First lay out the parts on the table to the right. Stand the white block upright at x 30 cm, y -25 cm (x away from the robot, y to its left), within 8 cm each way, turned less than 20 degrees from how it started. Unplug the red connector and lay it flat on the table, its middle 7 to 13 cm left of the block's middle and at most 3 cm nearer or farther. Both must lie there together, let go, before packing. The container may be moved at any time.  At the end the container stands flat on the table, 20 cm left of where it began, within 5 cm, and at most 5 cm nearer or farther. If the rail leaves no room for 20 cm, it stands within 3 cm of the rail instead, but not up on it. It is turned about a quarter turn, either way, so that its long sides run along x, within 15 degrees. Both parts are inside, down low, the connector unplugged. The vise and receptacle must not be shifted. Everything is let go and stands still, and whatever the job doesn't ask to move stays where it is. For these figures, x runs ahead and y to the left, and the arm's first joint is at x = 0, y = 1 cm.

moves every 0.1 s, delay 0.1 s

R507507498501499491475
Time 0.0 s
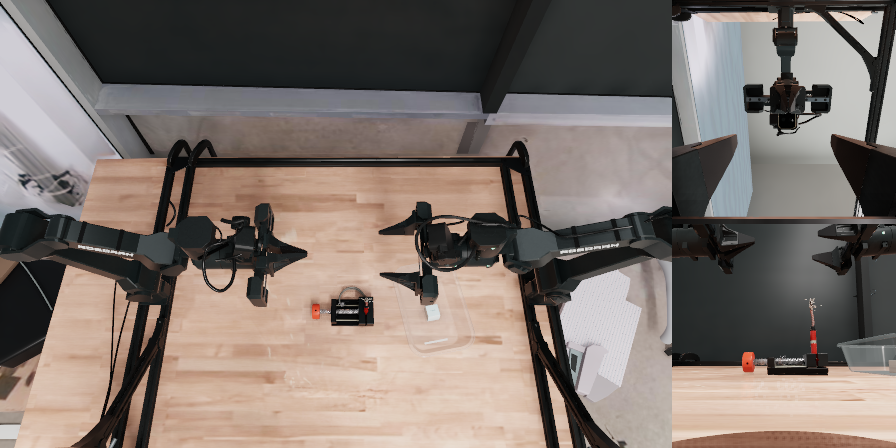C565 R514693325400508501499499400080

R514515497502498483475
R520521495502497476485
R523524494503496472500
R524523494503496471500
R524524494503496471500
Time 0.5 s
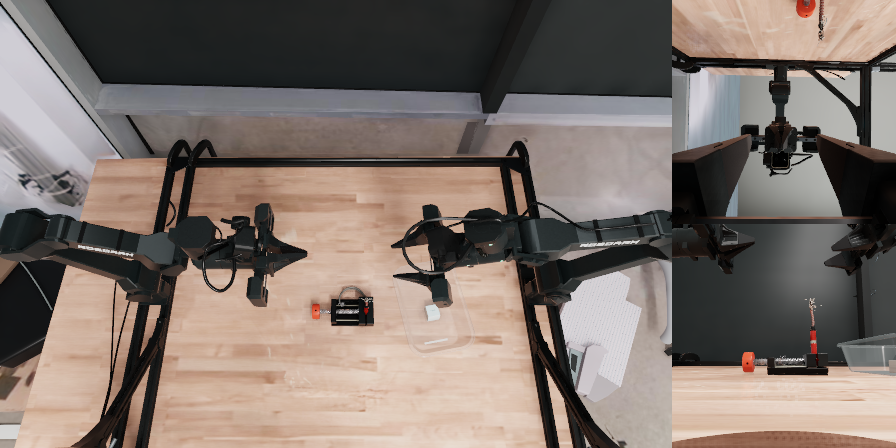C565 R523702323409542497504502400056

R524524494503497471500
R525524494503497471500
R525524495503497471500
R525525495503496471500
R525524495503496471500
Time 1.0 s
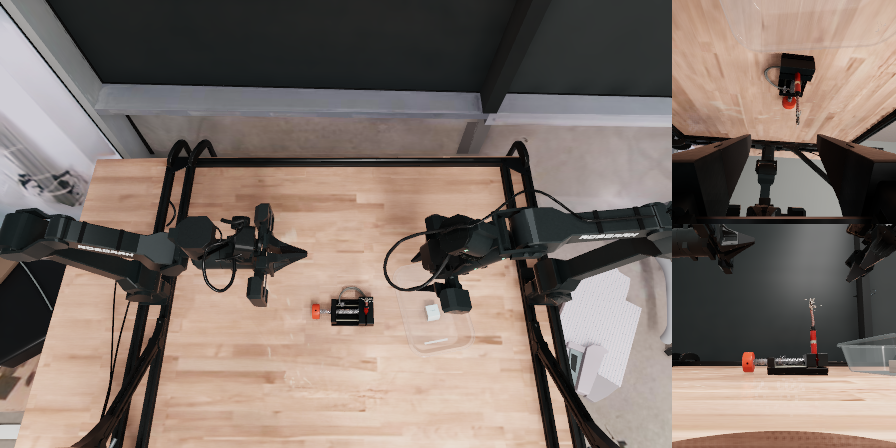C565 R535713320441581496511503401056

R525523495503496471500
R525523494503496470500
R525523494503496471500
R521519496503497476500
R517515497503498481500
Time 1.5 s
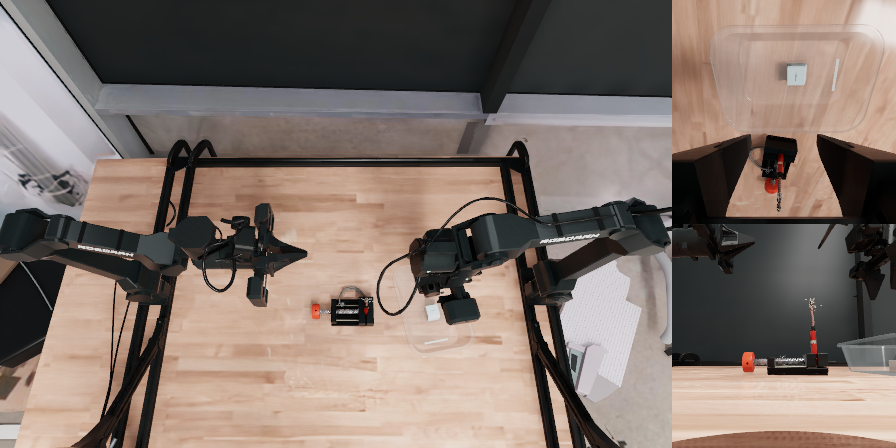C565 R547725317488599498519500402056

R508507498501499490500
R502503499500500497500
hold
hold
hold
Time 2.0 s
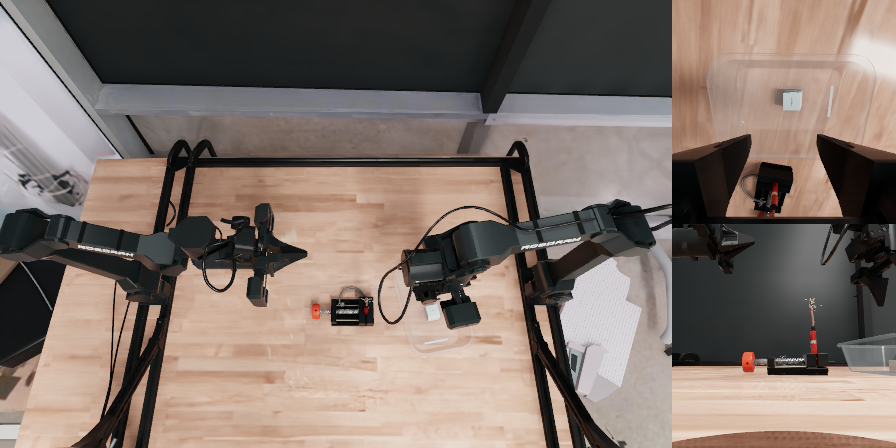C565 R550728317500600500520500402056

hold
R501510499
R501519497
R500534494
R499544492500499500500
R501547492
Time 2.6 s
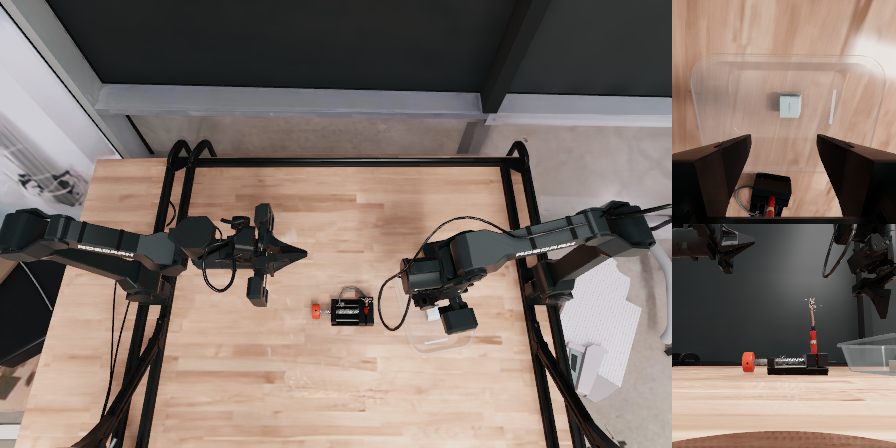C565 R550737315500600500520500402056

R501544494
R499537496
R499531499
R500523500
R501517500
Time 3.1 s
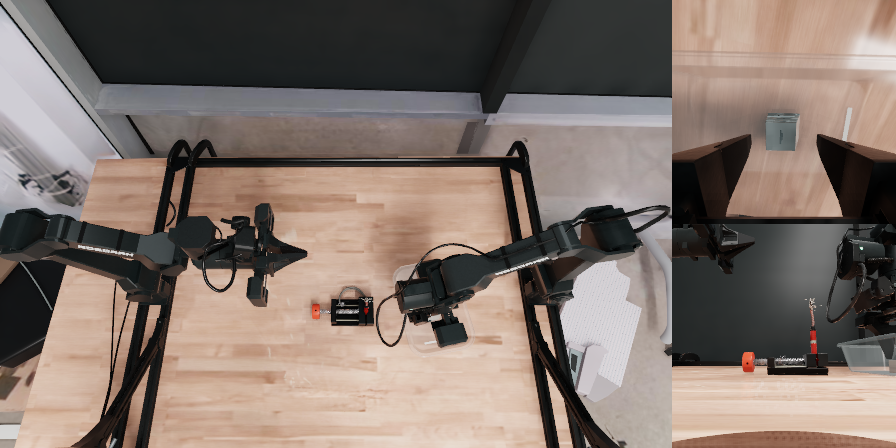C565 R550756313500600500521500402056

R500509500
R500503500
hold
hold
R499500500500500500462
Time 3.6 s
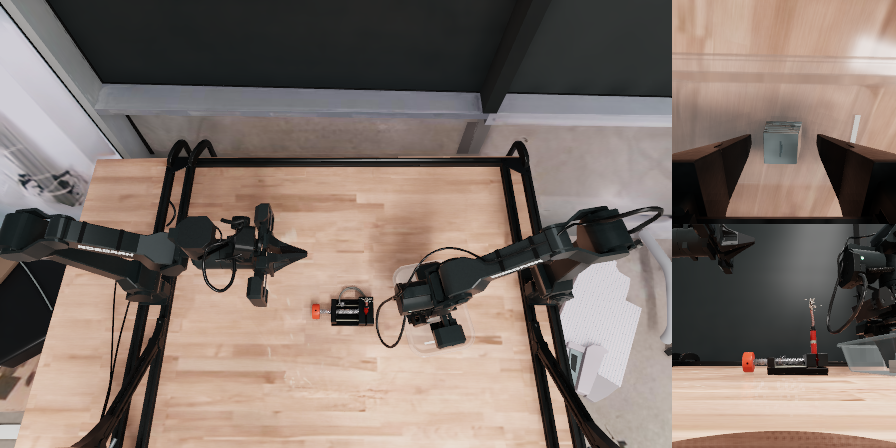C565 R550759313500600500521500402056

R500500500500500500462
R500499500500500500475
R500500500500500500489
R499500500500500500489
R500500501500500500489
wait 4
R500489500
R500478499
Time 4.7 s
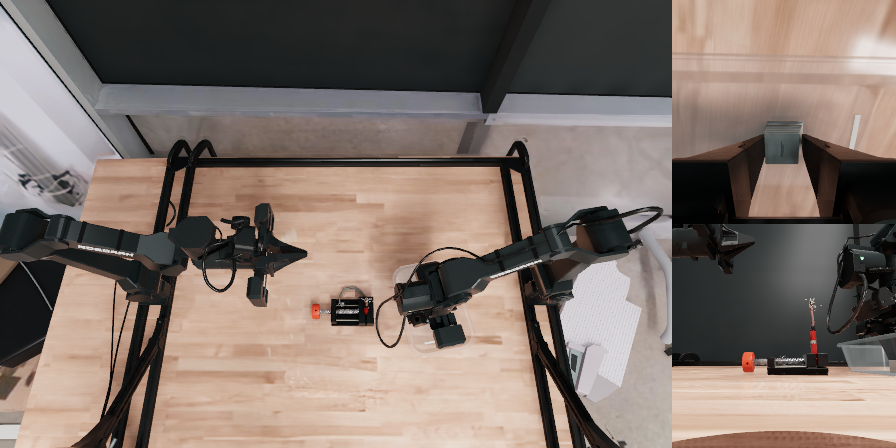C565 R550759313500600500521500402029

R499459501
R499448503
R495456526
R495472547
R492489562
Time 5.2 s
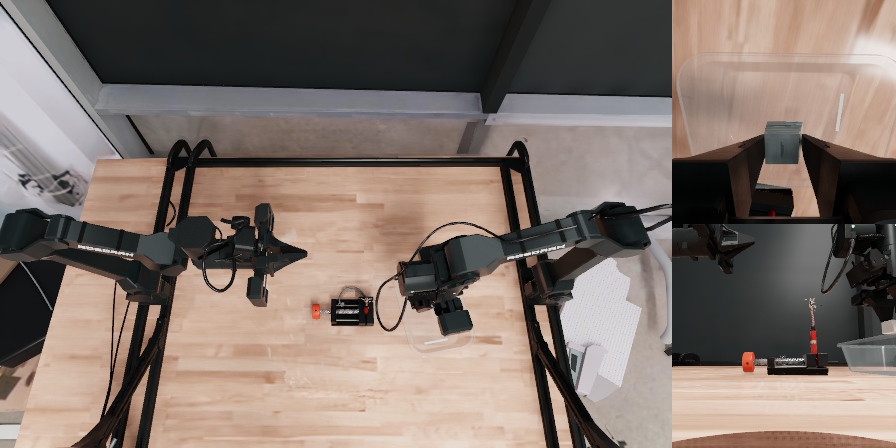C565 R549740319500600499520499402028

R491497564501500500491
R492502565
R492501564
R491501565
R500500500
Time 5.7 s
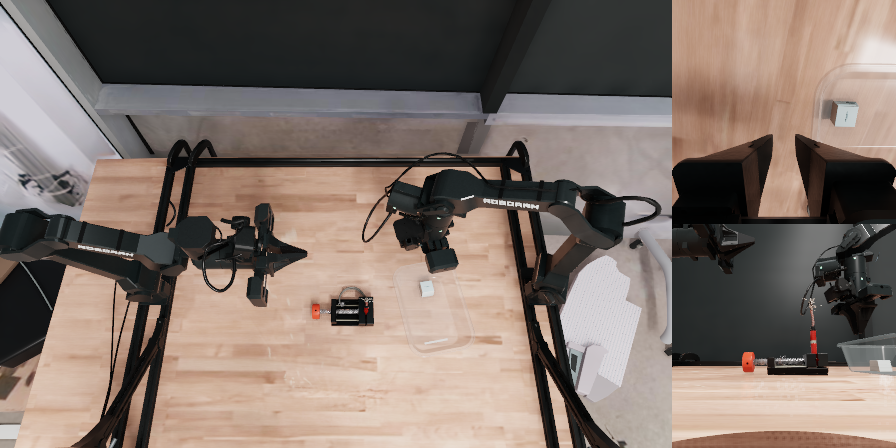C565 R545739351500600500520500402018

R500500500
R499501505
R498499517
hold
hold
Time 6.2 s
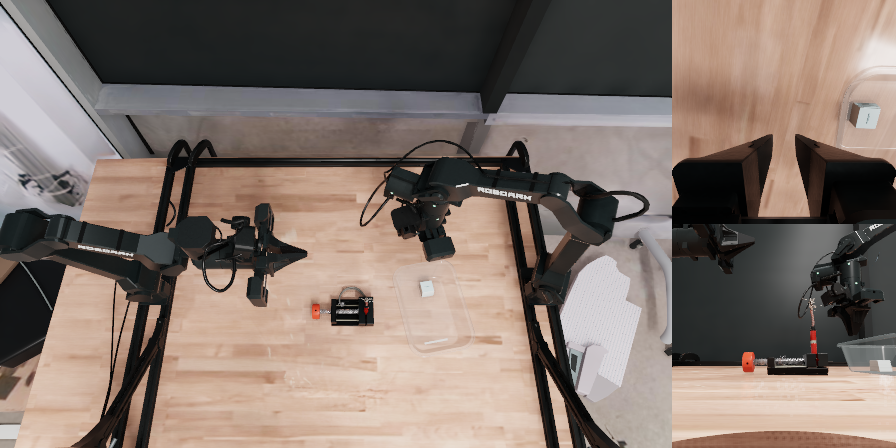C565 R544739355500600500521500402018

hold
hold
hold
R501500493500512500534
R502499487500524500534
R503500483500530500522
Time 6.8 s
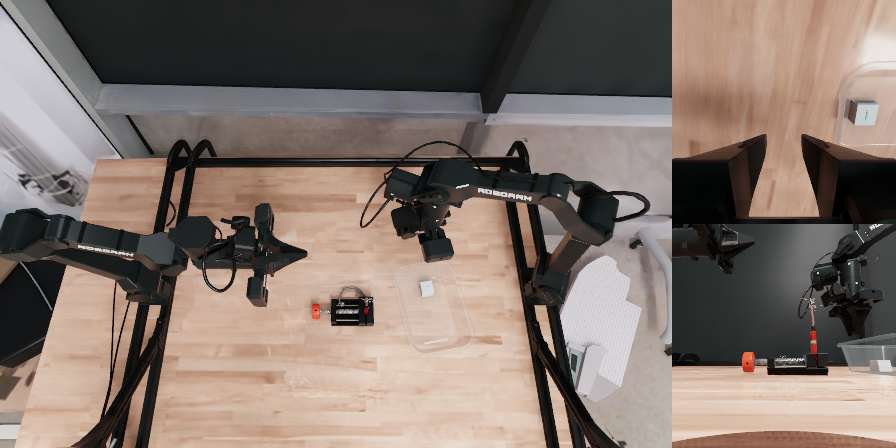C565 R545739353501600500511500401038

R502500482500530500500
R502500482500530500500
R501500483500530501500
R502500483500530500500
R502501483500530500500
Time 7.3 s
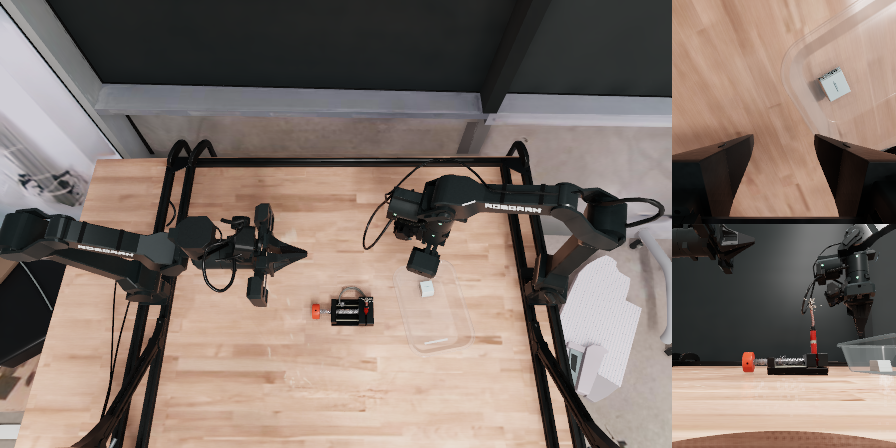C565 R546739345501600500460500409051

R502501482500530500500
R503500483500530500500
R502500483500530500500
R502500483500530500500
R502503484500530500500
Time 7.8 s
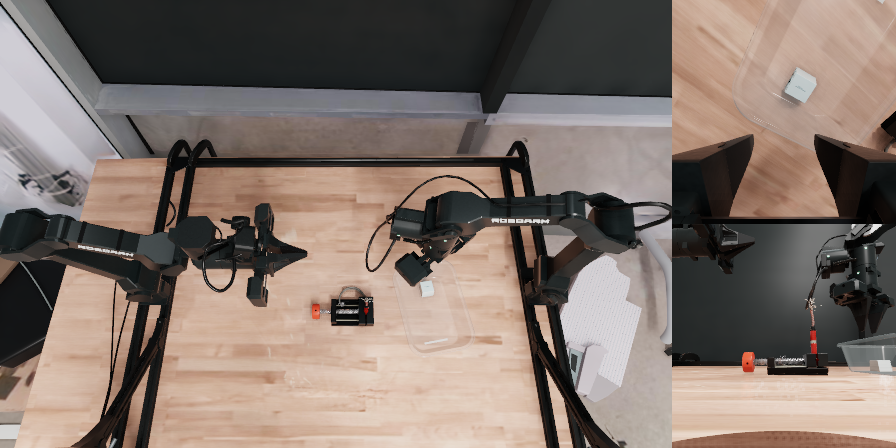C565 R547739336501600500419501441051

R502504486500530500500
R502506488500528500500
R501507489500525501500
R501518490500514501500
R501527491500504500500
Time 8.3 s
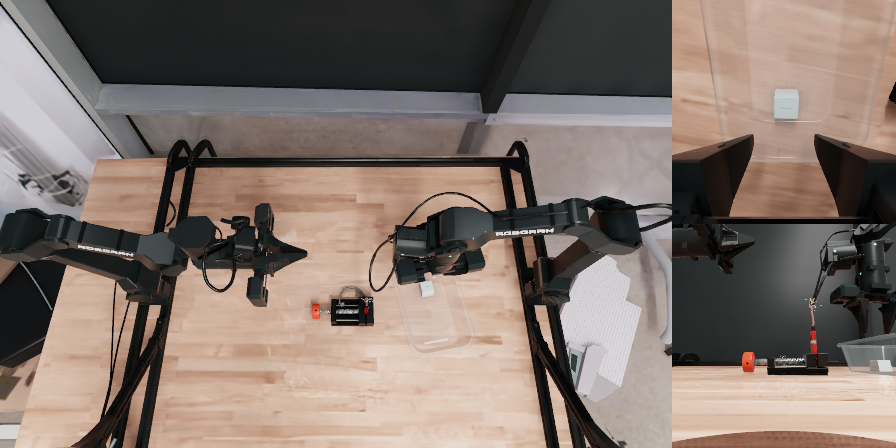C565 R548742330501600500401501484051

R501528495
R500524499
R500514500
R500505500
hold
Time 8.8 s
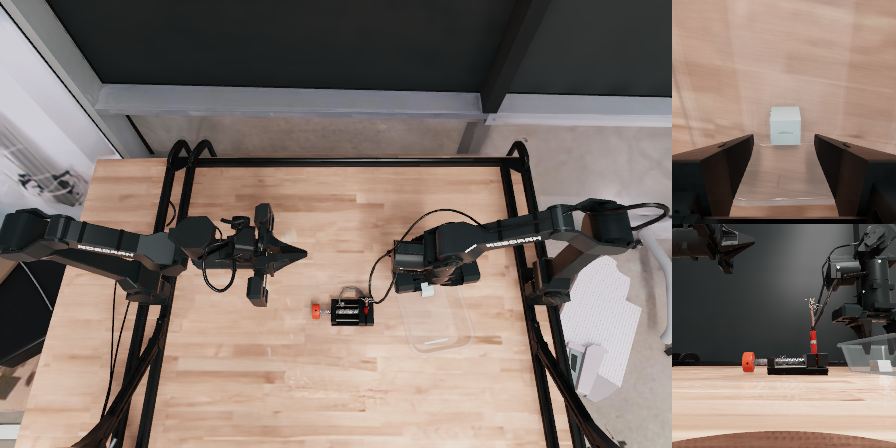C565 R548753328501600500401501485051

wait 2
R500508499
R500516499
R500518499
R499515500
R500508500500499500466
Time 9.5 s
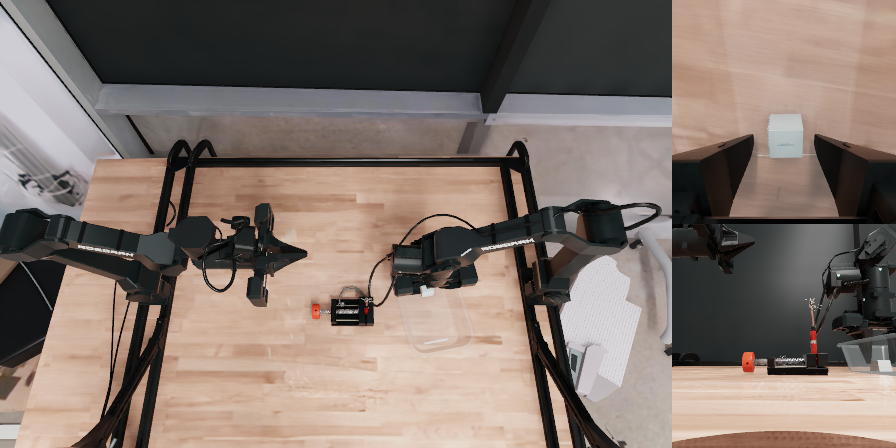C565 R548758328501600500401501485051

R500503500500500500466
R500500500500500500478
R500500500500500501490
R499500500500500501490
R500500500500500500490
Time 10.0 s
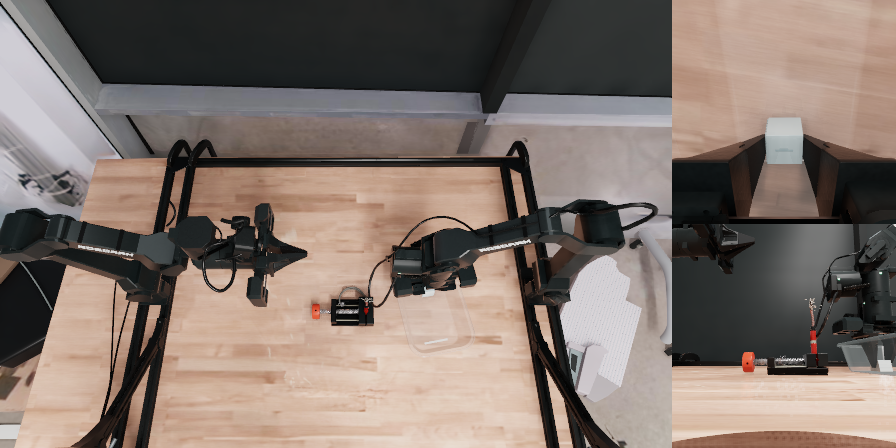C565 R548759328501600500401501485029

hold
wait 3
R500489500
R500478500
R499460501
R499448502
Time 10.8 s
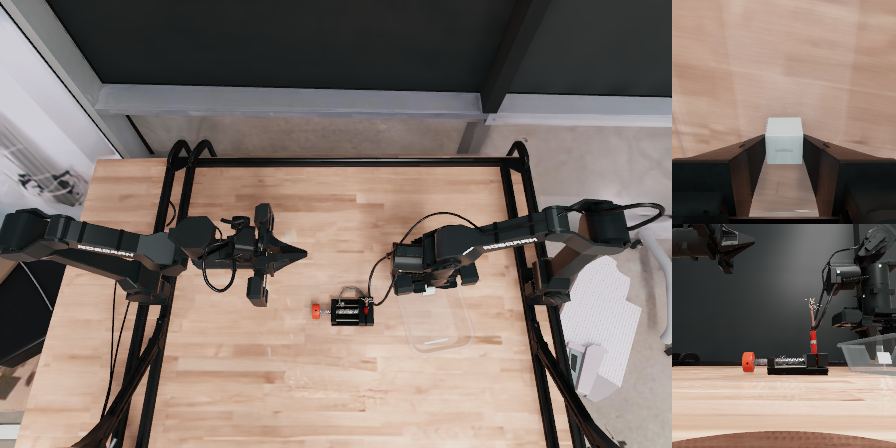C565 R548753328500600500401500485029

R496456524
R495471545500499500490
R492488561500498500490
R492497564500498500490
R492501565500498500490
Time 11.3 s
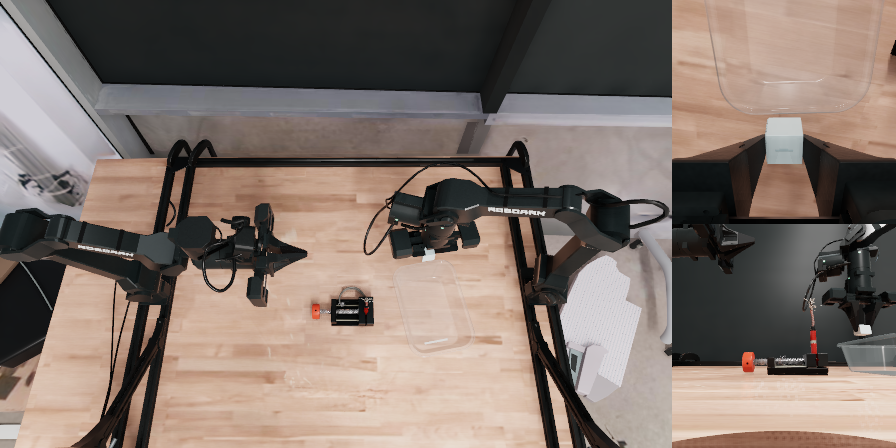C565 R545738346500600499401500483029

R491501565501498500490
R491502565501498500490
R492502565500498501490
R493506559500498501490
R493511554
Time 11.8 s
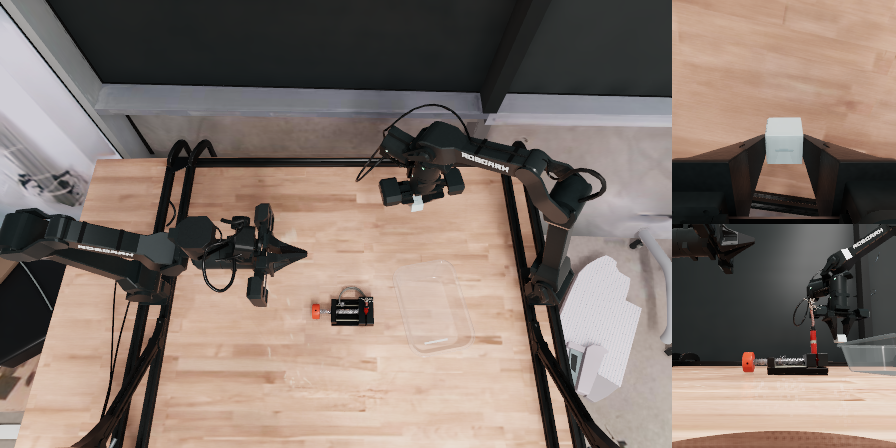C565 R541740378500600500402500480029

R495525534
R497535517
R499538505
R500534502
R501524500
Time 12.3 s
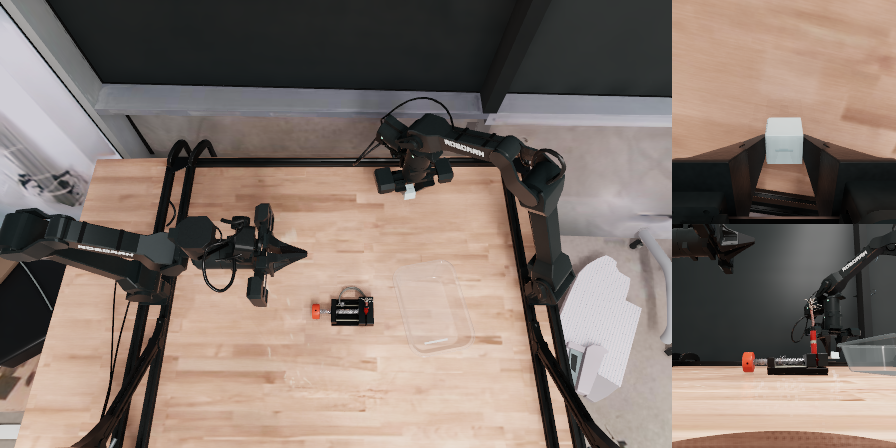C565 R540754391500600499402500480029

R499516500
R500507500
R500502499
R500500499500499500518
R500500499500499500518
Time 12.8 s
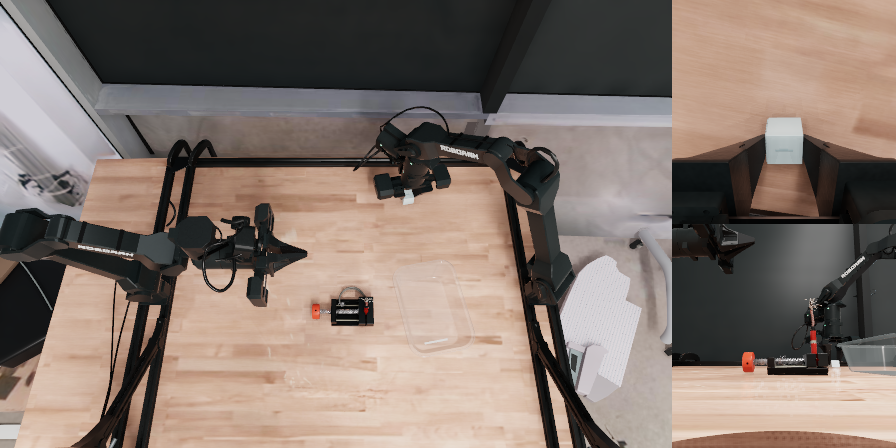C565 R540760391500600499402500480030

R500500500500500500514
hold
hold
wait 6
R500489500
R500478500
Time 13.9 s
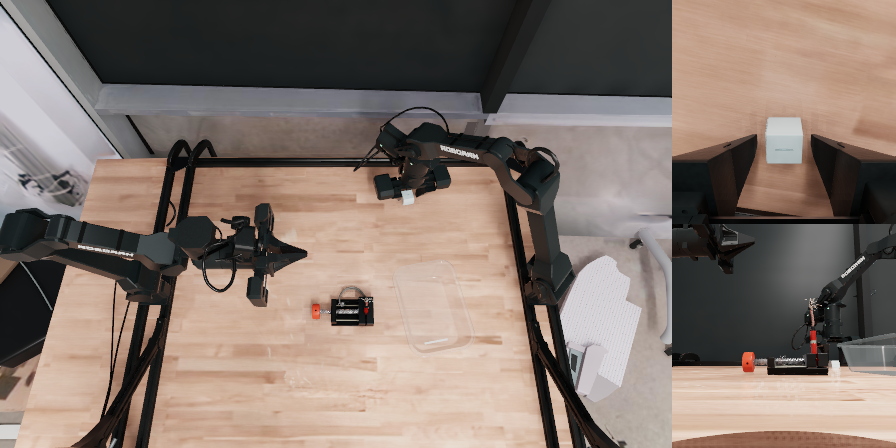C565 R540759390500600499402500479045

R501462495
R504453490
R512465470499500503500
R519481452499500505500
R523495441498500506500
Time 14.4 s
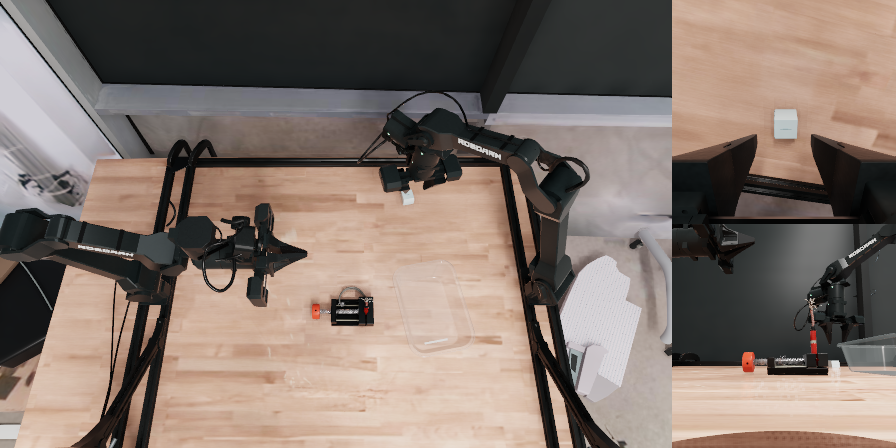C565 R543742383497600499402497479045

R522498441498500506500
R523501441498500506500
R524502441499501505500
R523501441499501505500
R523501441498500505500
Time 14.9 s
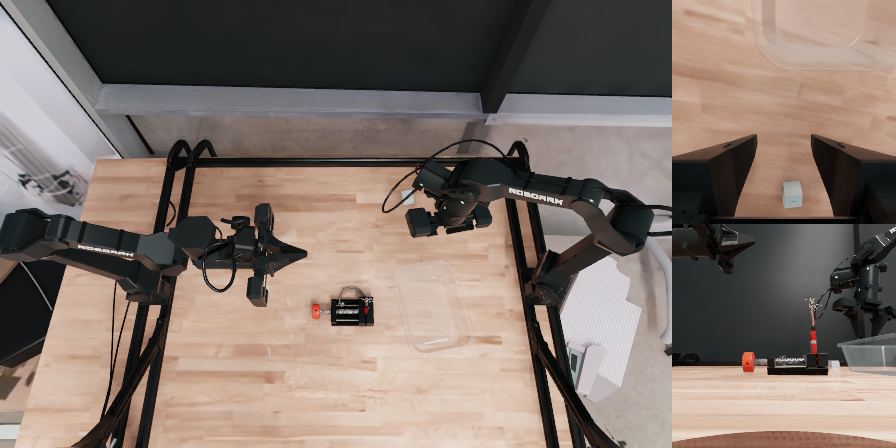C565 R554741353487599497403487479045

R523501441498500506500
R522501441498500506500
R520501449499501505500
R517501457499501504500
R512501471
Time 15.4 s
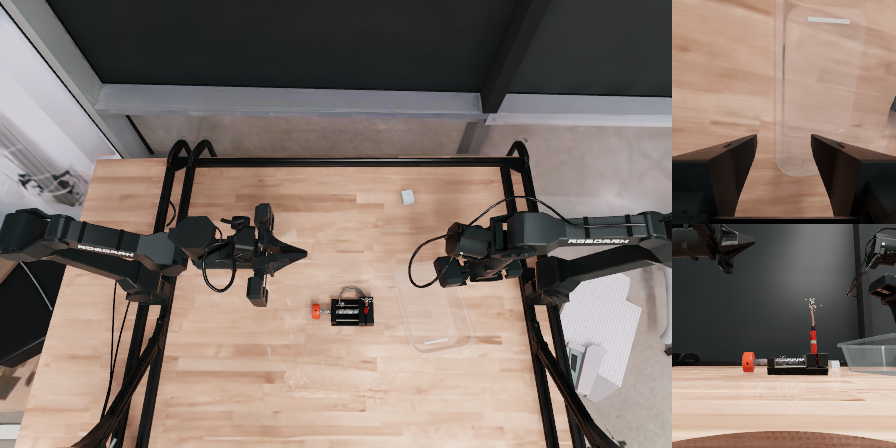C565 R565741325478597495405477480045

R508500481
R503500492
R502501498
hold
hold
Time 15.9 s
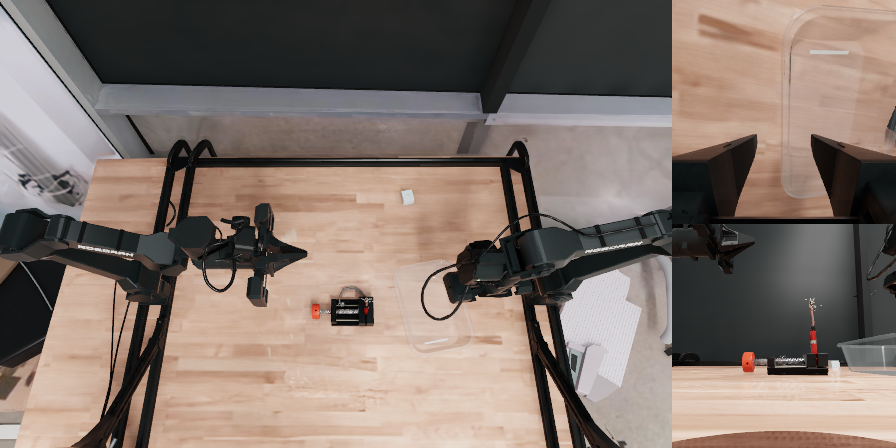C565 R568741318477597494405476481045

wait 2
R498508499500501501500
R496515498
R495519498
R495520499
R495519499
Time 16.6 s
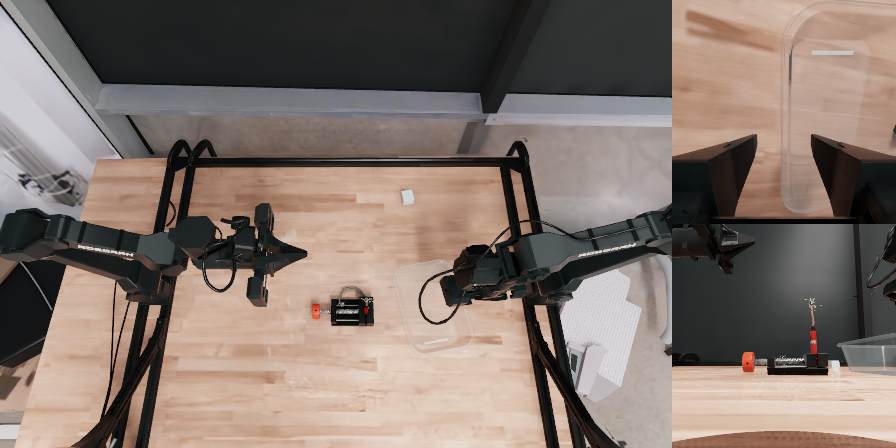C565 R566747318476597495405475481045

R495516499
R497509499500501500460
R499503500500501500460
R500500500500500500467
R500500500500500500487
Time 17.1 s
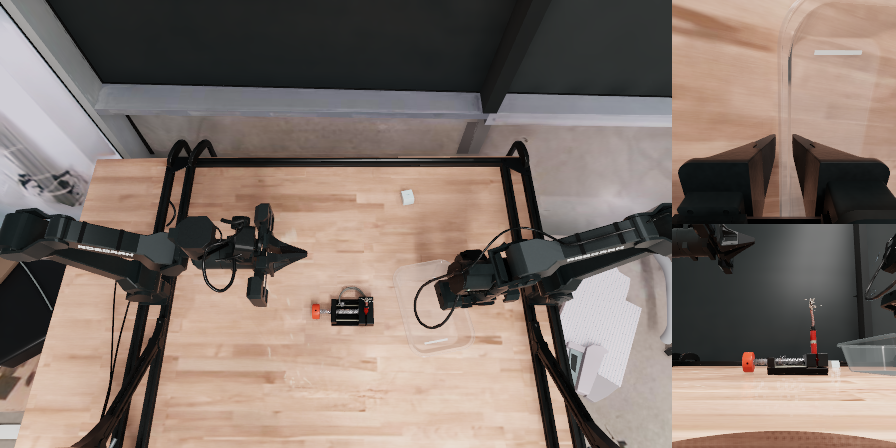C565 R565752317476597495405475482011

R500500500500500500492
R500501500500500500492
R500500500500500500492
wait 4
R500493497500496500492
R499486494500492500492
R496486487500483500492
R495491482500476500492
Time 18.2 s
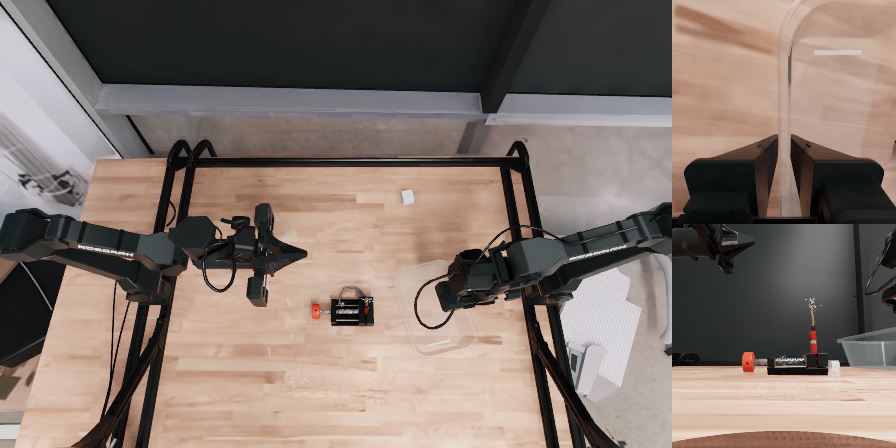C565 R565749316476597493406476474009

R494495478500472500492
R492497478500472500492
R491498478500473501492
R490499477500473501492
R488499475499473501492
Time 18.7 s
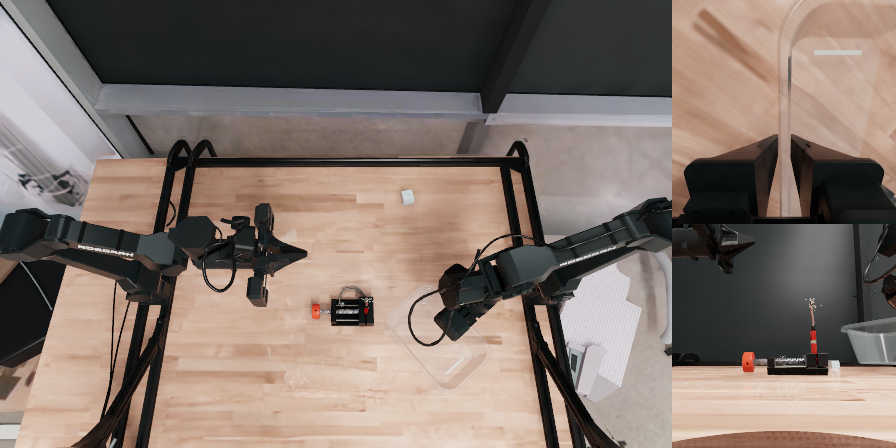C565 R561747305482597484428476435009

R487500474499473500492
R486499473500472500492
R486499472500472500492
R486500471500473501492
R485501469500473501492
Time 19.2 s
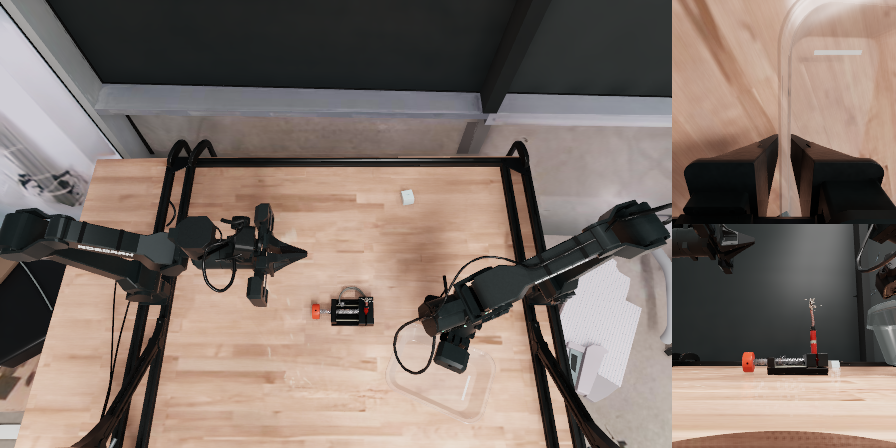C565 R555747292492597477466475409009

R486504471500474500492
R487507472500476500492
R492510483499486500492
R496511492499495501492
R499508498
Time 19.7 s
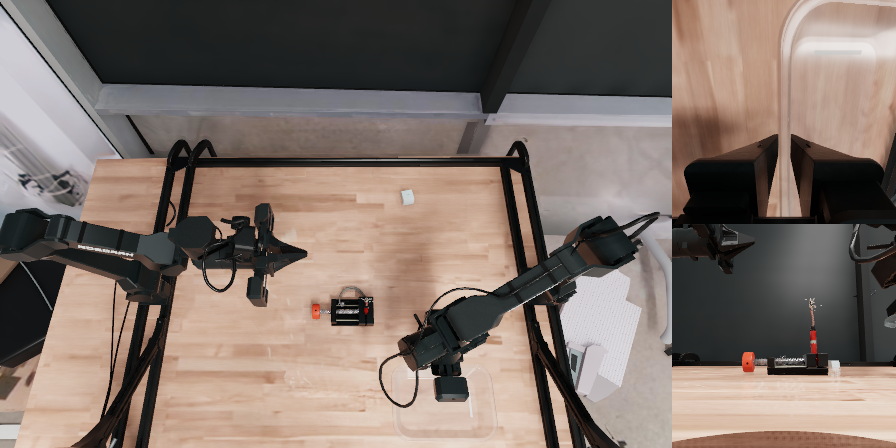C565 R549751280500597475500475403009

R499502499
R500501500501500499527
R500501501500500499527
R500501500500500500521
hold
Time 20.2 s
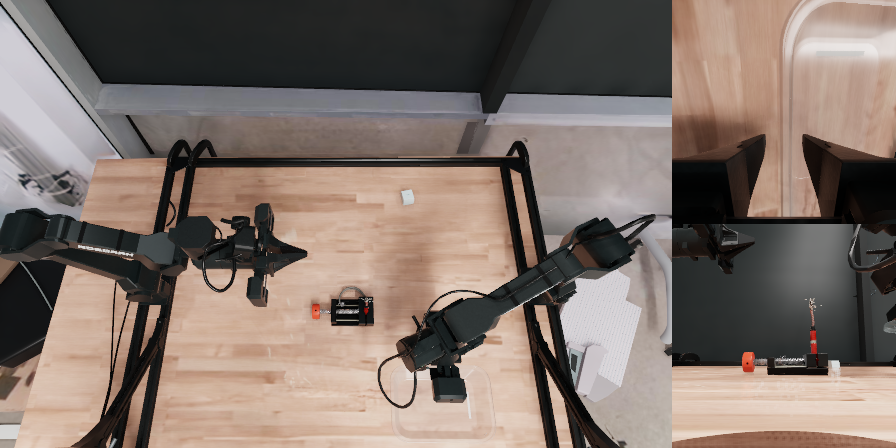C565 R549753280501597475500475403034

hold
hold
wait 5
R500488504
R500476507
R496470511501502503500
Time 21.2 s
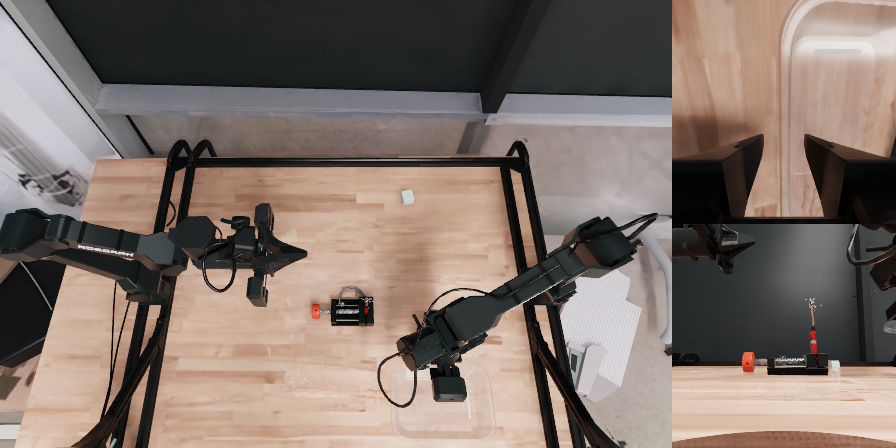C565 R549750281500597475500475403034

R493472513503503505500
R484482517507508514500
R477492521511513521500
R474498523512515525500
R472498523512515526500
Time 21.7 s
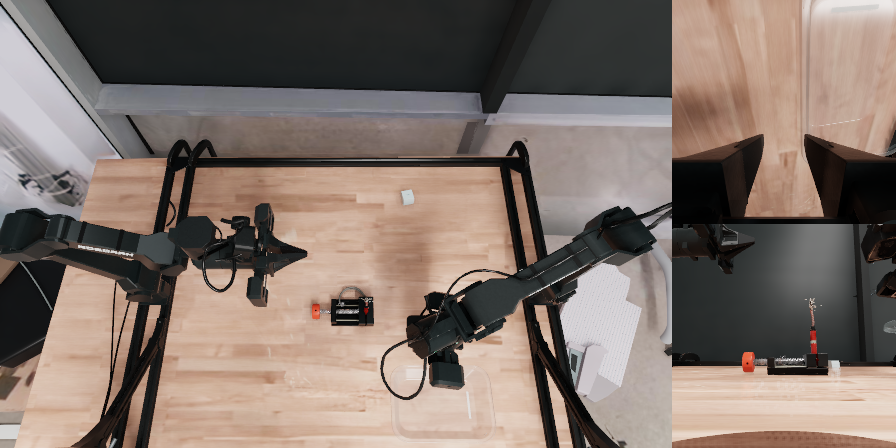C565 R542740289477596487492484402034

R473498523513514525500
R473498523513515524500
R472497524513515525500
R473498524512515525500
R472500523512515526500
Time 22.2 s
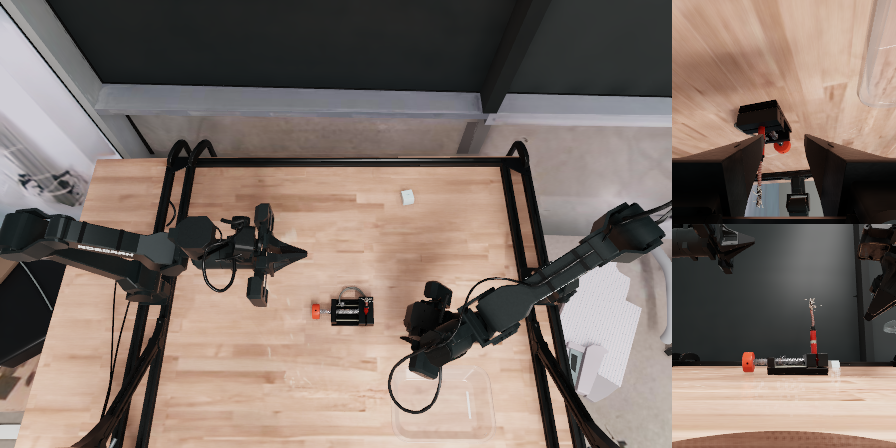C565 R528739300439577517471498404034

R474502522512515525500
R477505518511513522500
R480506515510511519500
R489504508506506511500
R497502503502502504500
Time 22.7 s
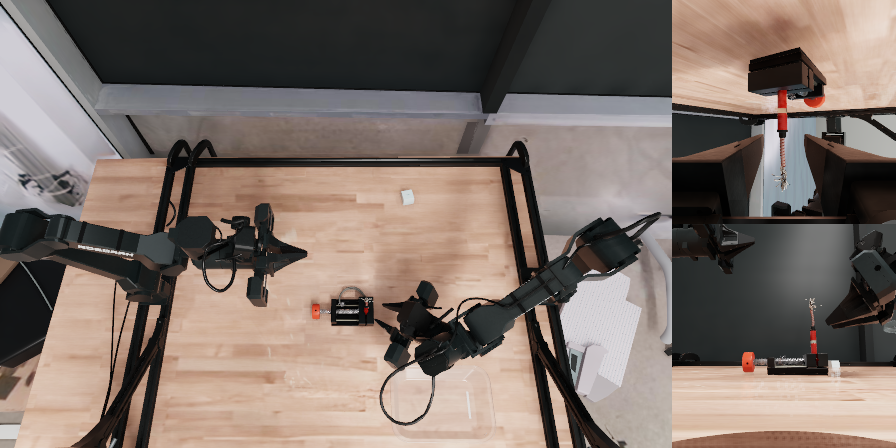C565 R517741309422544544451500413034

hold
hold
hold
hold
R495503504
R489506506
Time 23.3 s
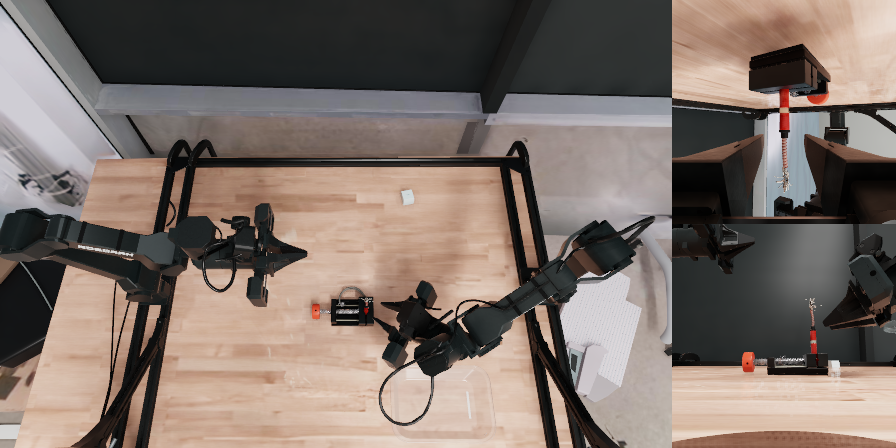C565 R516741310421543545450500413034

R486507507
R487507507
R489505506
R490505506
R494502503500501500466
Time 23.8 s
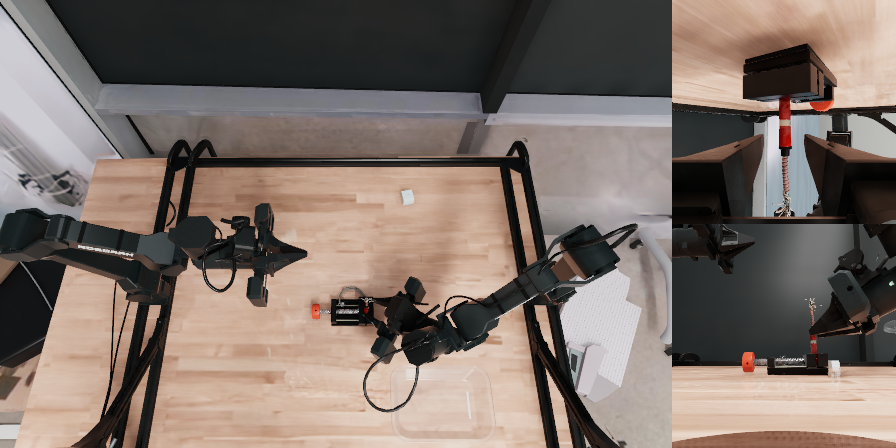C565 R511745313421543545450500413034

R497501501500501500466
R499499499500500500478
R500500500500500500490
R500500500500500500490
R500500500500500500490
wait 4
R502500503
R505501507
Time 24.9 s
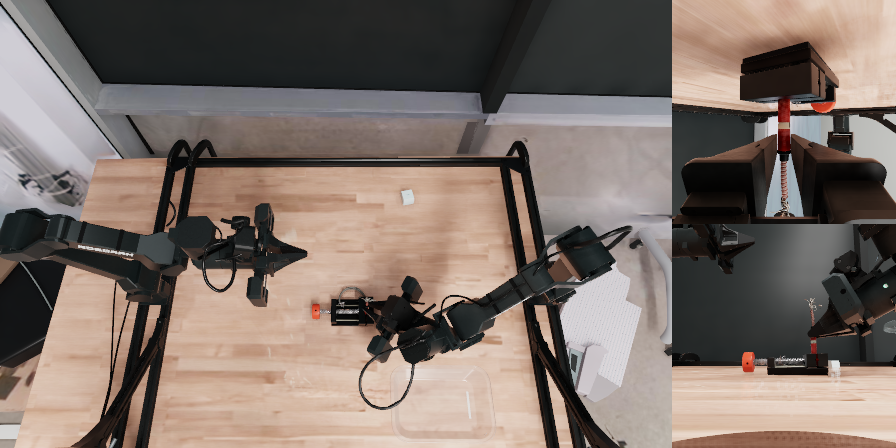C565 R509745313422543545450500413011

R504475506
R502451504
R501461503
R501486502
hold
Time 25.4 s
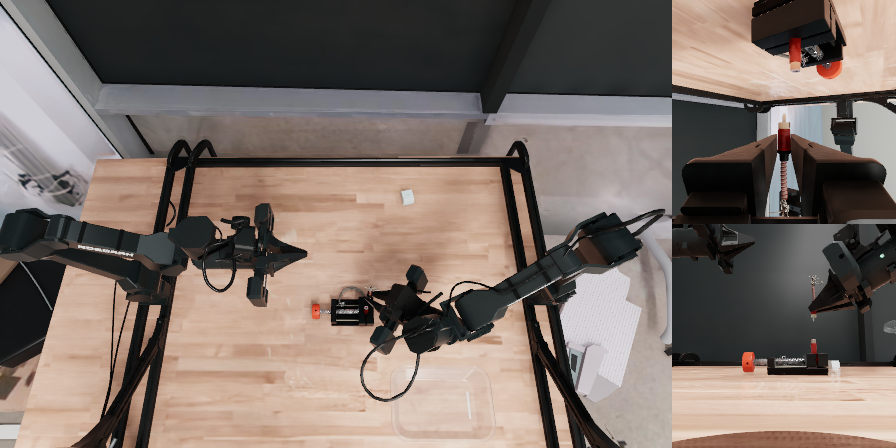C565 R510732316422543546449500414011

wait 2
R507501509498497492490
R513501517496495485490
R519503527494493478490
R522503531493492474490
R524505534492492472490
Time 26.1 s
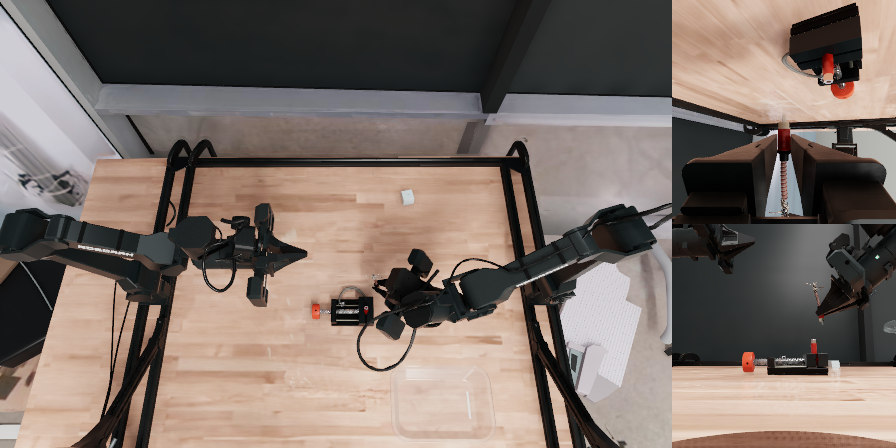C565 R516733323431562537456505410011

R524507534492491472490
R524510533493491472490
R524512532493491472490
R524514532492491472490
R524514532492491472490
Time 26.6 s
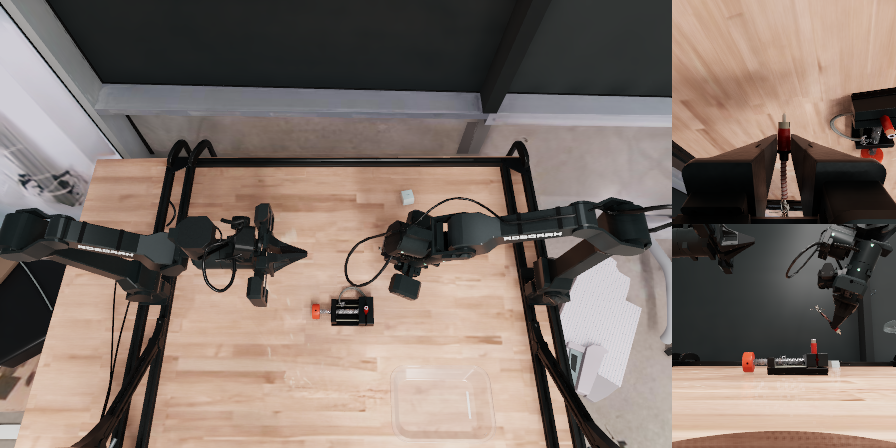C565 R528738340466592519474510404011

R523514533493491472490
R525515533492491471490
R524514533492492472490
R524513533493492473490
R520519527494493477490
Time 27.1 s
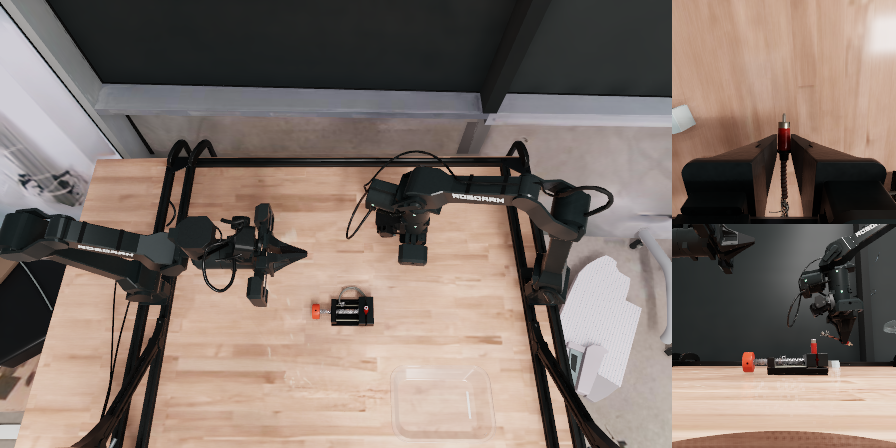C565 R540745357512599503492504400011

R516524523495494481490
R508529512497497490490
R502530505499499497490
R501523500
R500516500
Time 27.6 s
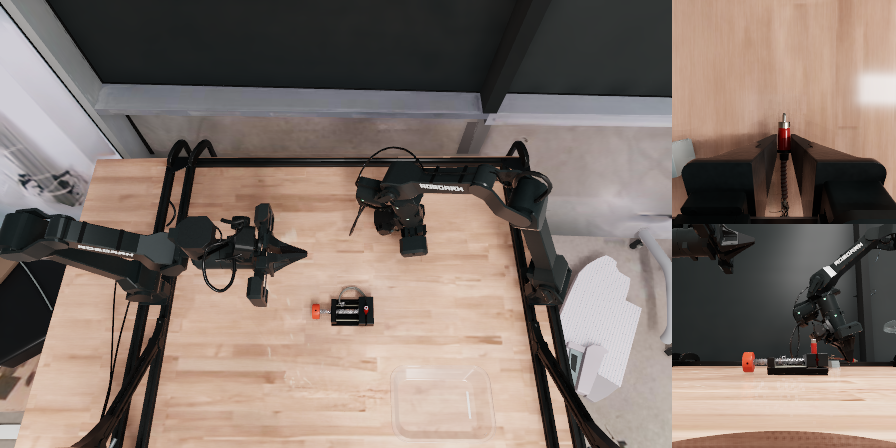C565 R545758364532595500499500400011

R500507500
R499503500
R501500500500500500518
R500499500500500500518
R500500500500500500515
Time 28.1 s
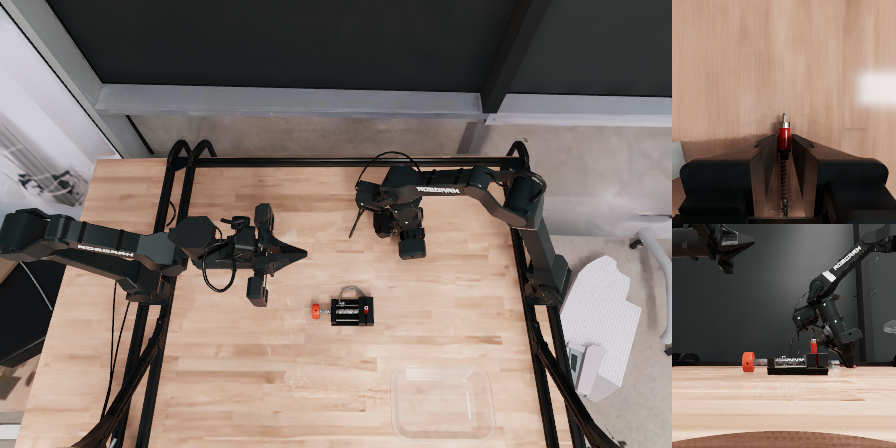C565 R545761364532595500499500400019

hold
hold
hold
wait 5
R500487500
R500475500
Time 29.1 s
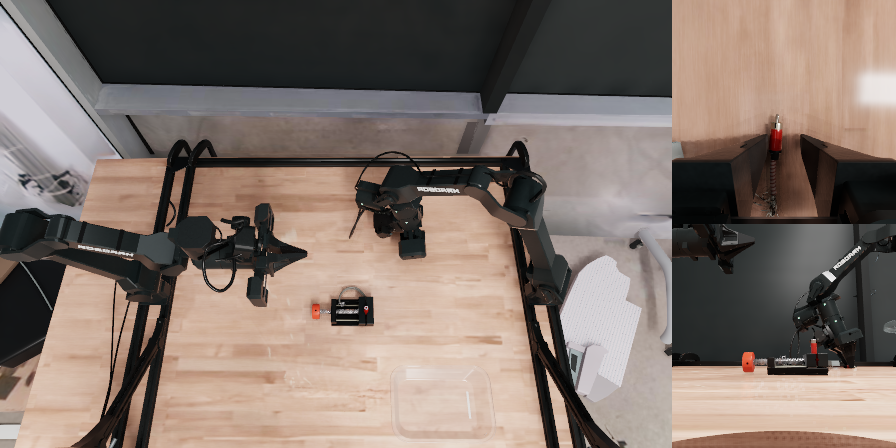C565 R545761364533595500499500400027

R498474504501504501525
R498478508502508502525
R497488513503519504515
R496494517505528506500
R496499519505532507500
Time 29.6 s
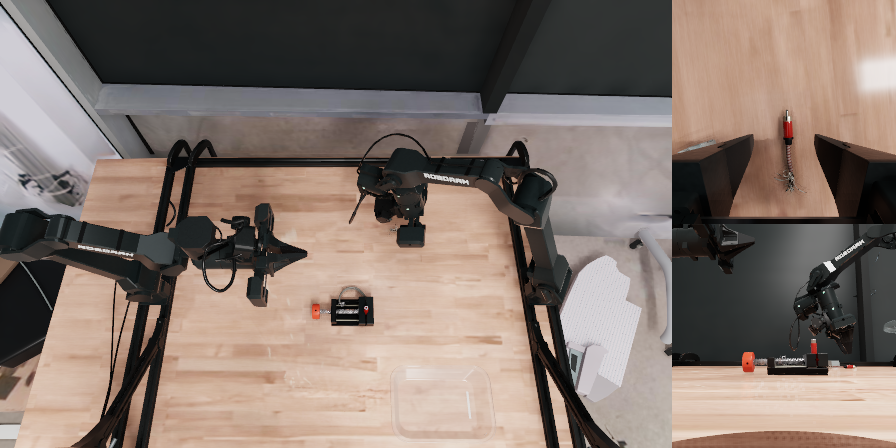C565 R544751368529596497482502402051

R495501521505532507500
R495502521505531507500
R495501521505531507500
R495502521505531507500
R495502521505531507500
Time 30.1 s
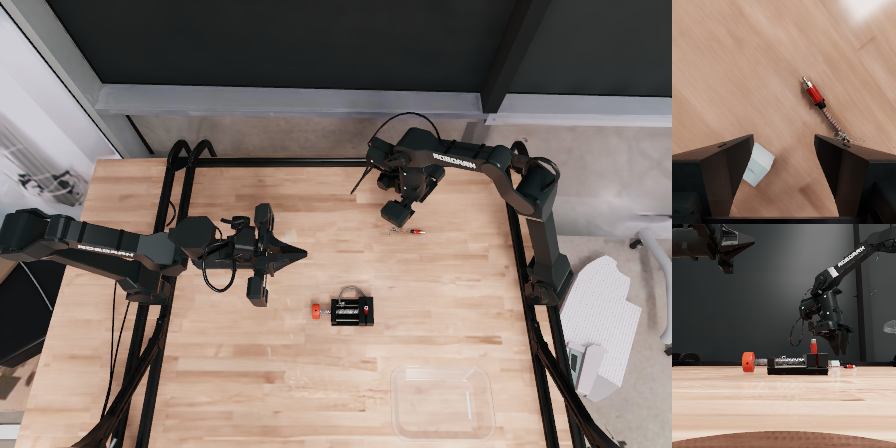C565 R542752378515599494433506426051

R495502522505532507500
R496502522505532507500
R495501521505530506500
R496501519505528506500
R498500511503516504500
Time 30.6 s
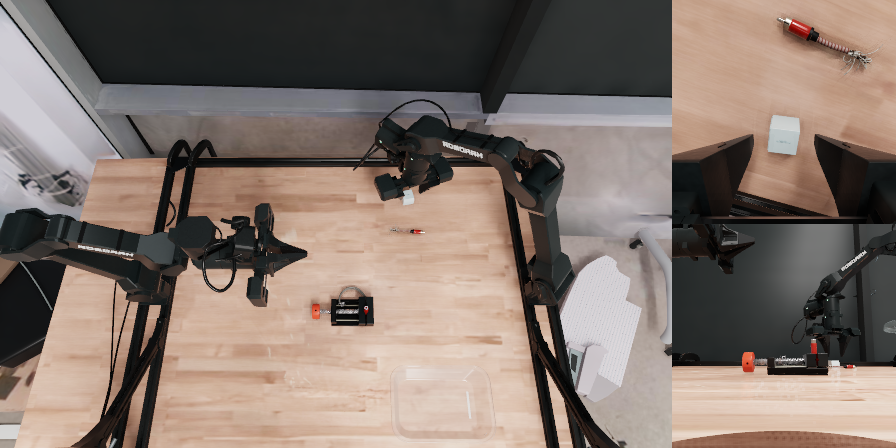C565 R540753389502600498404501472051

R499500503501505501500
hold
hold
hold
hold
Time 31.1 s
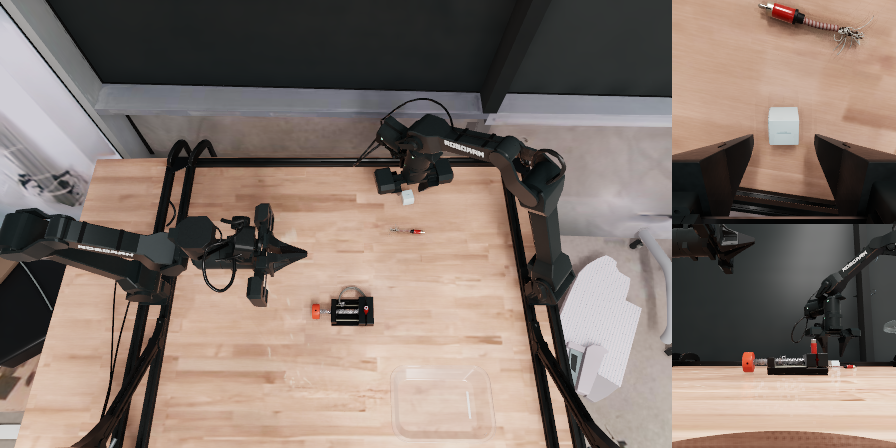C565 R540753390500600500402500481051

R499507500
R500516500
R500519500
R500516500
R500509500499500500466
R501503500499500500466
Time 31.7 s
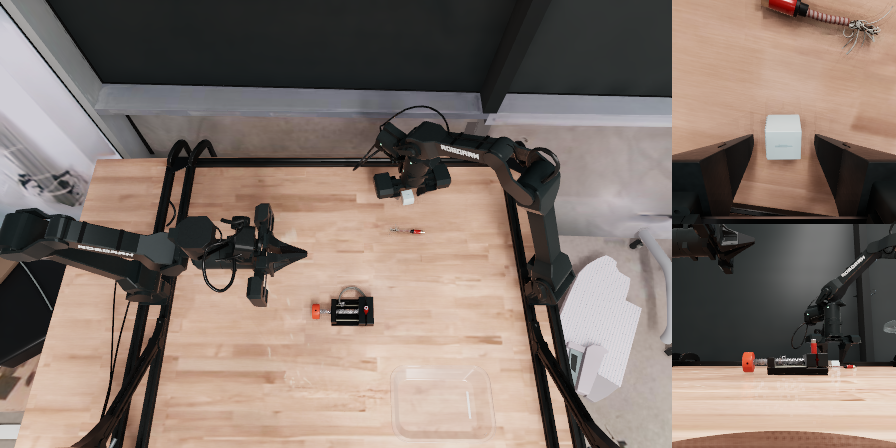C565 R540759391500600500402500481046

R500500500500500500478
R500500499500500500490
R501501499500500500490
R500500500500500500490
hold
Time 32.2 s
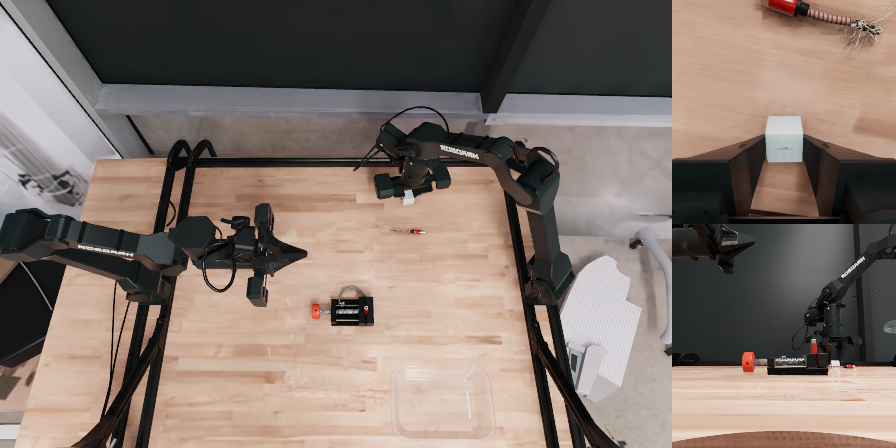C565 R540760391500600499402499481029

hold
hold
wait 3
R500489500
R500477500
R501461493501498500490
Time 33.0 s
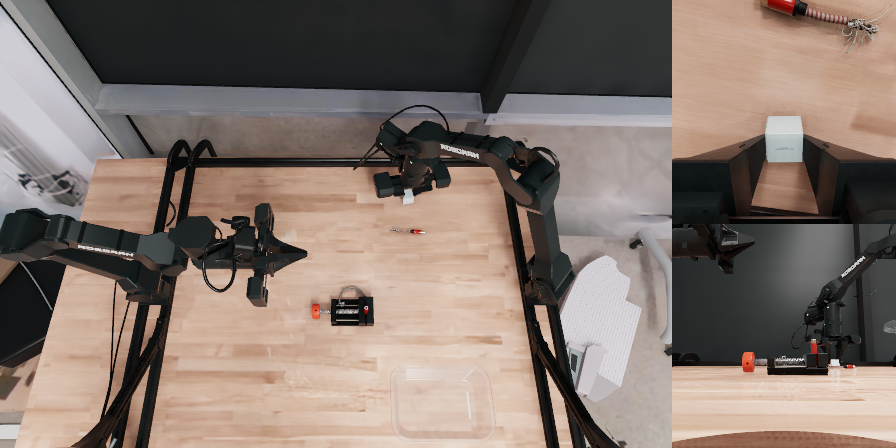C565 R540757391500600499402499481029

R502452484501496500490
R506465462500489500490
R509483444500482500490
R510495435500479500490
R510496435500479500490
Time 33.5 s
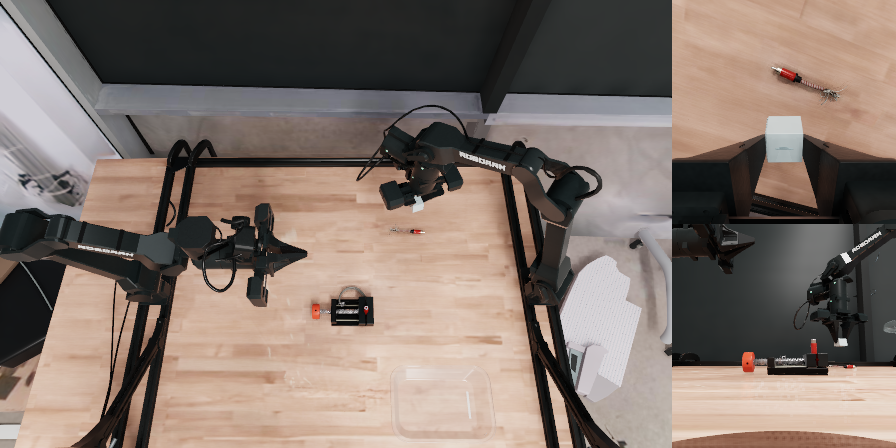C565 R543742374500600500407500464029

R511497435499480500490
R512497435500480500490
R511497434500480501490
R511497434500480500490
R511497435500481500490
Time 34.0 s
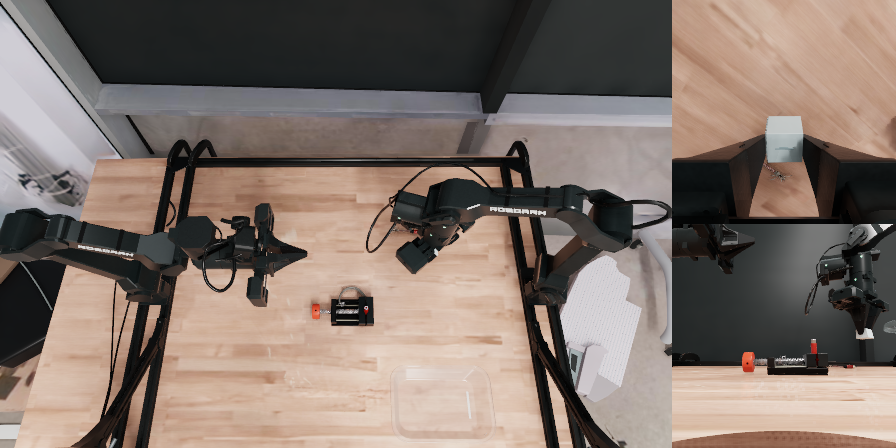C565 R548740341500600500426500433029

R511497435500481500490
R511497435500480500490
R511497435500480500490
R511497435500480500490
R510496435499480500490
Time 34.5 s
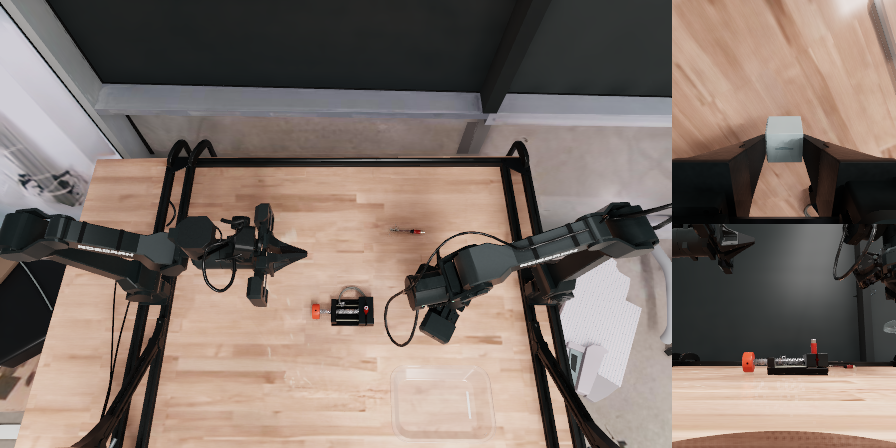C565 R553739308500600500453500412029

R510497435500481500490
R511497434500481500490
R511497434500480500490
R511497435500480500490
R509507445500483500490
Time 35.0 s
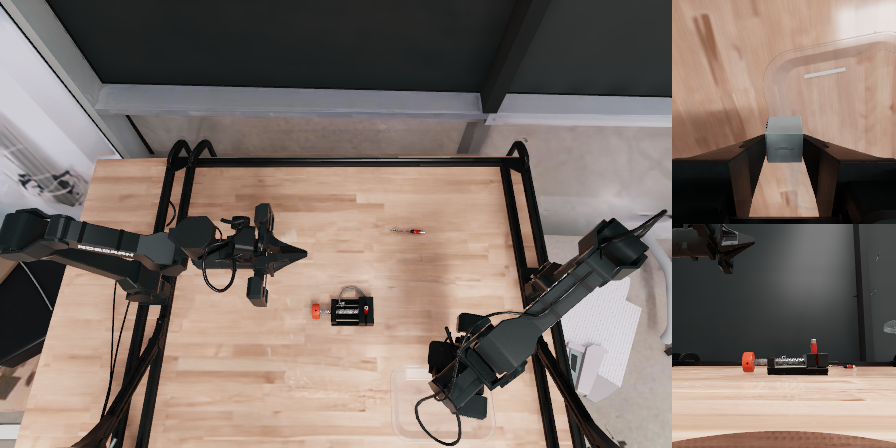C565 R558737275500600500485500401029

R508517455500486500490
R503531476500493500490
R501539490
R500540499
R500535499
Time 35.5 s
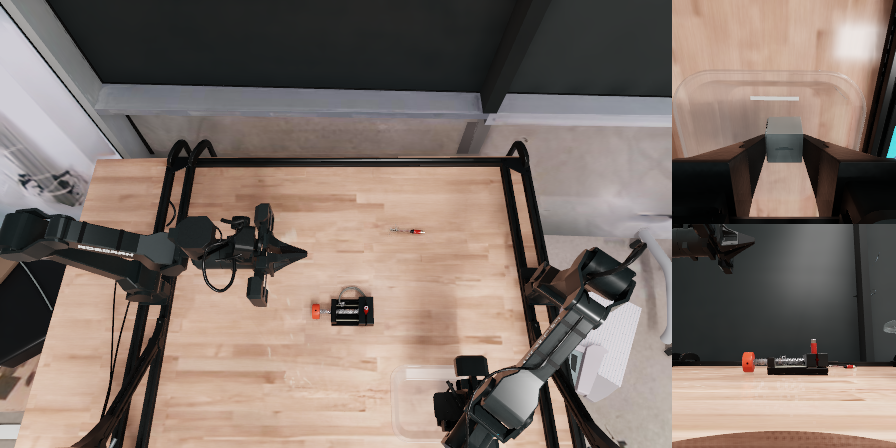C565 R561750260501600500501500400029

R500524500
R499516500
R500507500
R500503500
R500501500500500500516
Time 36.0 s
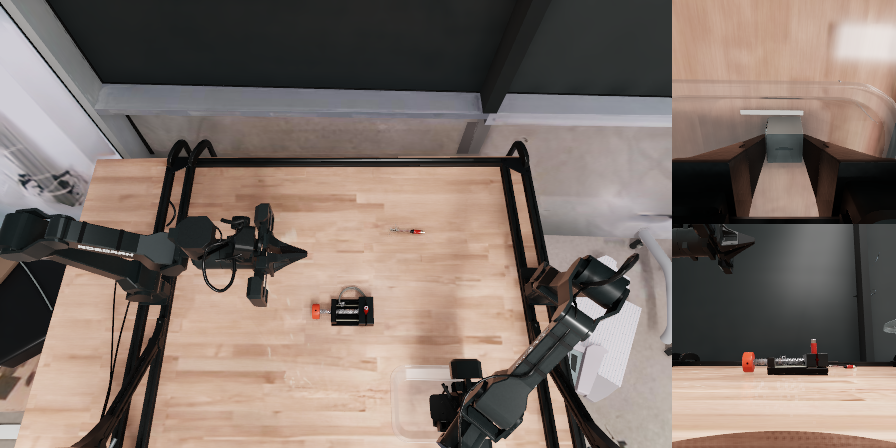C565 R561759260501600500501500400029

R500501500500500500516
R500500499500500500512
hold
hold
hold
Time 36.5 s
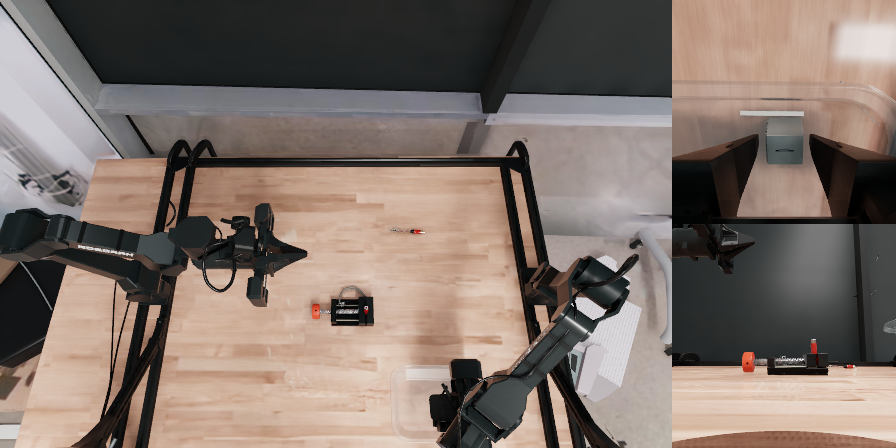C565 R561759260501600500501500400043

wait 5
R500488500
R500476500
R499458506
R499447512
R493461534
R491481556500501500500
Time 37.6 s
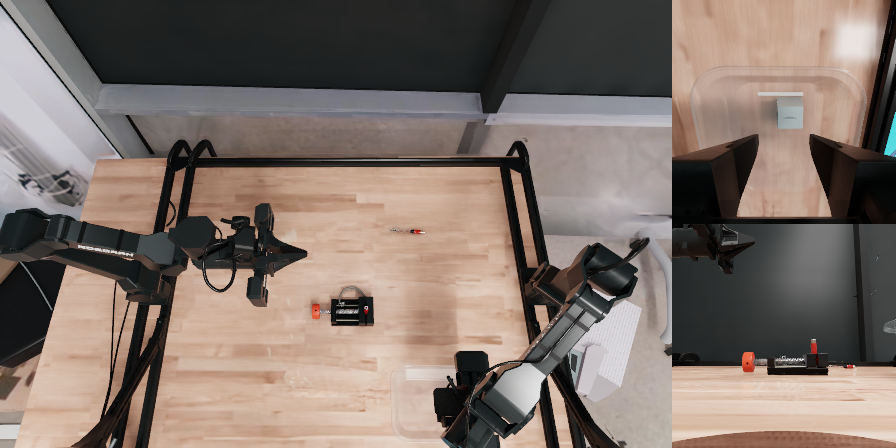C565 R560743264501600500501500400043

R489498568
R489502567500502500500
R489504567
R489504567500501501500
R489504568
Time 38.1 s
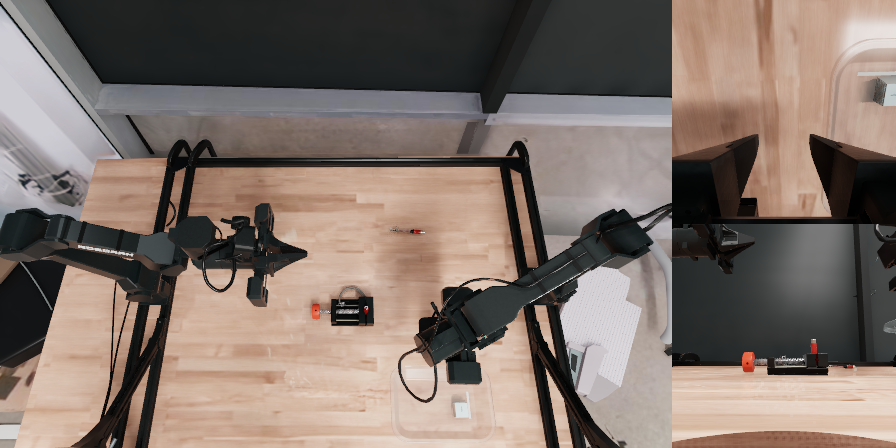C565 R555741296501600500498500400043

R490504568500501500500
R490504568
R489504567500502500500
R489504568
R489504568
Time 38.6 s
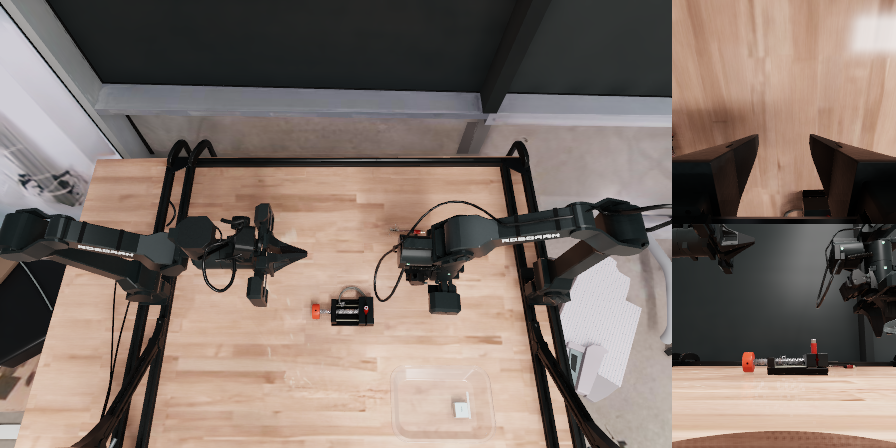C565 R550743330501600499495499400043

R489503568500501501500
R489503568
R491514557501502500500
R493526545
R496529524
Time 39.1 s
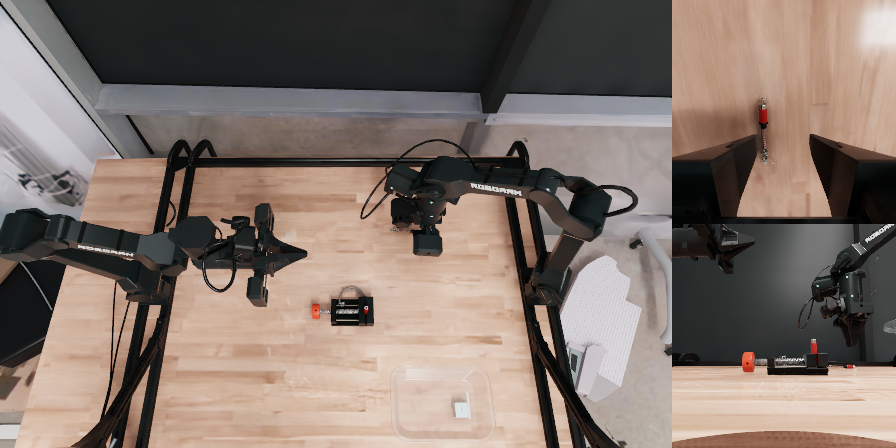C565 R545748362500600500493500400043

R498527511
R500515501
R501505500
hold
hold
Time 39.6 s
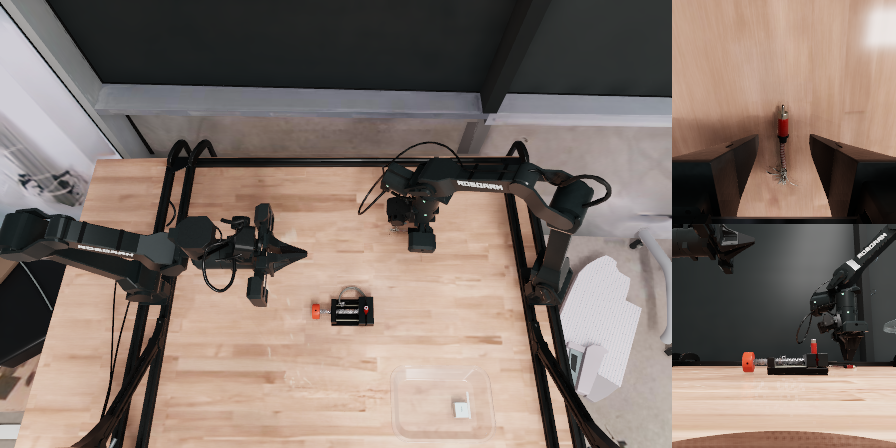C565 R544756366501600500493500400043

hold
R500507500
R500514500
R500515500
R500513500
R500507500500500500460
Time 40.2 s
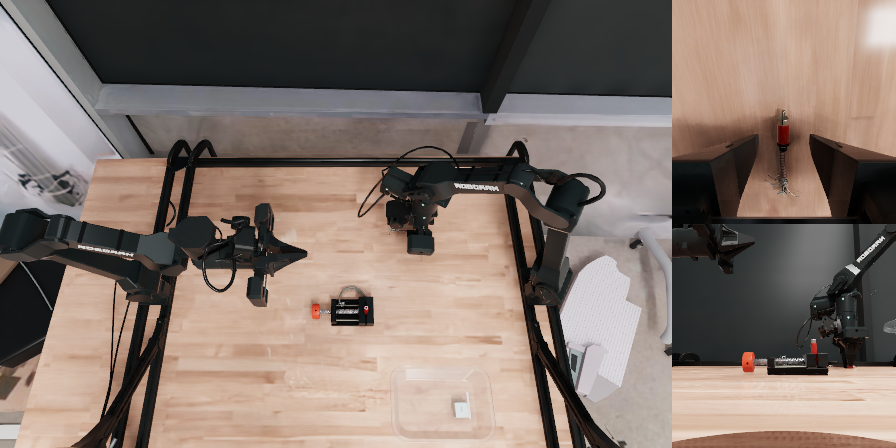C565 R544760366500600500493500400043

R500502500500500500460
R500500500500500500469
R500500500500500500490
R500500500500500500490
R500500500500500500490
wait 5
R500489500
R500478500
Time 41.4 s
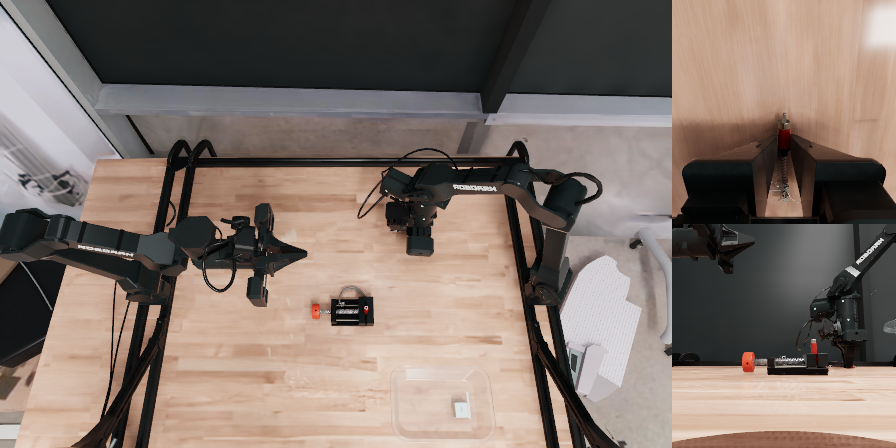C565 R544761366500600500493500400010

R500463492
R501454484
R501466462500499500490
R503482445
R503493436499498500490
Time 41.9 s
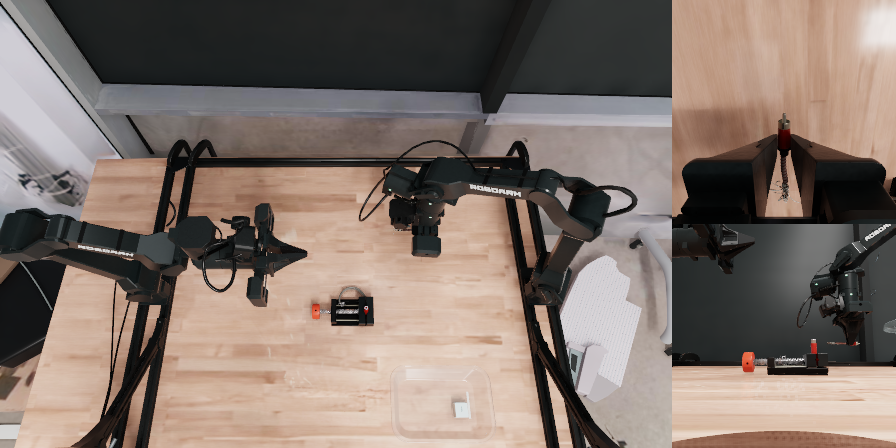C565 R544745356500600500494500400010

R503494437
R504495436500499500490
R504495435500498500490
R504495436
R503495437
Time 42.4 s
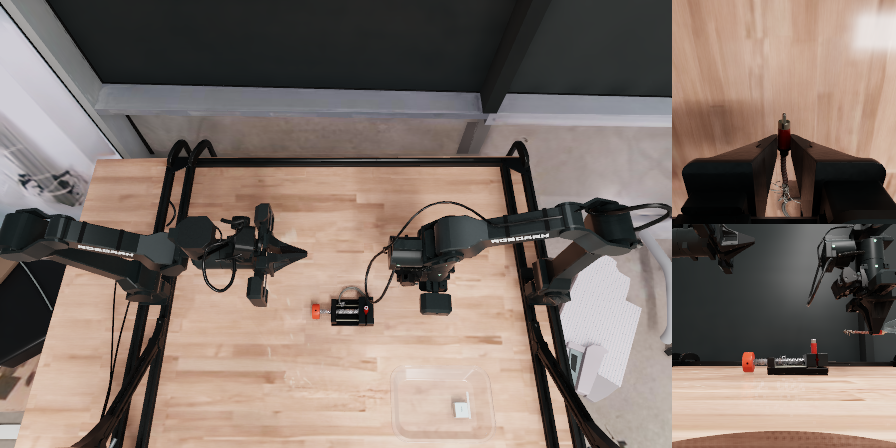C565 R546742323500600500497500400010

R503495436500499500490
R503495435
R503496436499498500490
R503495436
R503495436
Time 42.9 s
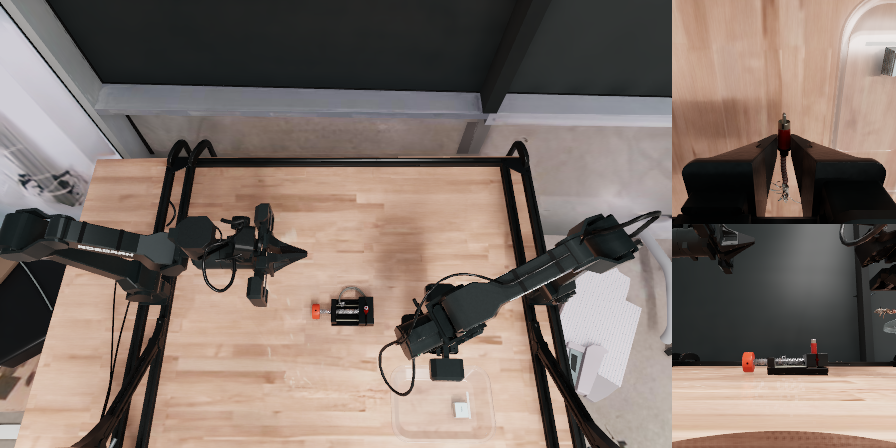C565 R547740291500600500499500400010

R503496436500499500490
R503508448
R502520461500498500490
R501533480
R500538492
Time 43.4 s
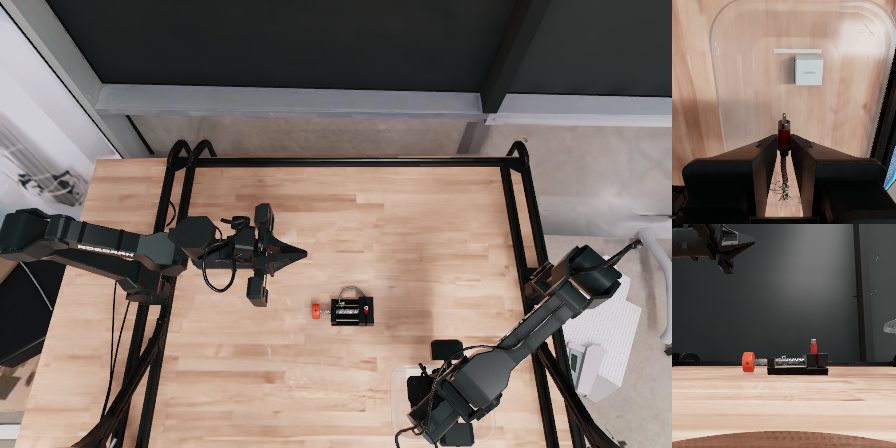C565 R549744266500600500502500400010

R500538500
R499534501
R500524501
R500516500
R500507500
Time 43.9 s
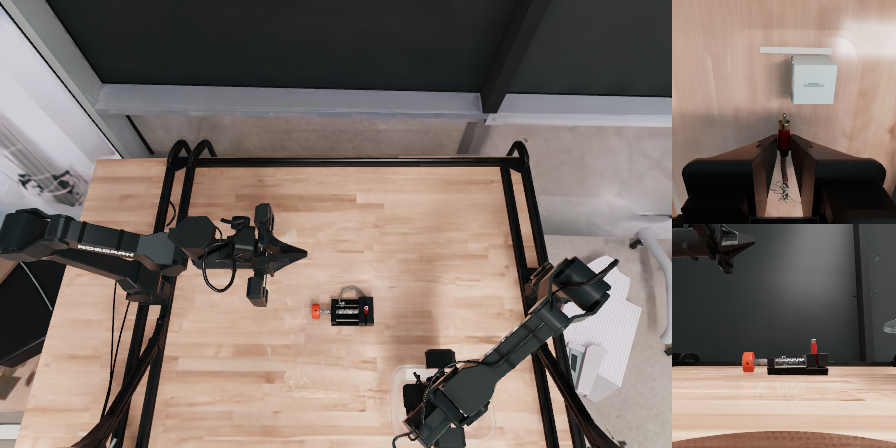C565 R549760265500600500502500400010

R499502500
R499500500500501500518
R500500500500500500518
R501501500500500500515
hold
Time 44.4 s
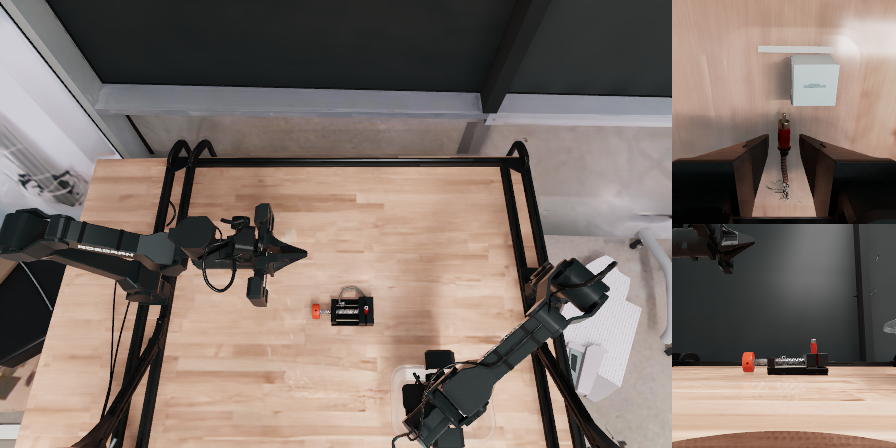C565 R548761265500600500501500400026

hold
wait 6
R499490500
R499479500
R499463501
R500453503
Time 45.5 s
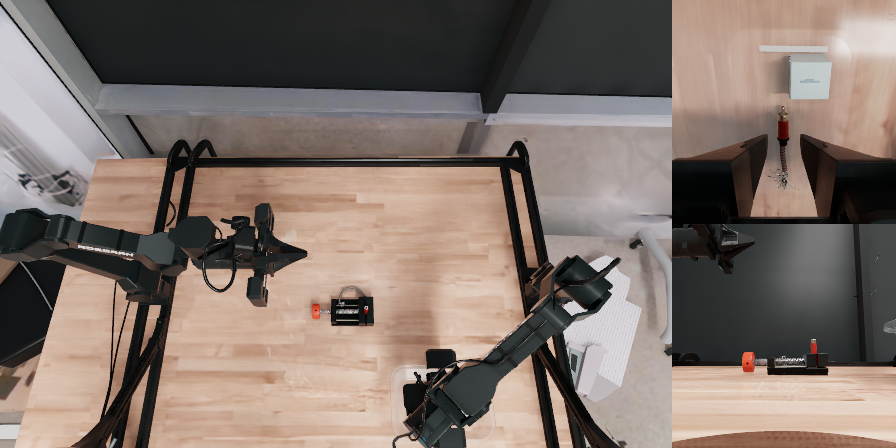C565 R548755265500600499501499400027

R498450517
R497452531
R496463540
R495473540
R497484531
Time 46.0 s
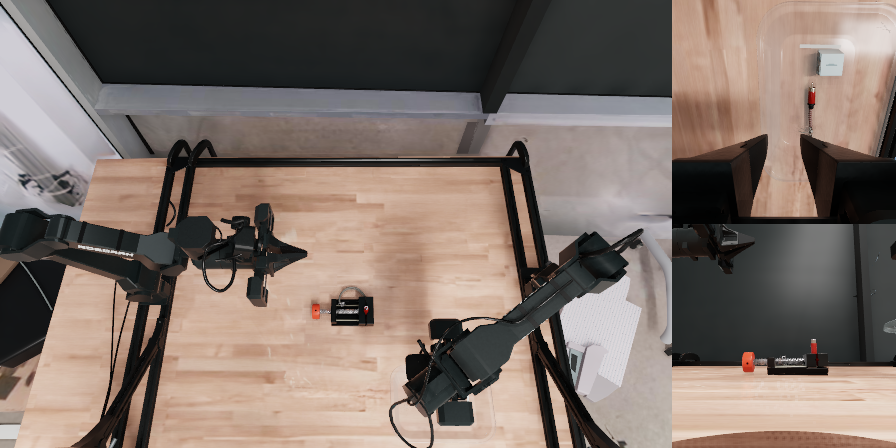C565 R547733277500600499501499400027

R498488522
R499494510
R500499503
hold
hold
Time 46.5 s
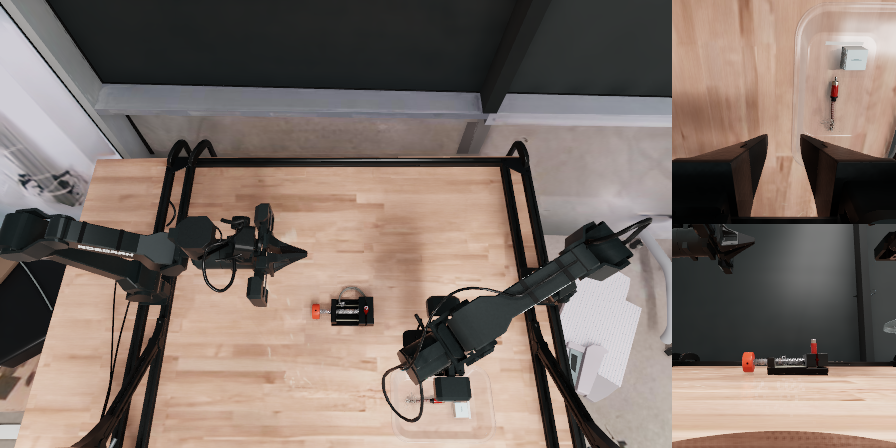C565 R546729285500600499501499400027

hold
hold
hold
hold
hold
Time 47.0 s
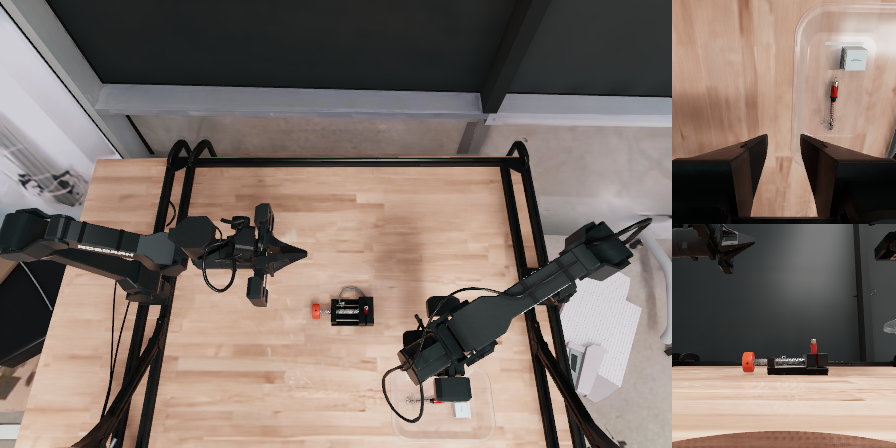C565 R546729285500600499501499400027

hold
hold
hold
hold
hold
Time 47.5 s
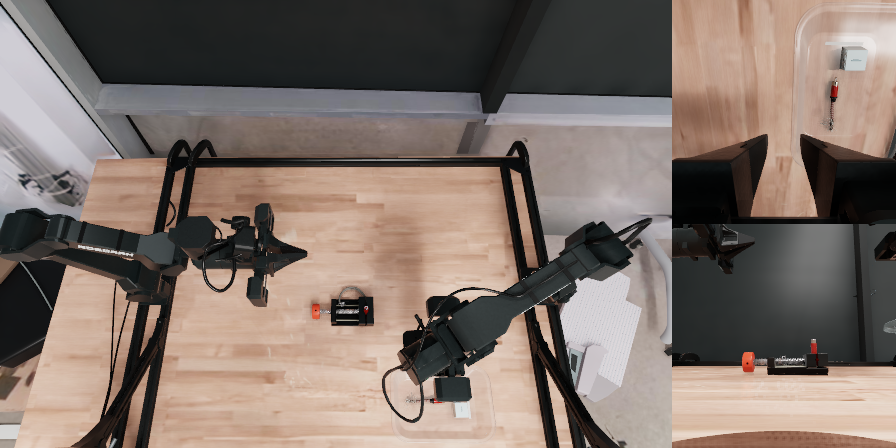C565 R546729285500600499501499400027

done
